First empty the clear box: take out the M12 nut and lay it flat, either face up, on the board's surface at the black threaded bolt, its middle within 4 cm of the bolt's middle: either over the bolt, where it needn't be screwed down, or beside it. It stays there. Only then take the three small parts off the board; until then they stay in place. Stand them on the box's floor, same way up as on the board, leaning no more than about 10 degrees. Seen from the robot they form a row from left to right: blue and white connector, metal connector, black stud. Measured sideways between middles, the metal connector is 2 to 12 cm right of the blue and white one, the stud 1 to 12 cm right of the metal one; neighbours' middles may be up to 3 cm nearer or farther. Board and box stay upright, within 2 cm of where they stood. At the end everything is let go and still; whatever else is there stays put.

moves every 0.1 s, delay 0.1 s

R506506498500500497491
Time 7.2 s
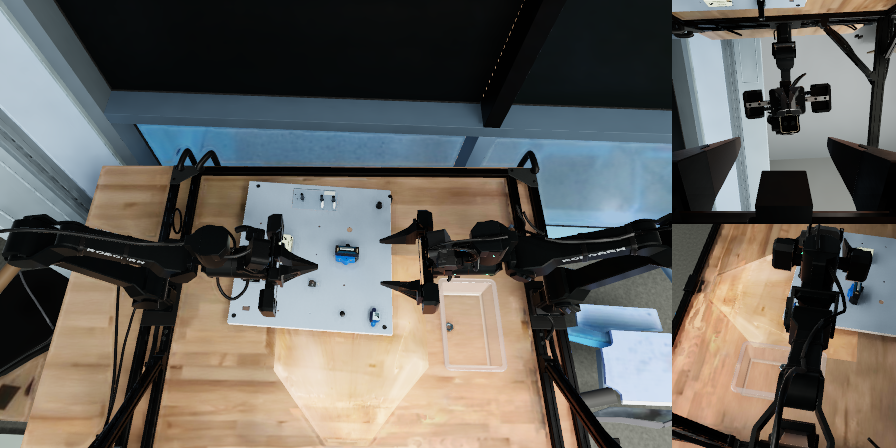C564 R521696326401514503496495400080

R511512497500500494491
R523527493501500486484
R532537491501500481489
R540546489501500477484
R543549487501499476489
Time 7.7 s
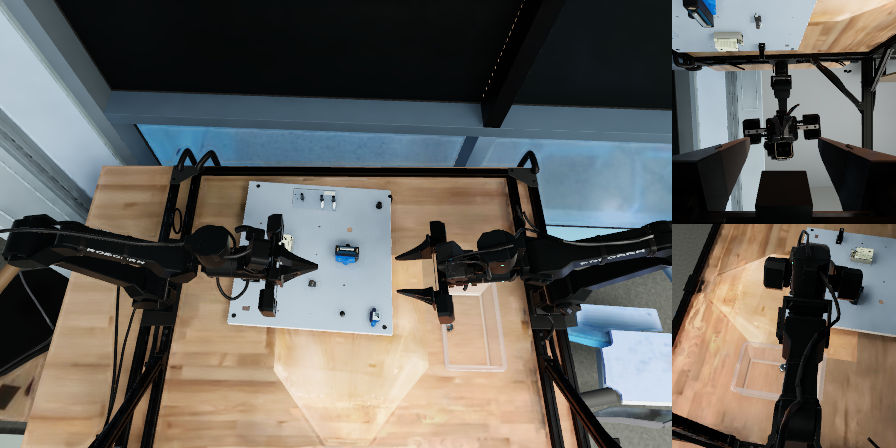C564 R534710321407537502497497400058

R545550487501499475484
R545550487501500475489
R545549487501500475493
R545550487502500474500
R541552489502499476500
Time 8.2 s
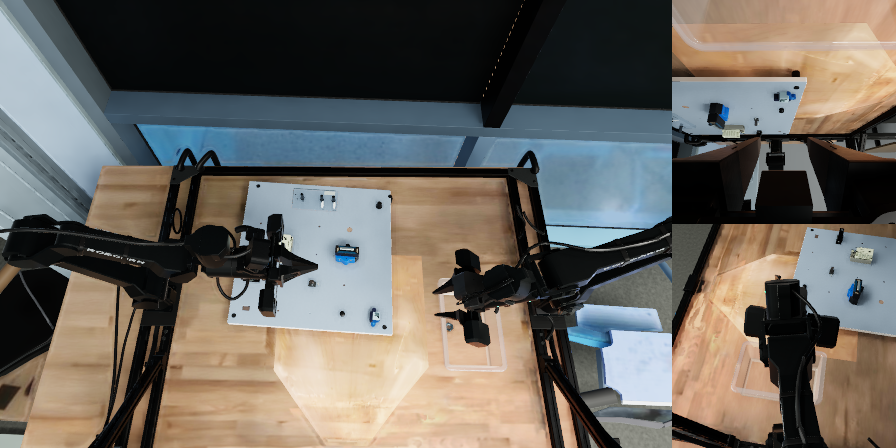C564 R557734313432573501497499400042

R536555490501499478500
R523550494501500486500
R512542496500500493500
R504528499500501497500
R502518500
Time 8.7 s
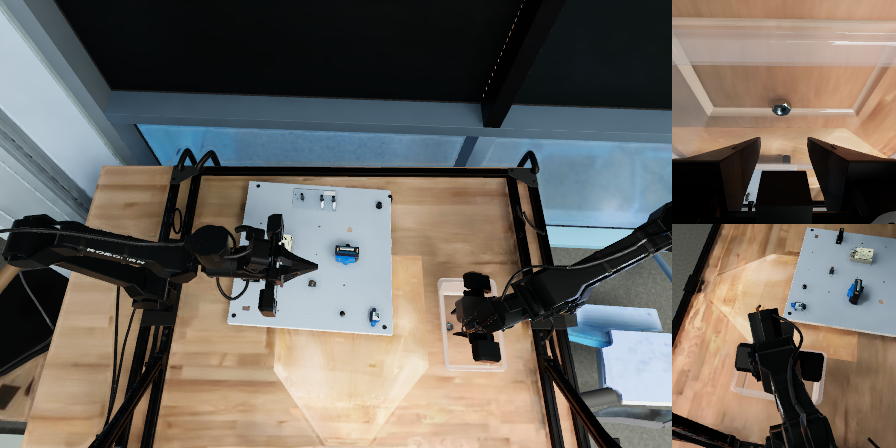C564 R568755310450586501498500400042

R500507500
R501503501
hold
hold
R500502501500500496500
R499503501500500492500
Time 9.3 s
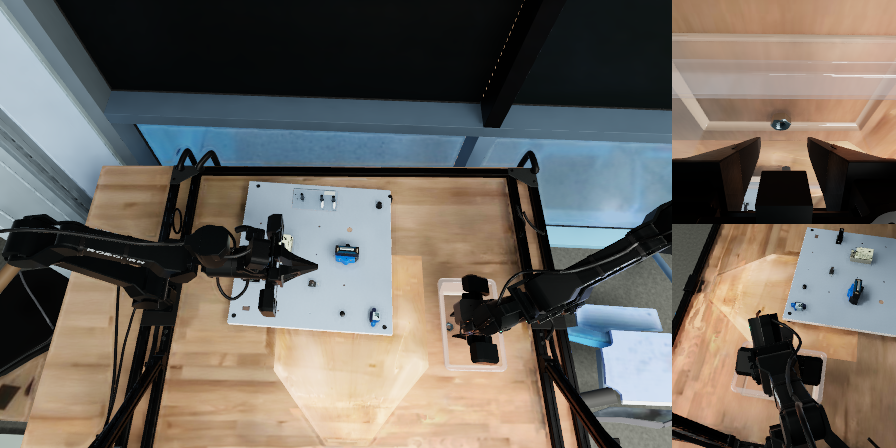C564 R568757310451587501497500400042

R499506501501500485500
R500508501501500480500
R500508502501500482500
R500507501500500486500
R500507501500500490500
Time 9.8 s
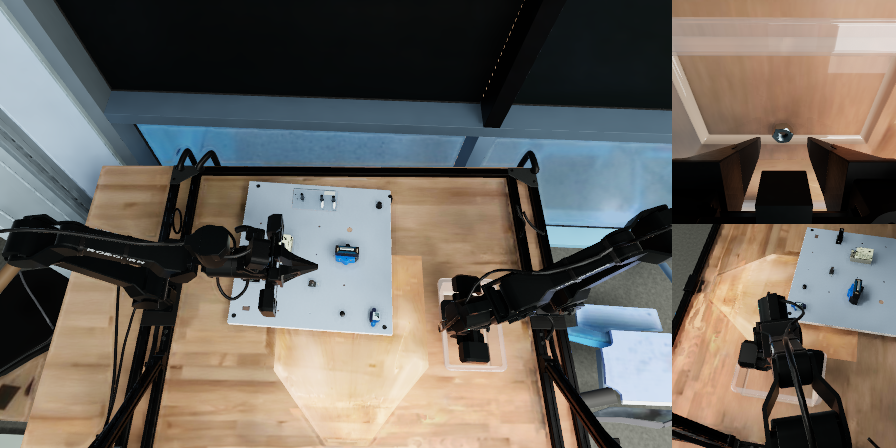C564 R568760310477597501498500400042

R500507501500500493500
R500507501500500497500
R499505500
R500503500500500500460
R501502500500500499460
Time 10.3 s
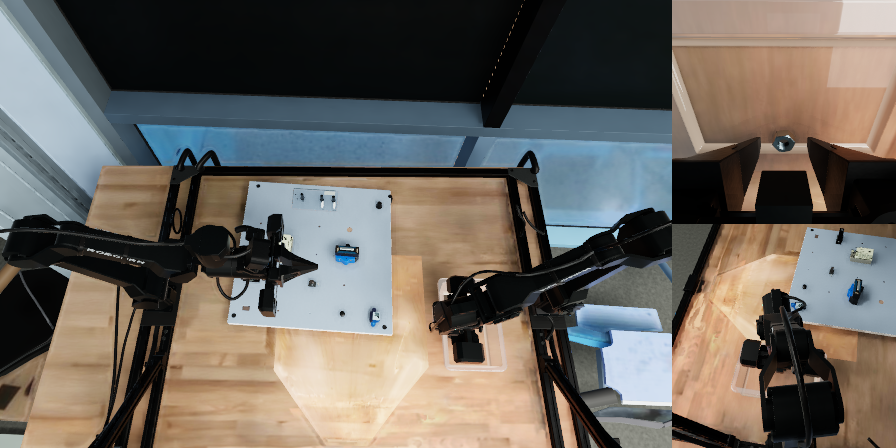C564 R568763310482598500497500400030

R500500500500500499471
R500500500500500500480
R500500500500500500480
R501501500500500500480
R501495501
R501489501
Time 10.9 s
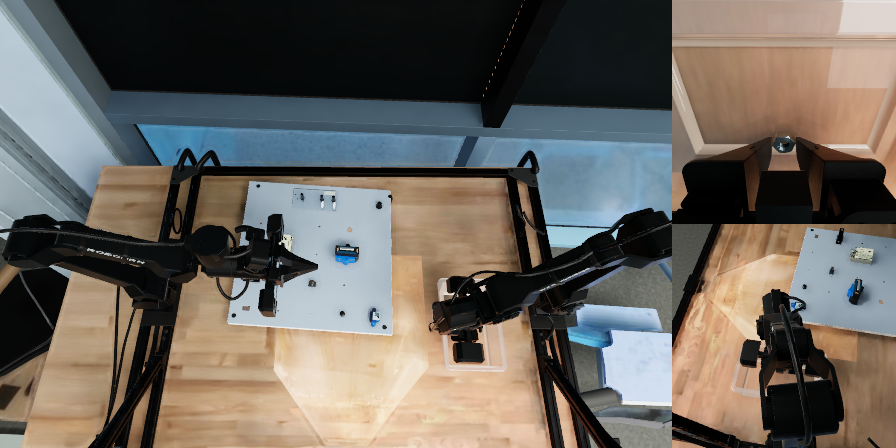C564 R569762310483598501497500400021

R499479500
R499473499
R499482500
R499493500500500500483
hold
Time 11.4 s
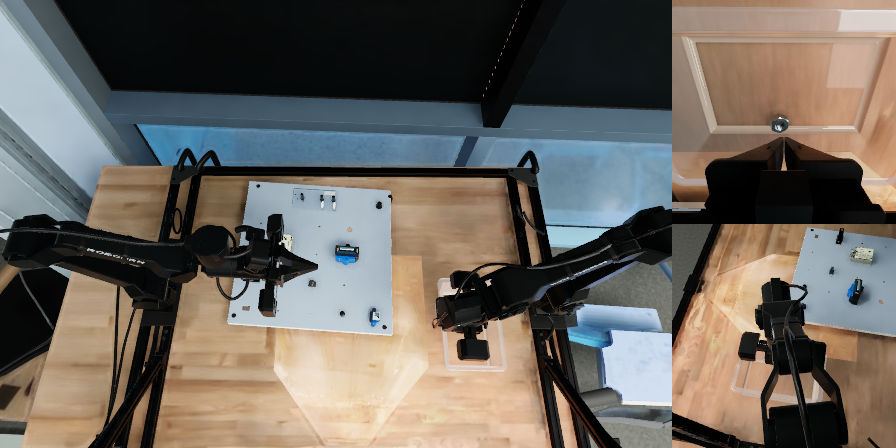C564 R568754310483598501497500400000

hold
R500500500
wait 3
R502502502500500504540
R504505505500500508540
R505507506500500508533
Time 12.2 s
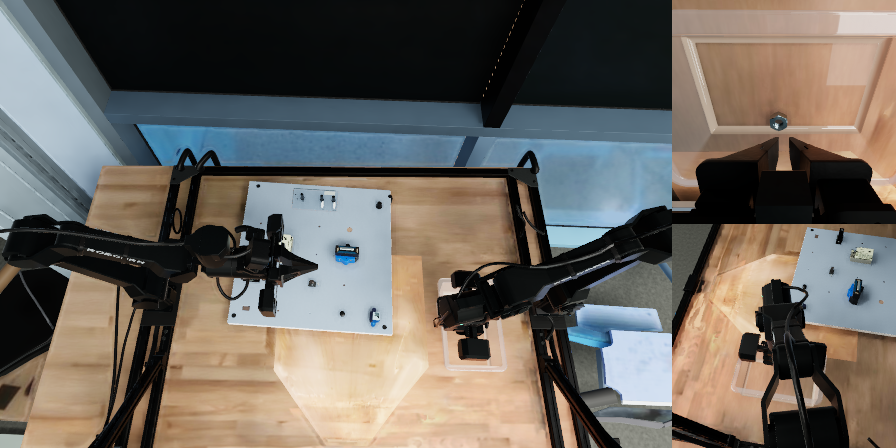C564 R569755311478598501497500400028

R504506505500501507514
R502503503500501504500
hold
hold
hold
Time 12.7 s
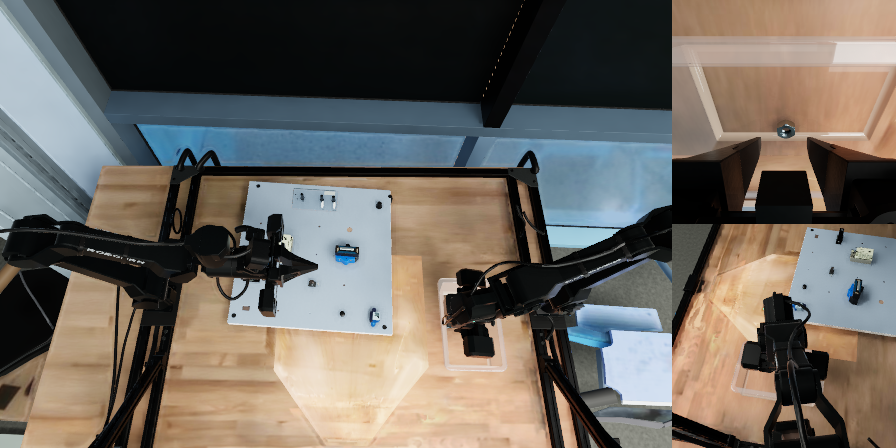C564 R570757313472596501497500400042

hold
R498505499500500495500
R495510498500500491500
R495512498500499492500
R495513498500499494500
R497510499
R498507499
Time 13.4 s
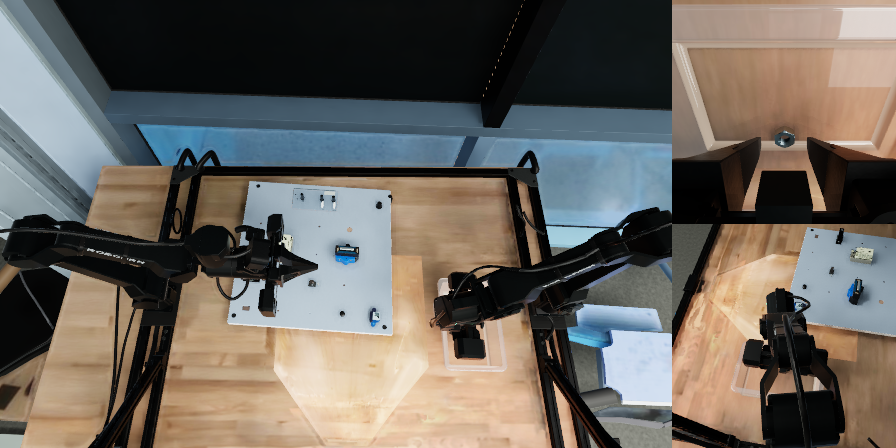C564 R568761312482598501497500400042

R499503500500500500460
R500502500500500500460
R500501500500500500471
R501501500500500500482
R501500500500500500482
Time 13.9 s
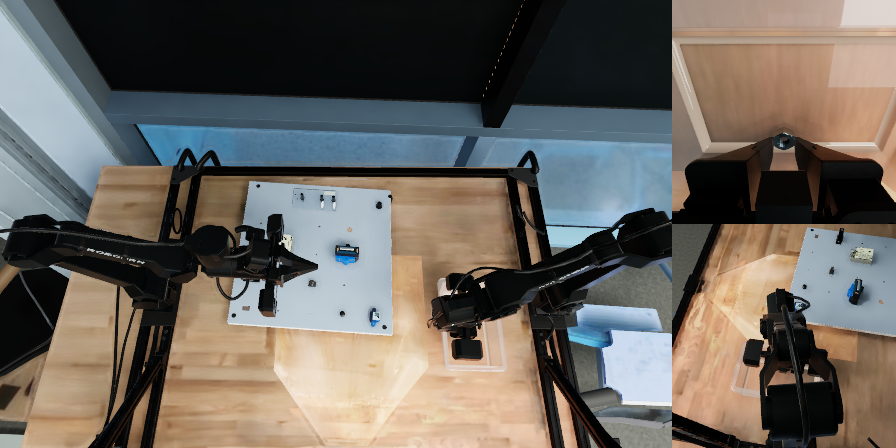C564 R568762312482598501497500400018

R501501500500500500482
R501495500
R501489500
R499480500
R500474500
R500482500
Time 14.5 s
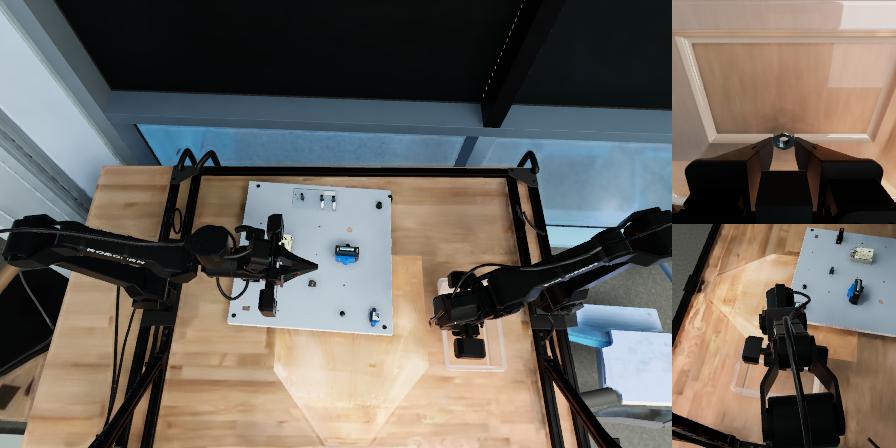C564 R568756312482598501497500400018

R500494500
hold
hold
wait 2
R500491500
R500482500
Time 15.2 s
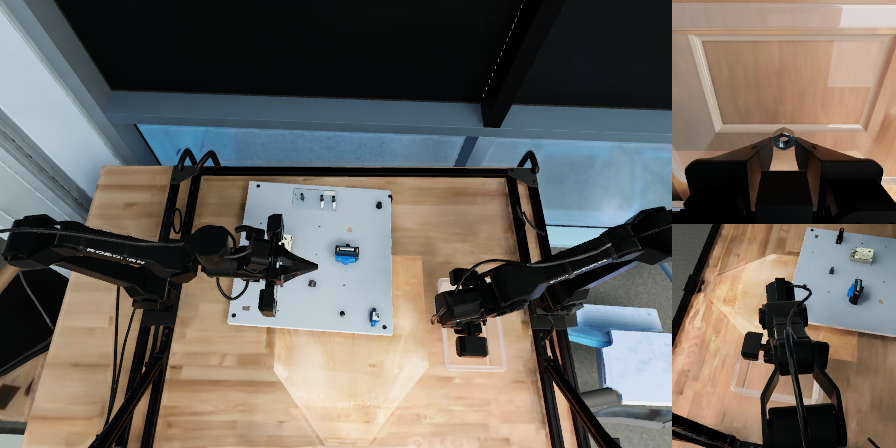C564 R568753312482598501497500400018

R498467500500501500490
R497457500500502500490
R486461500500503500490
R476472500500504501490
R460491500500508500490
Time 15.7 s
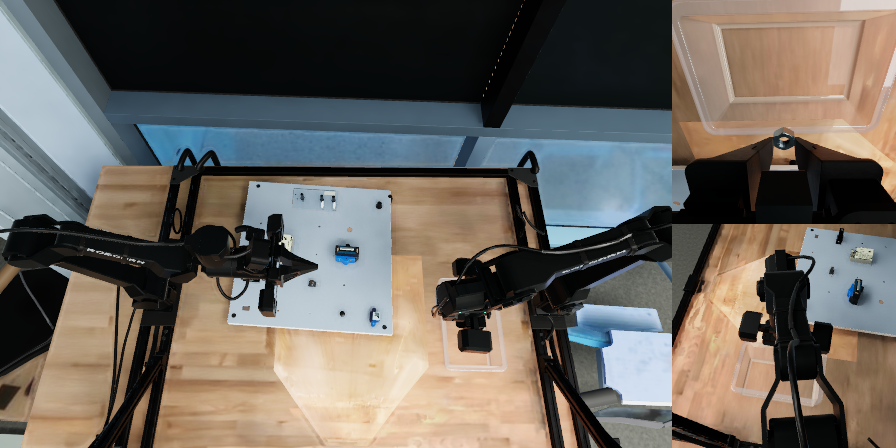C564 R563737312482598501493500400018

R448504500500511500490
R440513500499513500490
R438516500499514501490
R437516500500514501490
R437516500500514501490
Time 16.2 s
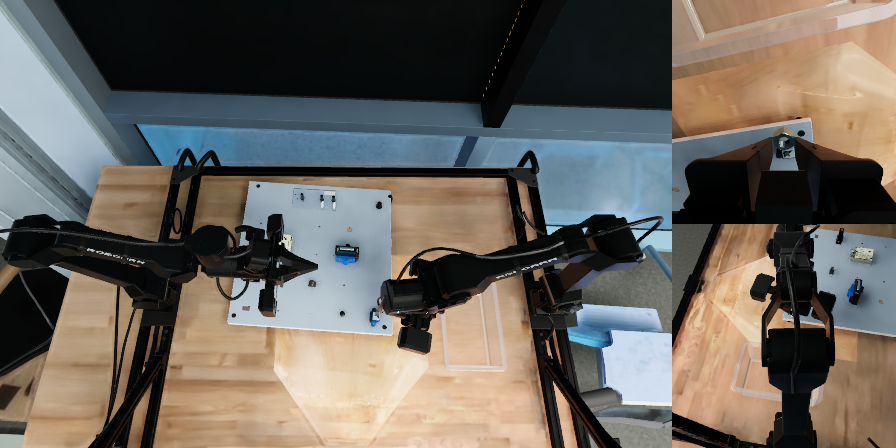C564 R534743313483598505472500404018

R443515500499512500490
R449513499499511500490
R465513500500508500490
R477515500500505500490
R489514500
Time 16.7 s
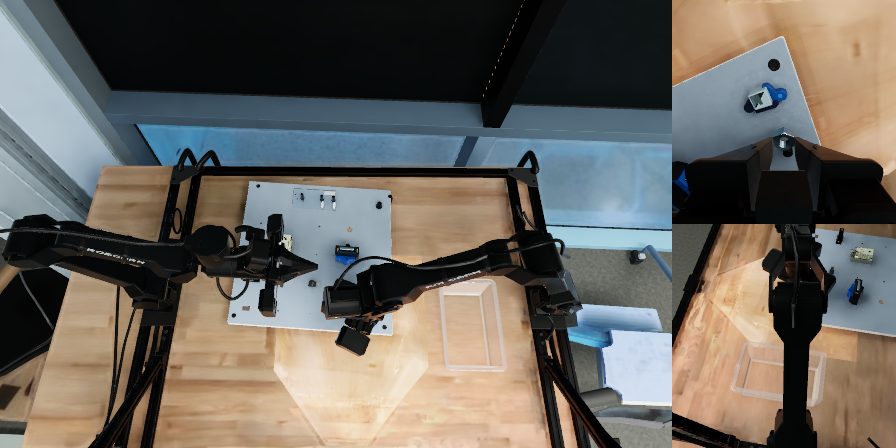C564 R513751313485599507457500410018

R494511500500502500490
R498508500
R499506500
R499503500500500501514
R500501500500500500513
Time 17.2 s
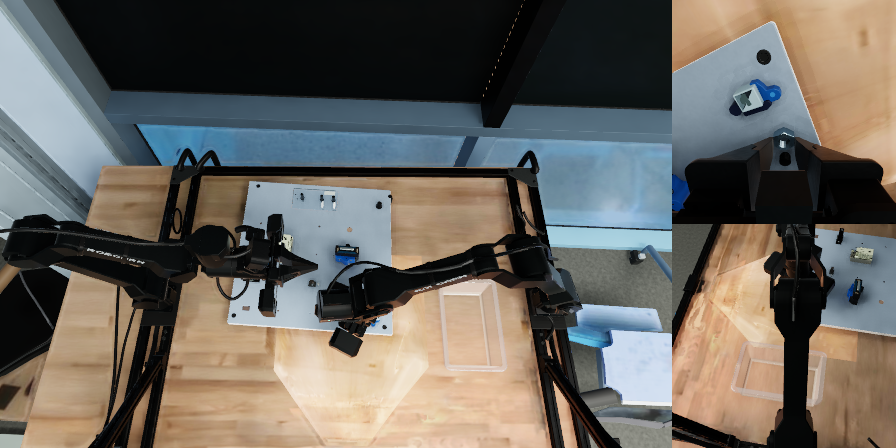C564 R512755314485598508455500411019

R500501500500500500512
hold
hold
hold
hold
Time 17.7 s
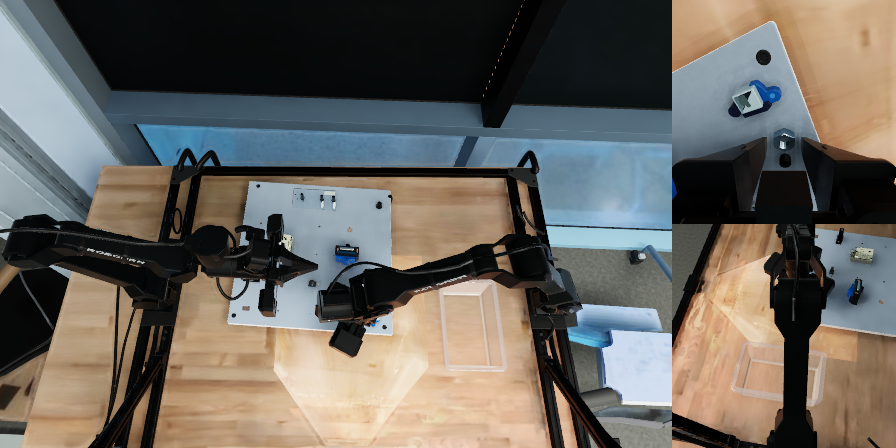C564 R512756314484598508455500411031

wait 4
R505498500500497499500
R509496501500493498500
R518492502499486495516
R525489502499481493516
R526489502500481493525
R522492501500484495517
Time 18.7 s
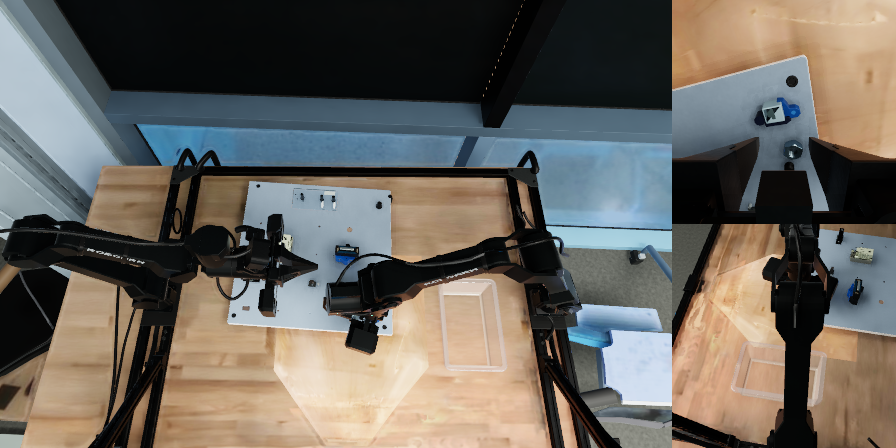C564 R519752314490599503474501403048

R515495501499489496510
R509497501499493498500
R504498501500497499500
hold
hold
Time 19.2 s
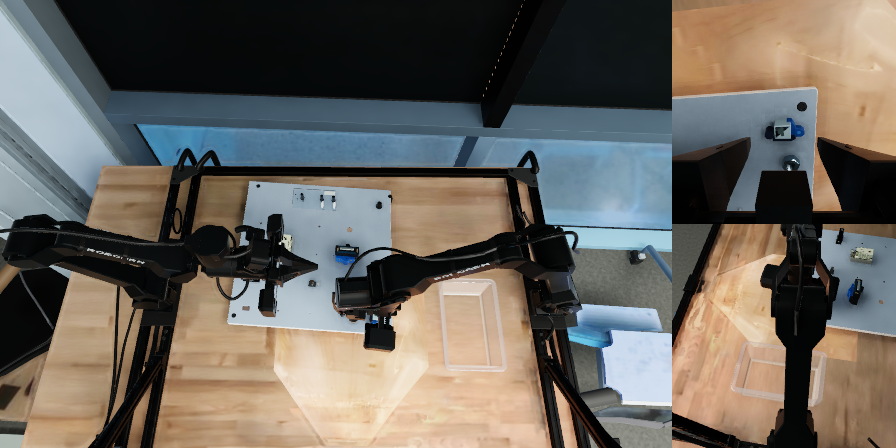C564 R525749314494600501488500401061

hold
hold
R499506500
R498513500
R498515500
R499513500
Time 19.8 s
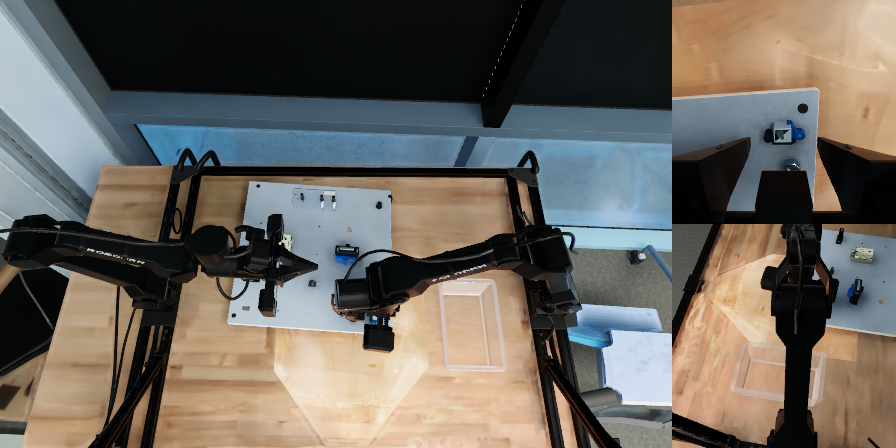C564 R524753314494600501488500401061

R499508500
R499506500
R500503500500500500460
R501502500500500500460
R501501500500500500460
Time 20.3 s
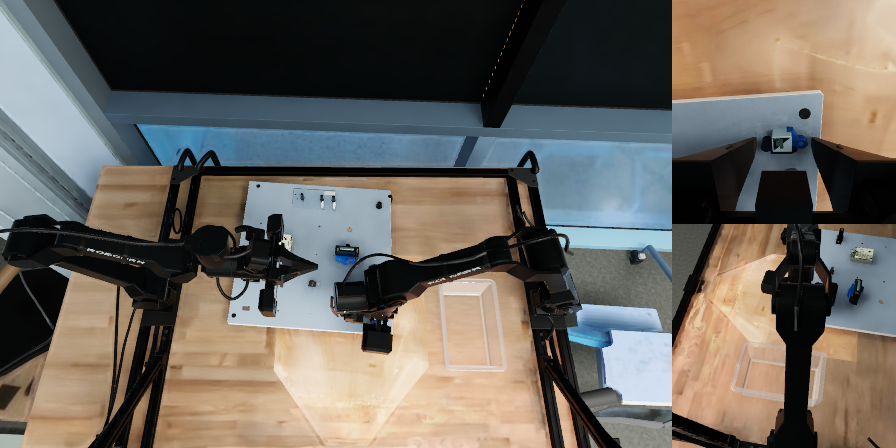C564 R524755314494600501488500401041

R500500500500500500460
R500500500500500500460
R500500500500500500460
R501495500
R500489500
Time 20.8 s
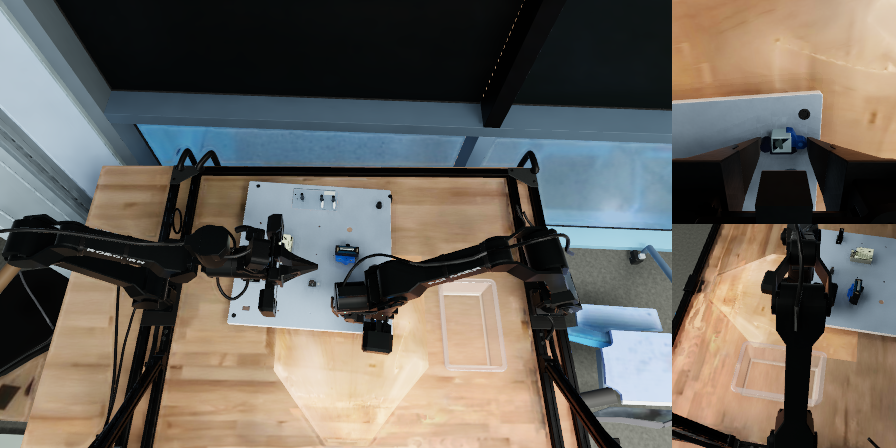C564 R524755314494600501488500401041

R500479500
R500472500
R500482500
R500494500
hold
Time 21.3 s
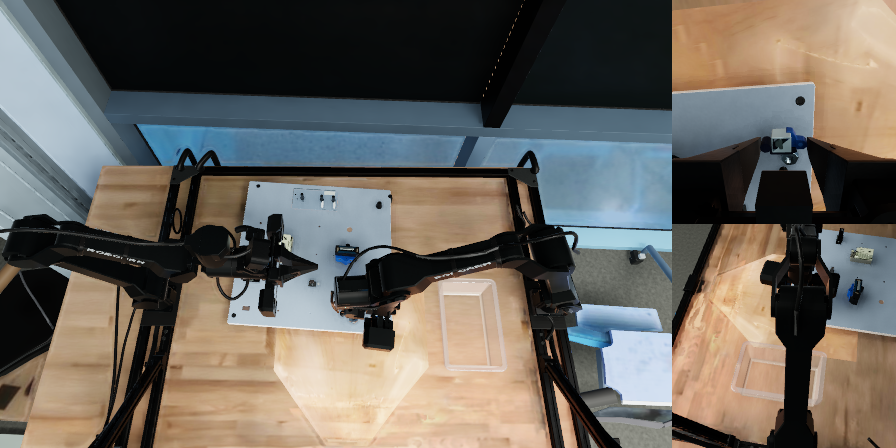C564 R524747314494600501488500401041

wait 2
R509499498
R517499497
R534497493500498500490
R547496490500497500490
R559495488500496499490
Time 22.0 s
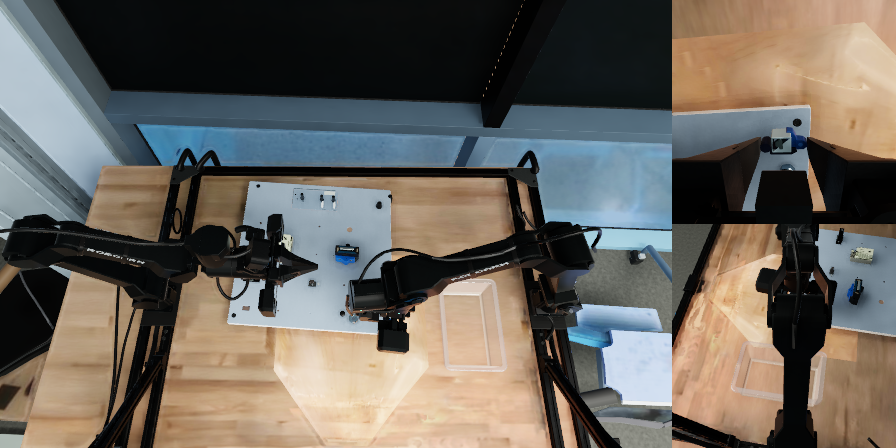C564 R536746311494600501491500400041

R563494488500497499490
R564494487500497500490
R564495487499497500490
R555503489
R547512490500498500490
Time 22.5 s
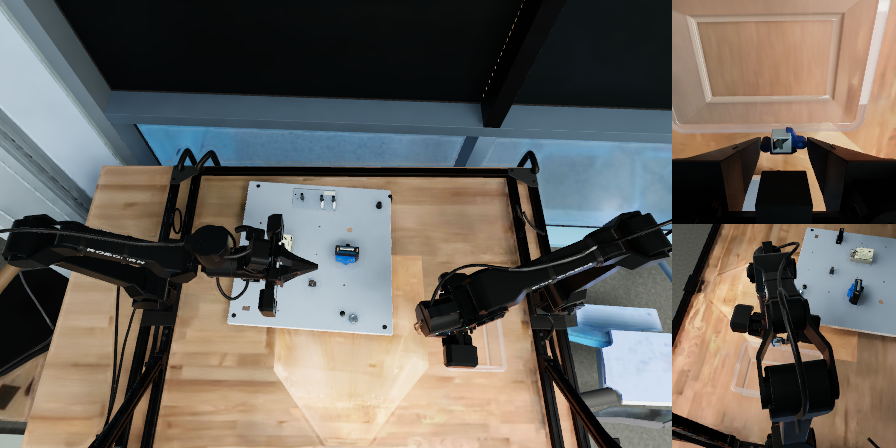C564 R567743304495600500496500400041

R530528494
R517539496
R506536499
R501527499
R499518500
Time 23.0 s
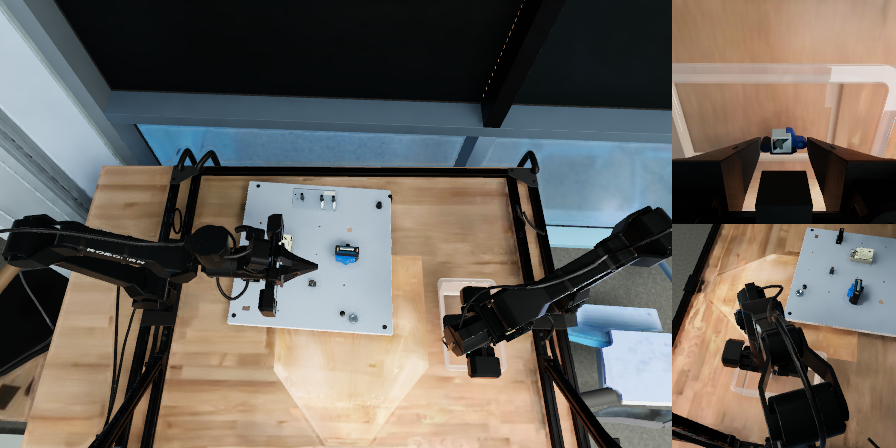C564 R576757302494600501497501400041

R500514500
R499509500
R500507500
R500503500500499500514
R500501500500499500509
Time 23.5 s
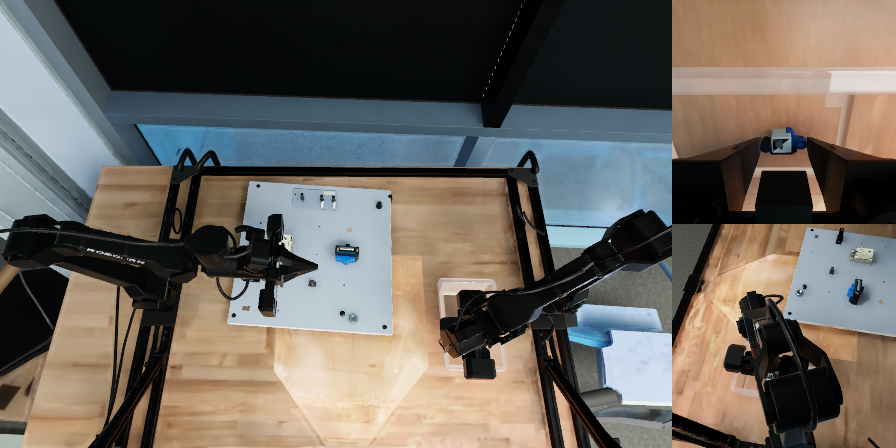C564 R575763302494600501497501400042

R500500500500500500507
hold
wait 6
R500490500
R500481500
R498463501500499501500
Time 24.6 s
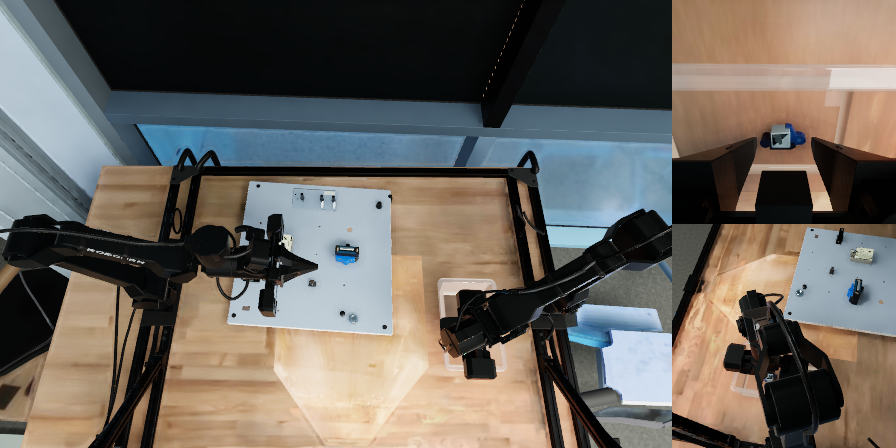C564 R575759302494600501497501400050

R497451503500499501500
R481455507499499504492
R470467512500498504492
R451483517500496507491
R441494521500495508495
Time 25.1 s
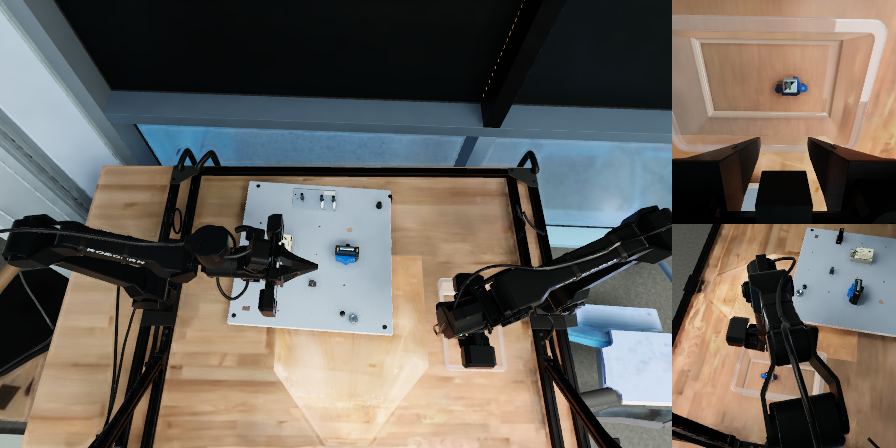C564 R564741307488599500500500400041

R435501524499496509493
R434501524499495509500
R434501523499495509500
R434501523499495510500
R434501523499495510500
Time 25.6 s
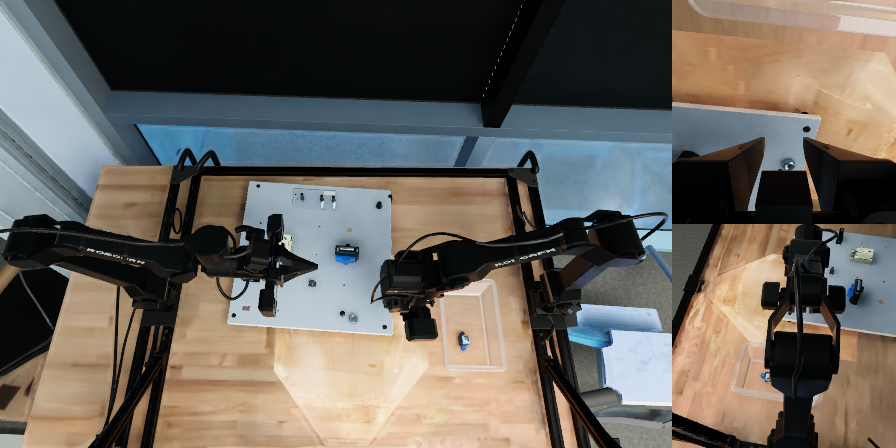C564 R531743320473596497508499400035

R434501523500495509500
R434500523500495509500
R434500523499496509500
R445501519499496508500
R454502515499496507500
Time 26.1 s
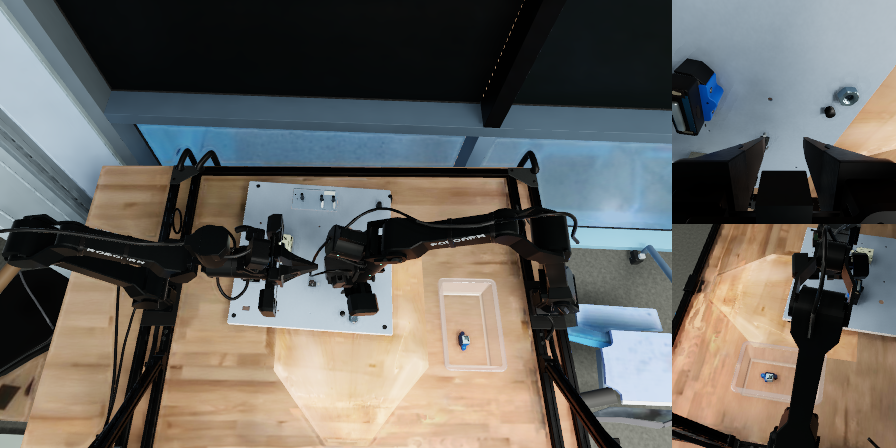C564 R499745333459591494515500401035

R472506508500497504500
R485508503500499503500
R495506501
R499503500
hold
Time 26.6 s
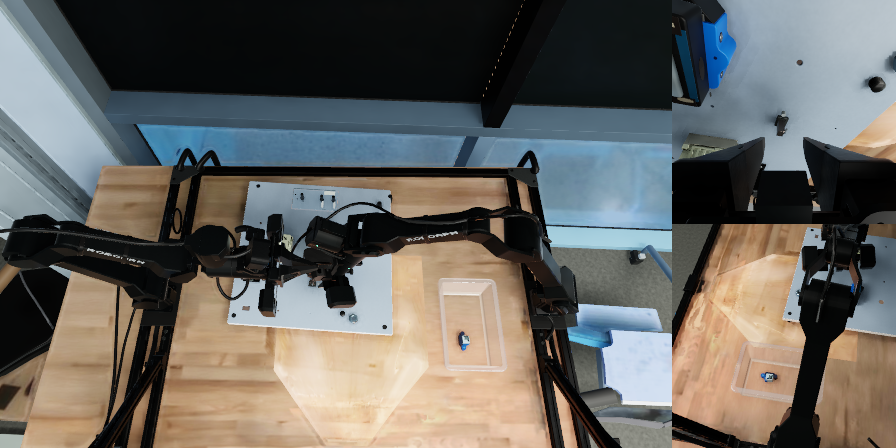C564 R492748335455589492518501402035

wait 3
R494506500
R488511500
R488512499
R492512500
R496509500
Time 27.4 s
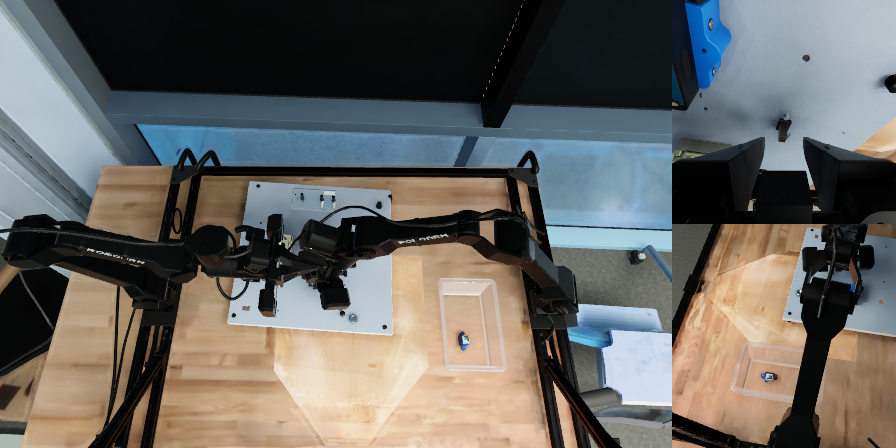C564 R488752335455589492518501402035

R498507500
R499503500500500500466
R500501500500500499466
R500501500500500499478
R499500500500500500489
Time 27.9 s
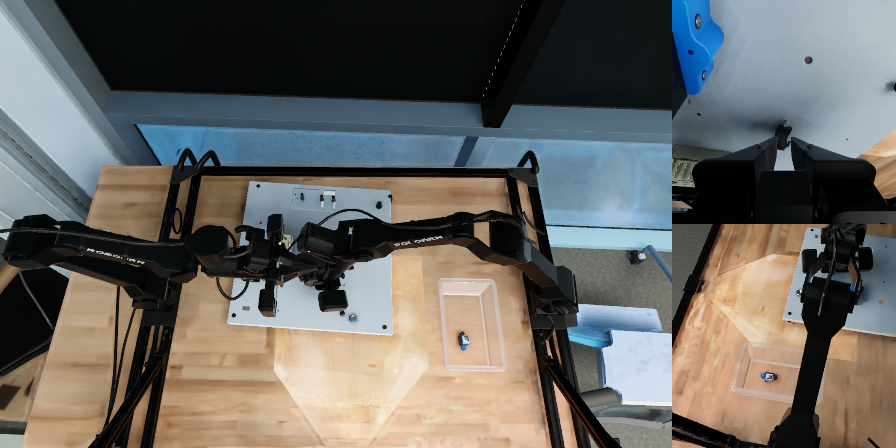C564 R488754335455589492518500402012

R500500500500500500489
R500500500500500500489
R500495500
R500489501
R500478500
R500471500
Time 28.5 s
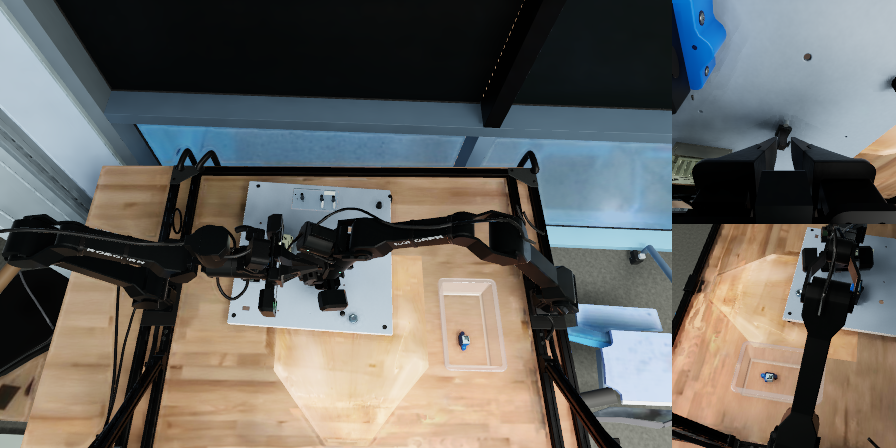C564 R488750335456589492518501402012

R500481499
R500493500
hold
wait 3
R505494500
R512489499500502499490
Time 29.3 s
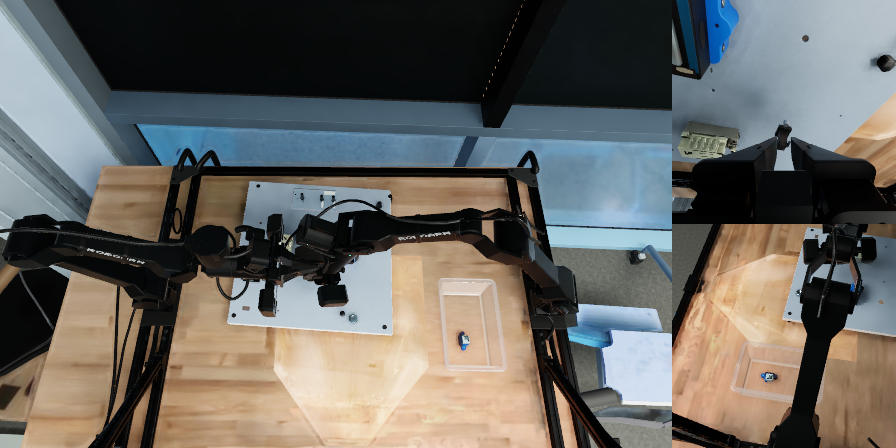C564 R488745335455589492518501402012

R527490496499504499490
R540494491499504499490
R553499488500504498490
R560499487500504499490
R564500487500504499490
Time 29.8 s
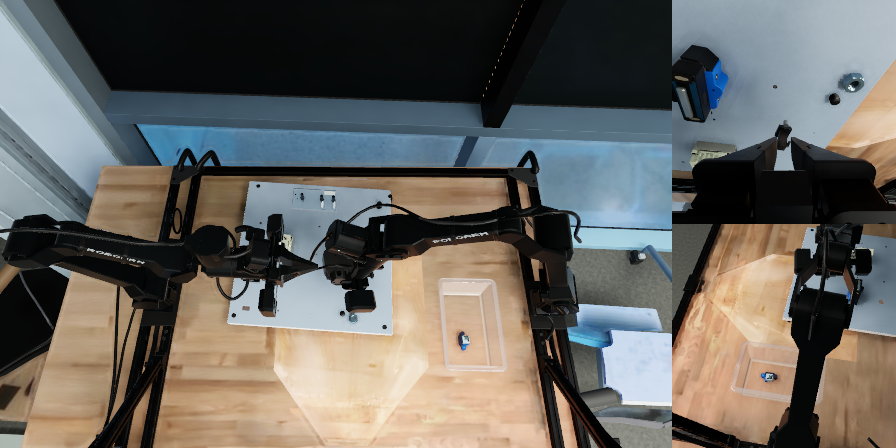C564 R509742330457590495512500401012

R564500486500504499490
R564499487500504499490
R563499486500504499490
R563499486500504499490
R564499486499504498490
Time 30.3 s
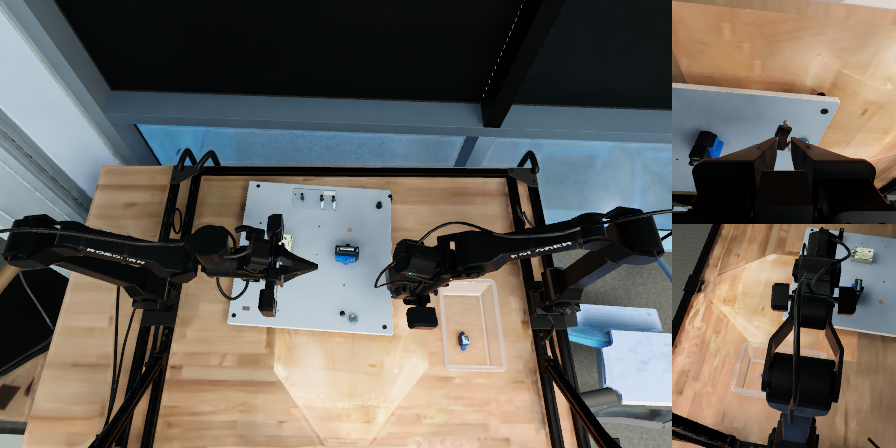C564 R541740321458591498505500400012

R565500487499504498490
R564501486499504498490
R555509488500503499490
R546516490500503500490
R529531493
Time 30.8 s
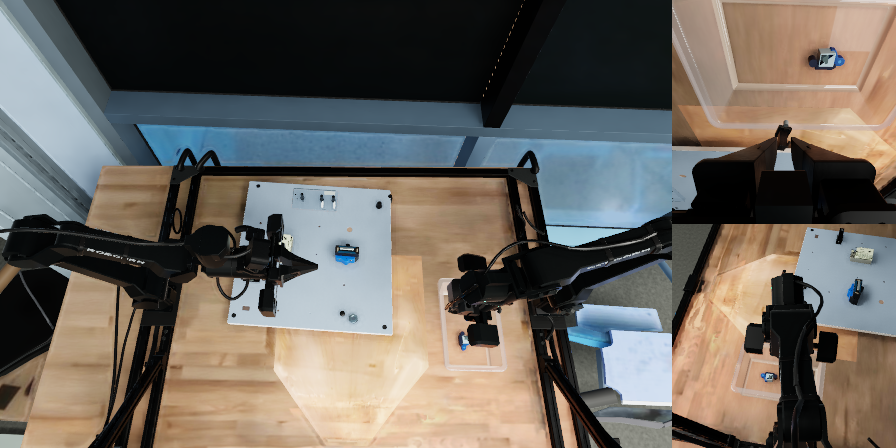C564 R570743314460592500499500400012

R516540496
R506536499
R502528499
R499518500
R499513500
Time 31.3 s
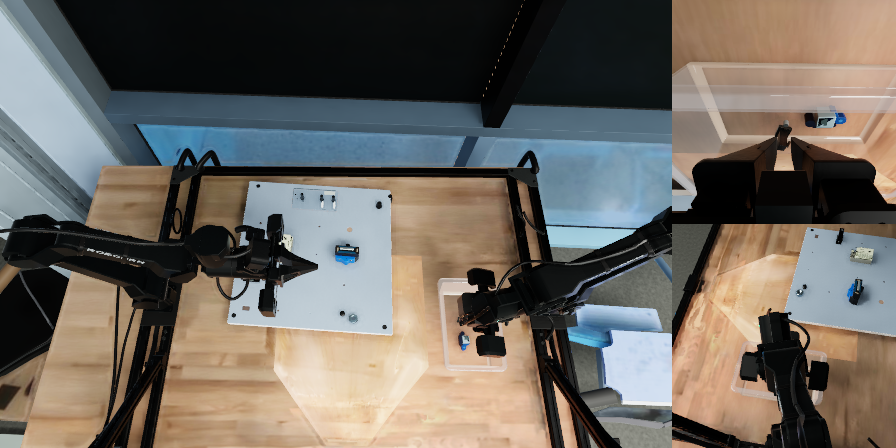C564 R574758313460592501498500400012

R500509500
R500507500
R500503500500500499514
R500501500500500499509
R500499500499500500507
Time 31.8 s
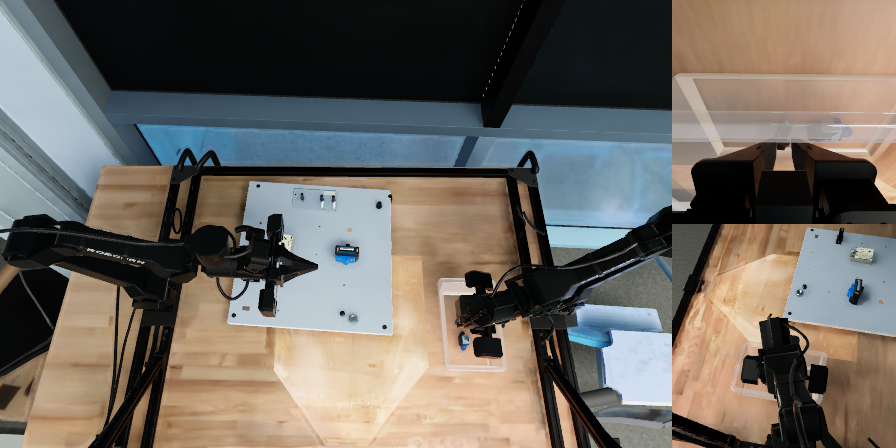C564 R574761313461592501498500400021

hold
R500500499
hold
hold
hold
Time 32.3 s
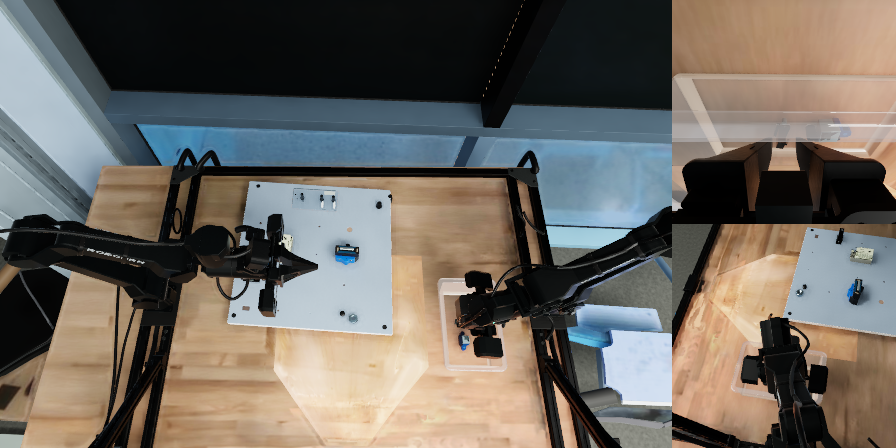C564 R574761313461592500498499400021

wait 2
R500490500
R500480500
R498464505500500499500
R497454509500500498500
R487461525501500497507
R480476538501500495507
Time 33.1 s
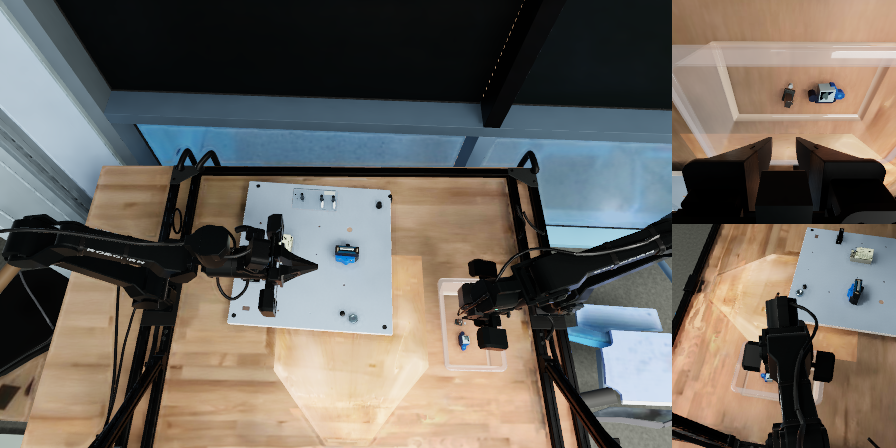C564 R571744317463593501497499400022

R472494552502499493510
R467503559501499492506
R465507563501500491507
R464505562501500492505
R465506562501500492500
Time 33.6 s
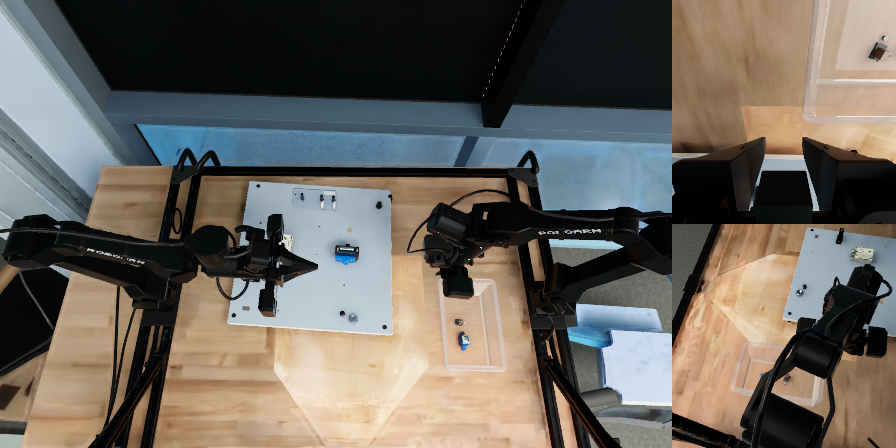C564 R556744346476597501497500400035

R465506562501500492500
R466506562501500491500
R465505562501500491500
R470504553500500493500
R475503545500500494500
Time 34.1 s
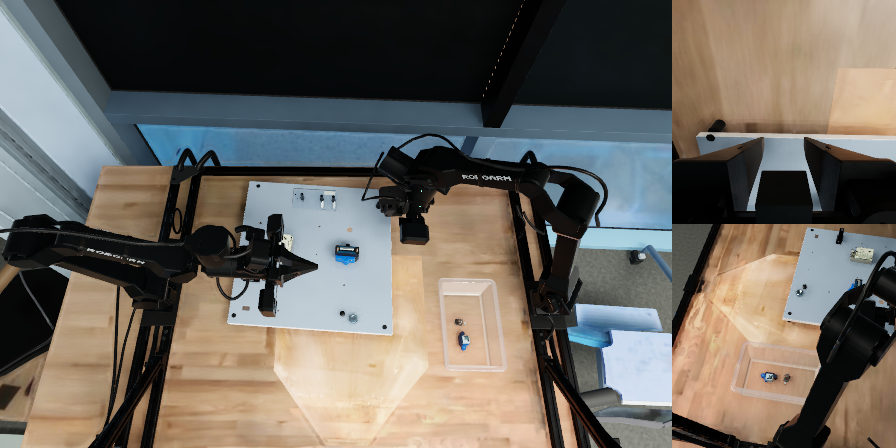C564 R541747377490599501497501400036

R483503529500500496500
R490502518501500497500
R496501507
R499500502
hold
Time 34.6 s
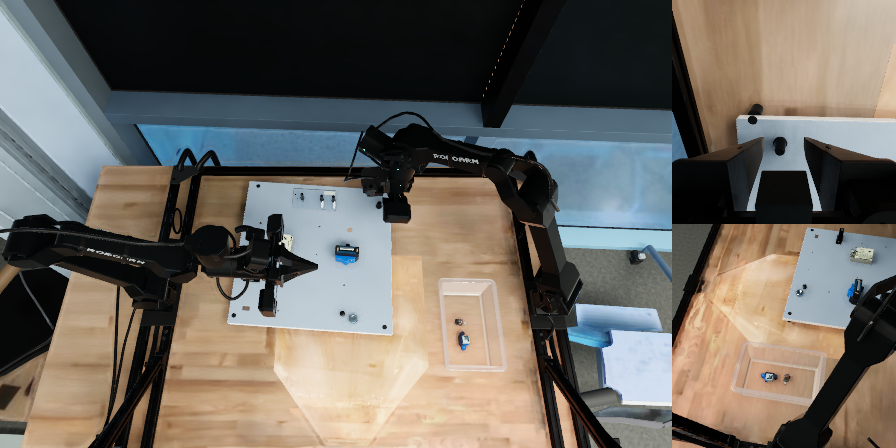C564 R536748386494600501497501400036

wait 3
R494503501
R488506503
R486510503
R487513502499500500500
R491512501
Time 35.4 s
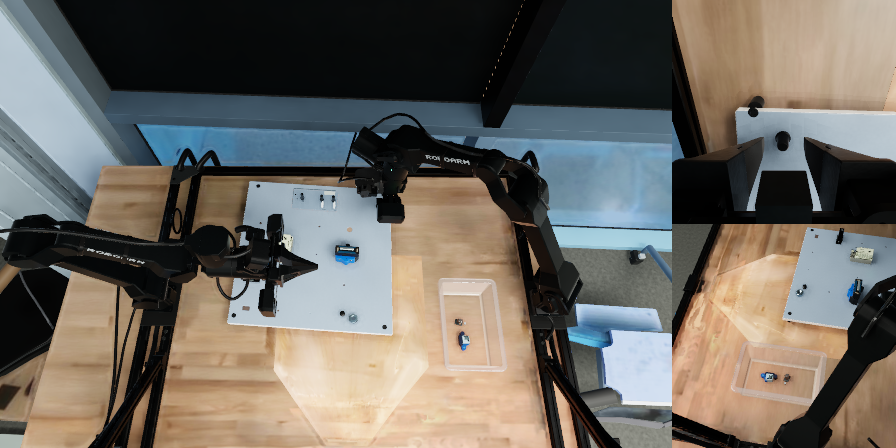C564 R532752387495600501498501400036

R494509501
R497506500
R498505500
R498502500500500500464
R500502500500500500464
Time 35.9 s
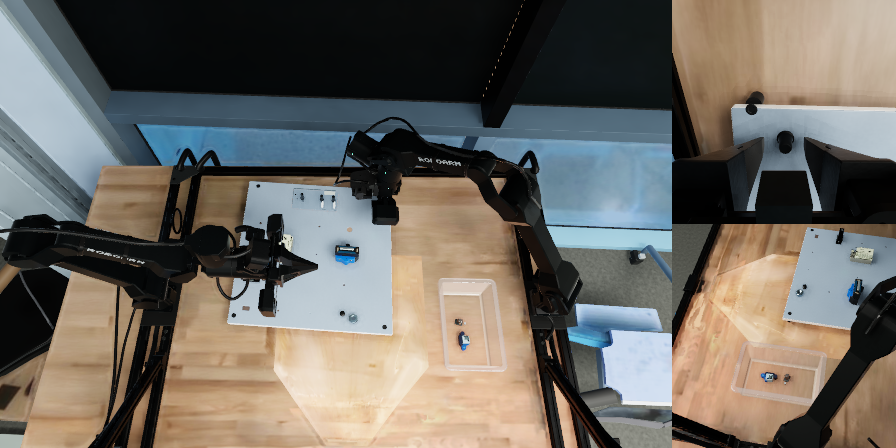C564 R530755388494600501498501400030

R500500499500501500477
R500500499500501500485
R500500499500500500485
R500500500500500500485
R500495500
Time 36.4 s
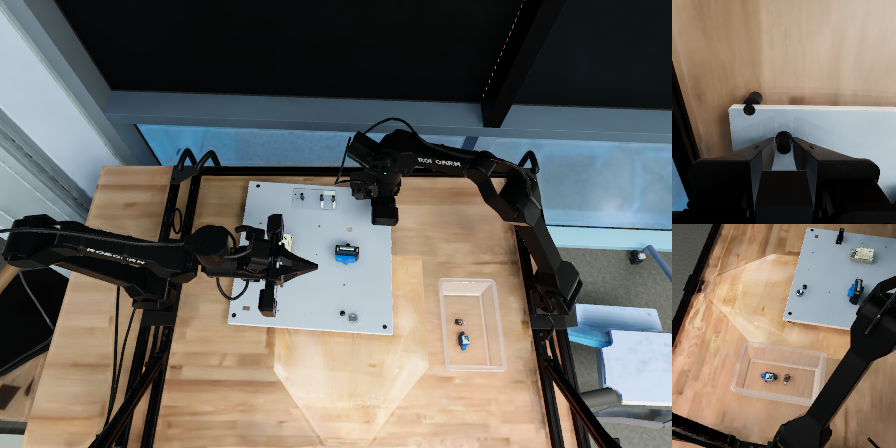C564 R530755387494600501497501400015

R500489499
R500480500
R500472500
R500482500
R500494500
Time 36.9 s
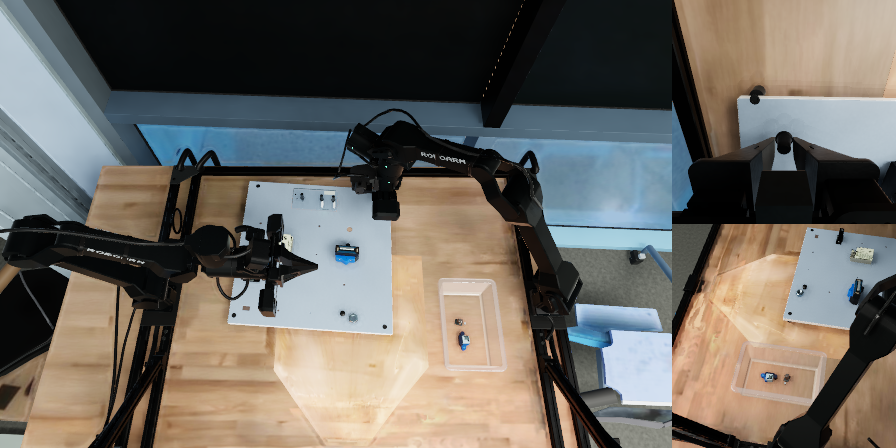C564 R530747387494600501497501400015

hold
hold
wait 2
R505499493
R511500486
R522499471
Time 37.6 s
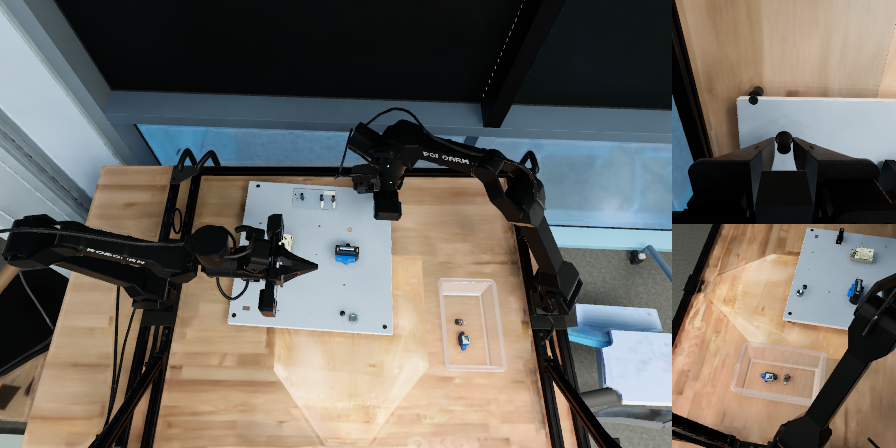C564 R532747385495600501497500400015

R530497460
R536497451
R539497448499500500490
R541497447
R540496447
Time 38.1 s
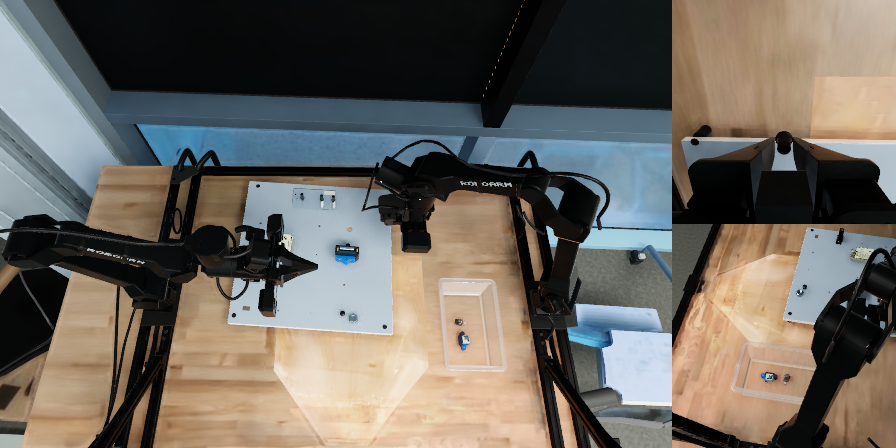C564 R549745360495600500497500400015

R540496447
R540496447
R541497446499500500490
R541497447
R536505453
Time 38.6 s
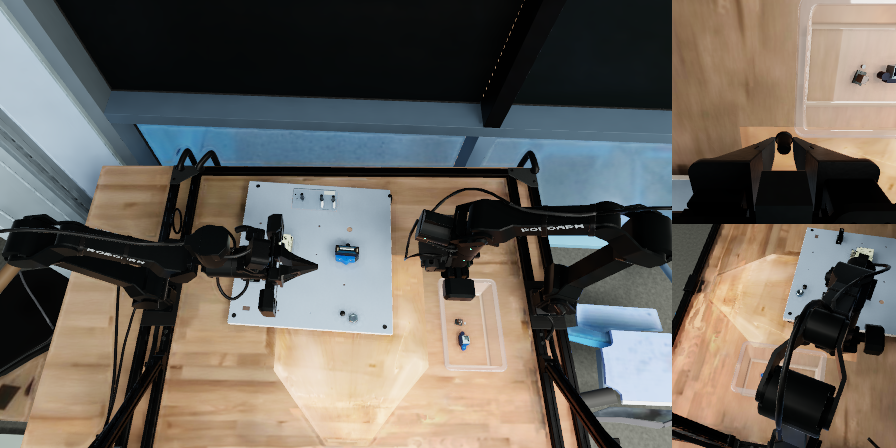C564 R568742333495600500498500400015

R531512460
R520527473
R511539484499500501490
R504537494
R501530498
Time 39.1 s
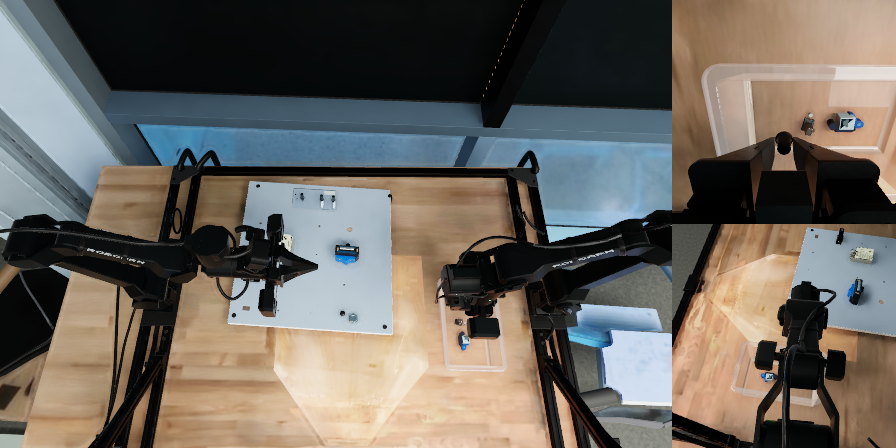C564 R577755320494600500498500400015

R499519500
R499514500
R500509500
R499507500
R500503500500500500514
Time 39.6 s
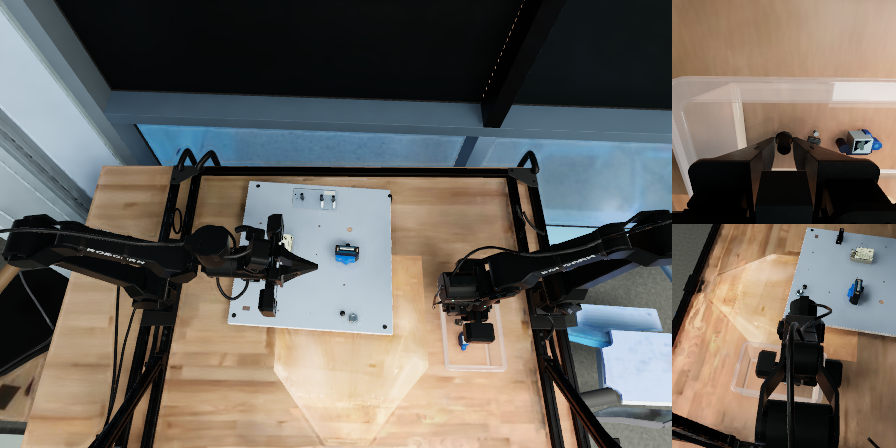C564 R577762320494600500498500400015

R500501500500500500510
R500500500500500500508
hold
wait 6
R500491500
R499481500
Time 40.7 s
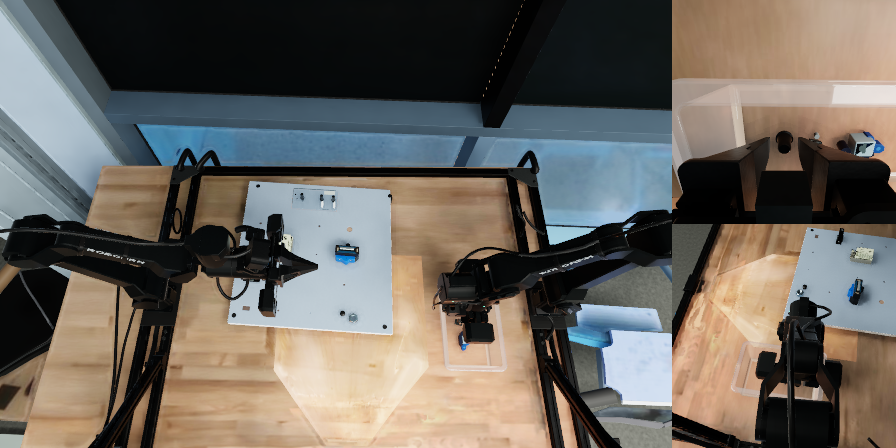C564 R577761320493600500498500400025

R501464500
R502451501
R499451512500500500535
R497458522500500499535
R493470532501500500524
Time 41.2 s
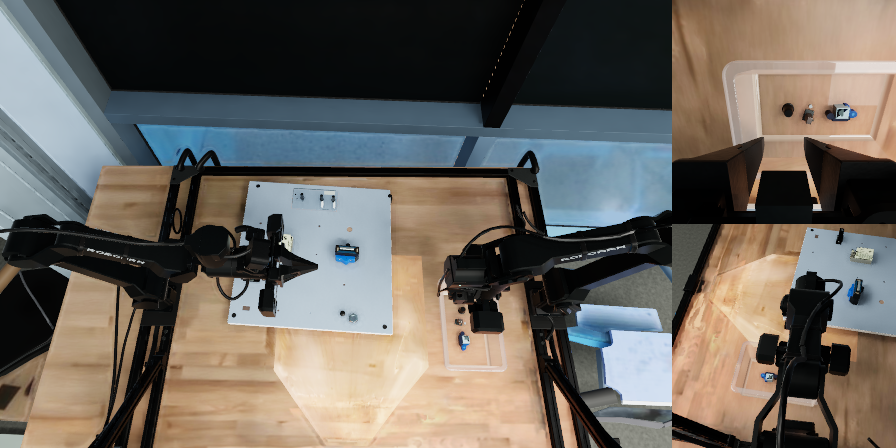C564 R576741325494600500497500400054

R492480536501500500506
R495490528
R497494517
R499498507
R500499502
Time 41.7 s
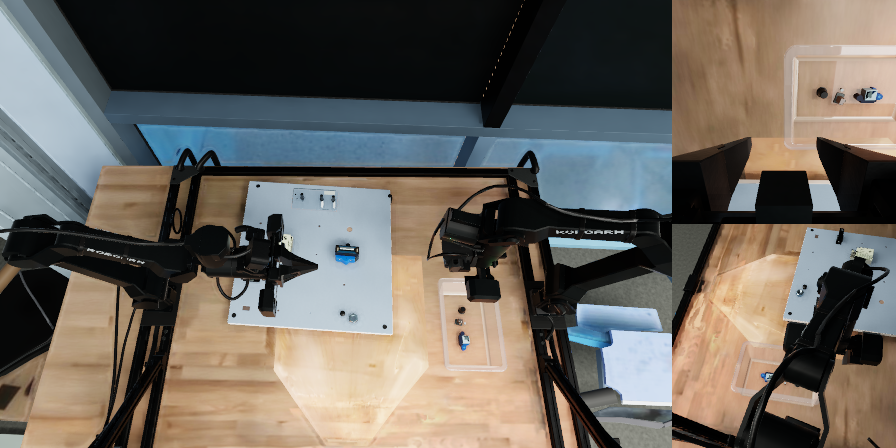C564 R574735336494600500497500400060

hold
hold
hold
hold
hold
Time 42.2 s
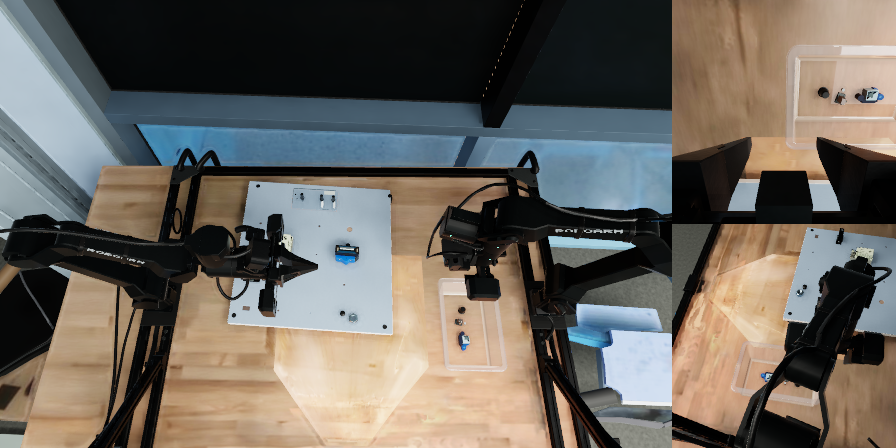C564 R574735336494600500498500400060

hold
hold
hold
hold
hold
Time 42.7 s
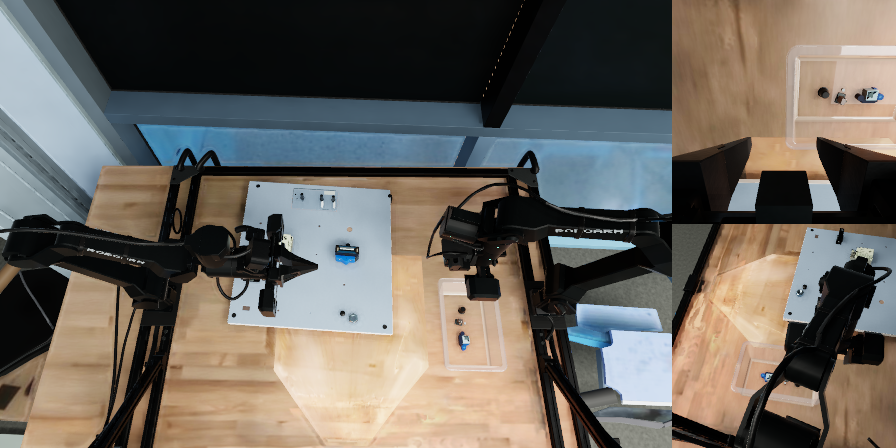C564 R574735336494600500498500400060

hold
hold
hold
hold
hold
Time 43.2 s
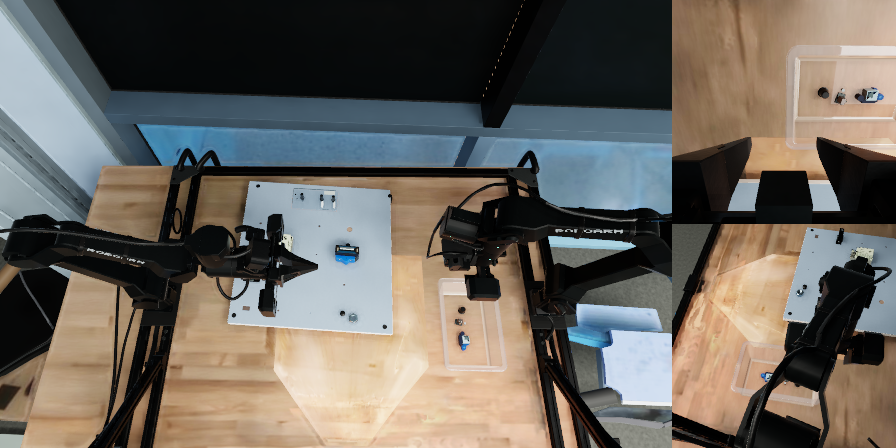C564 R574735336494600500498500400060

done
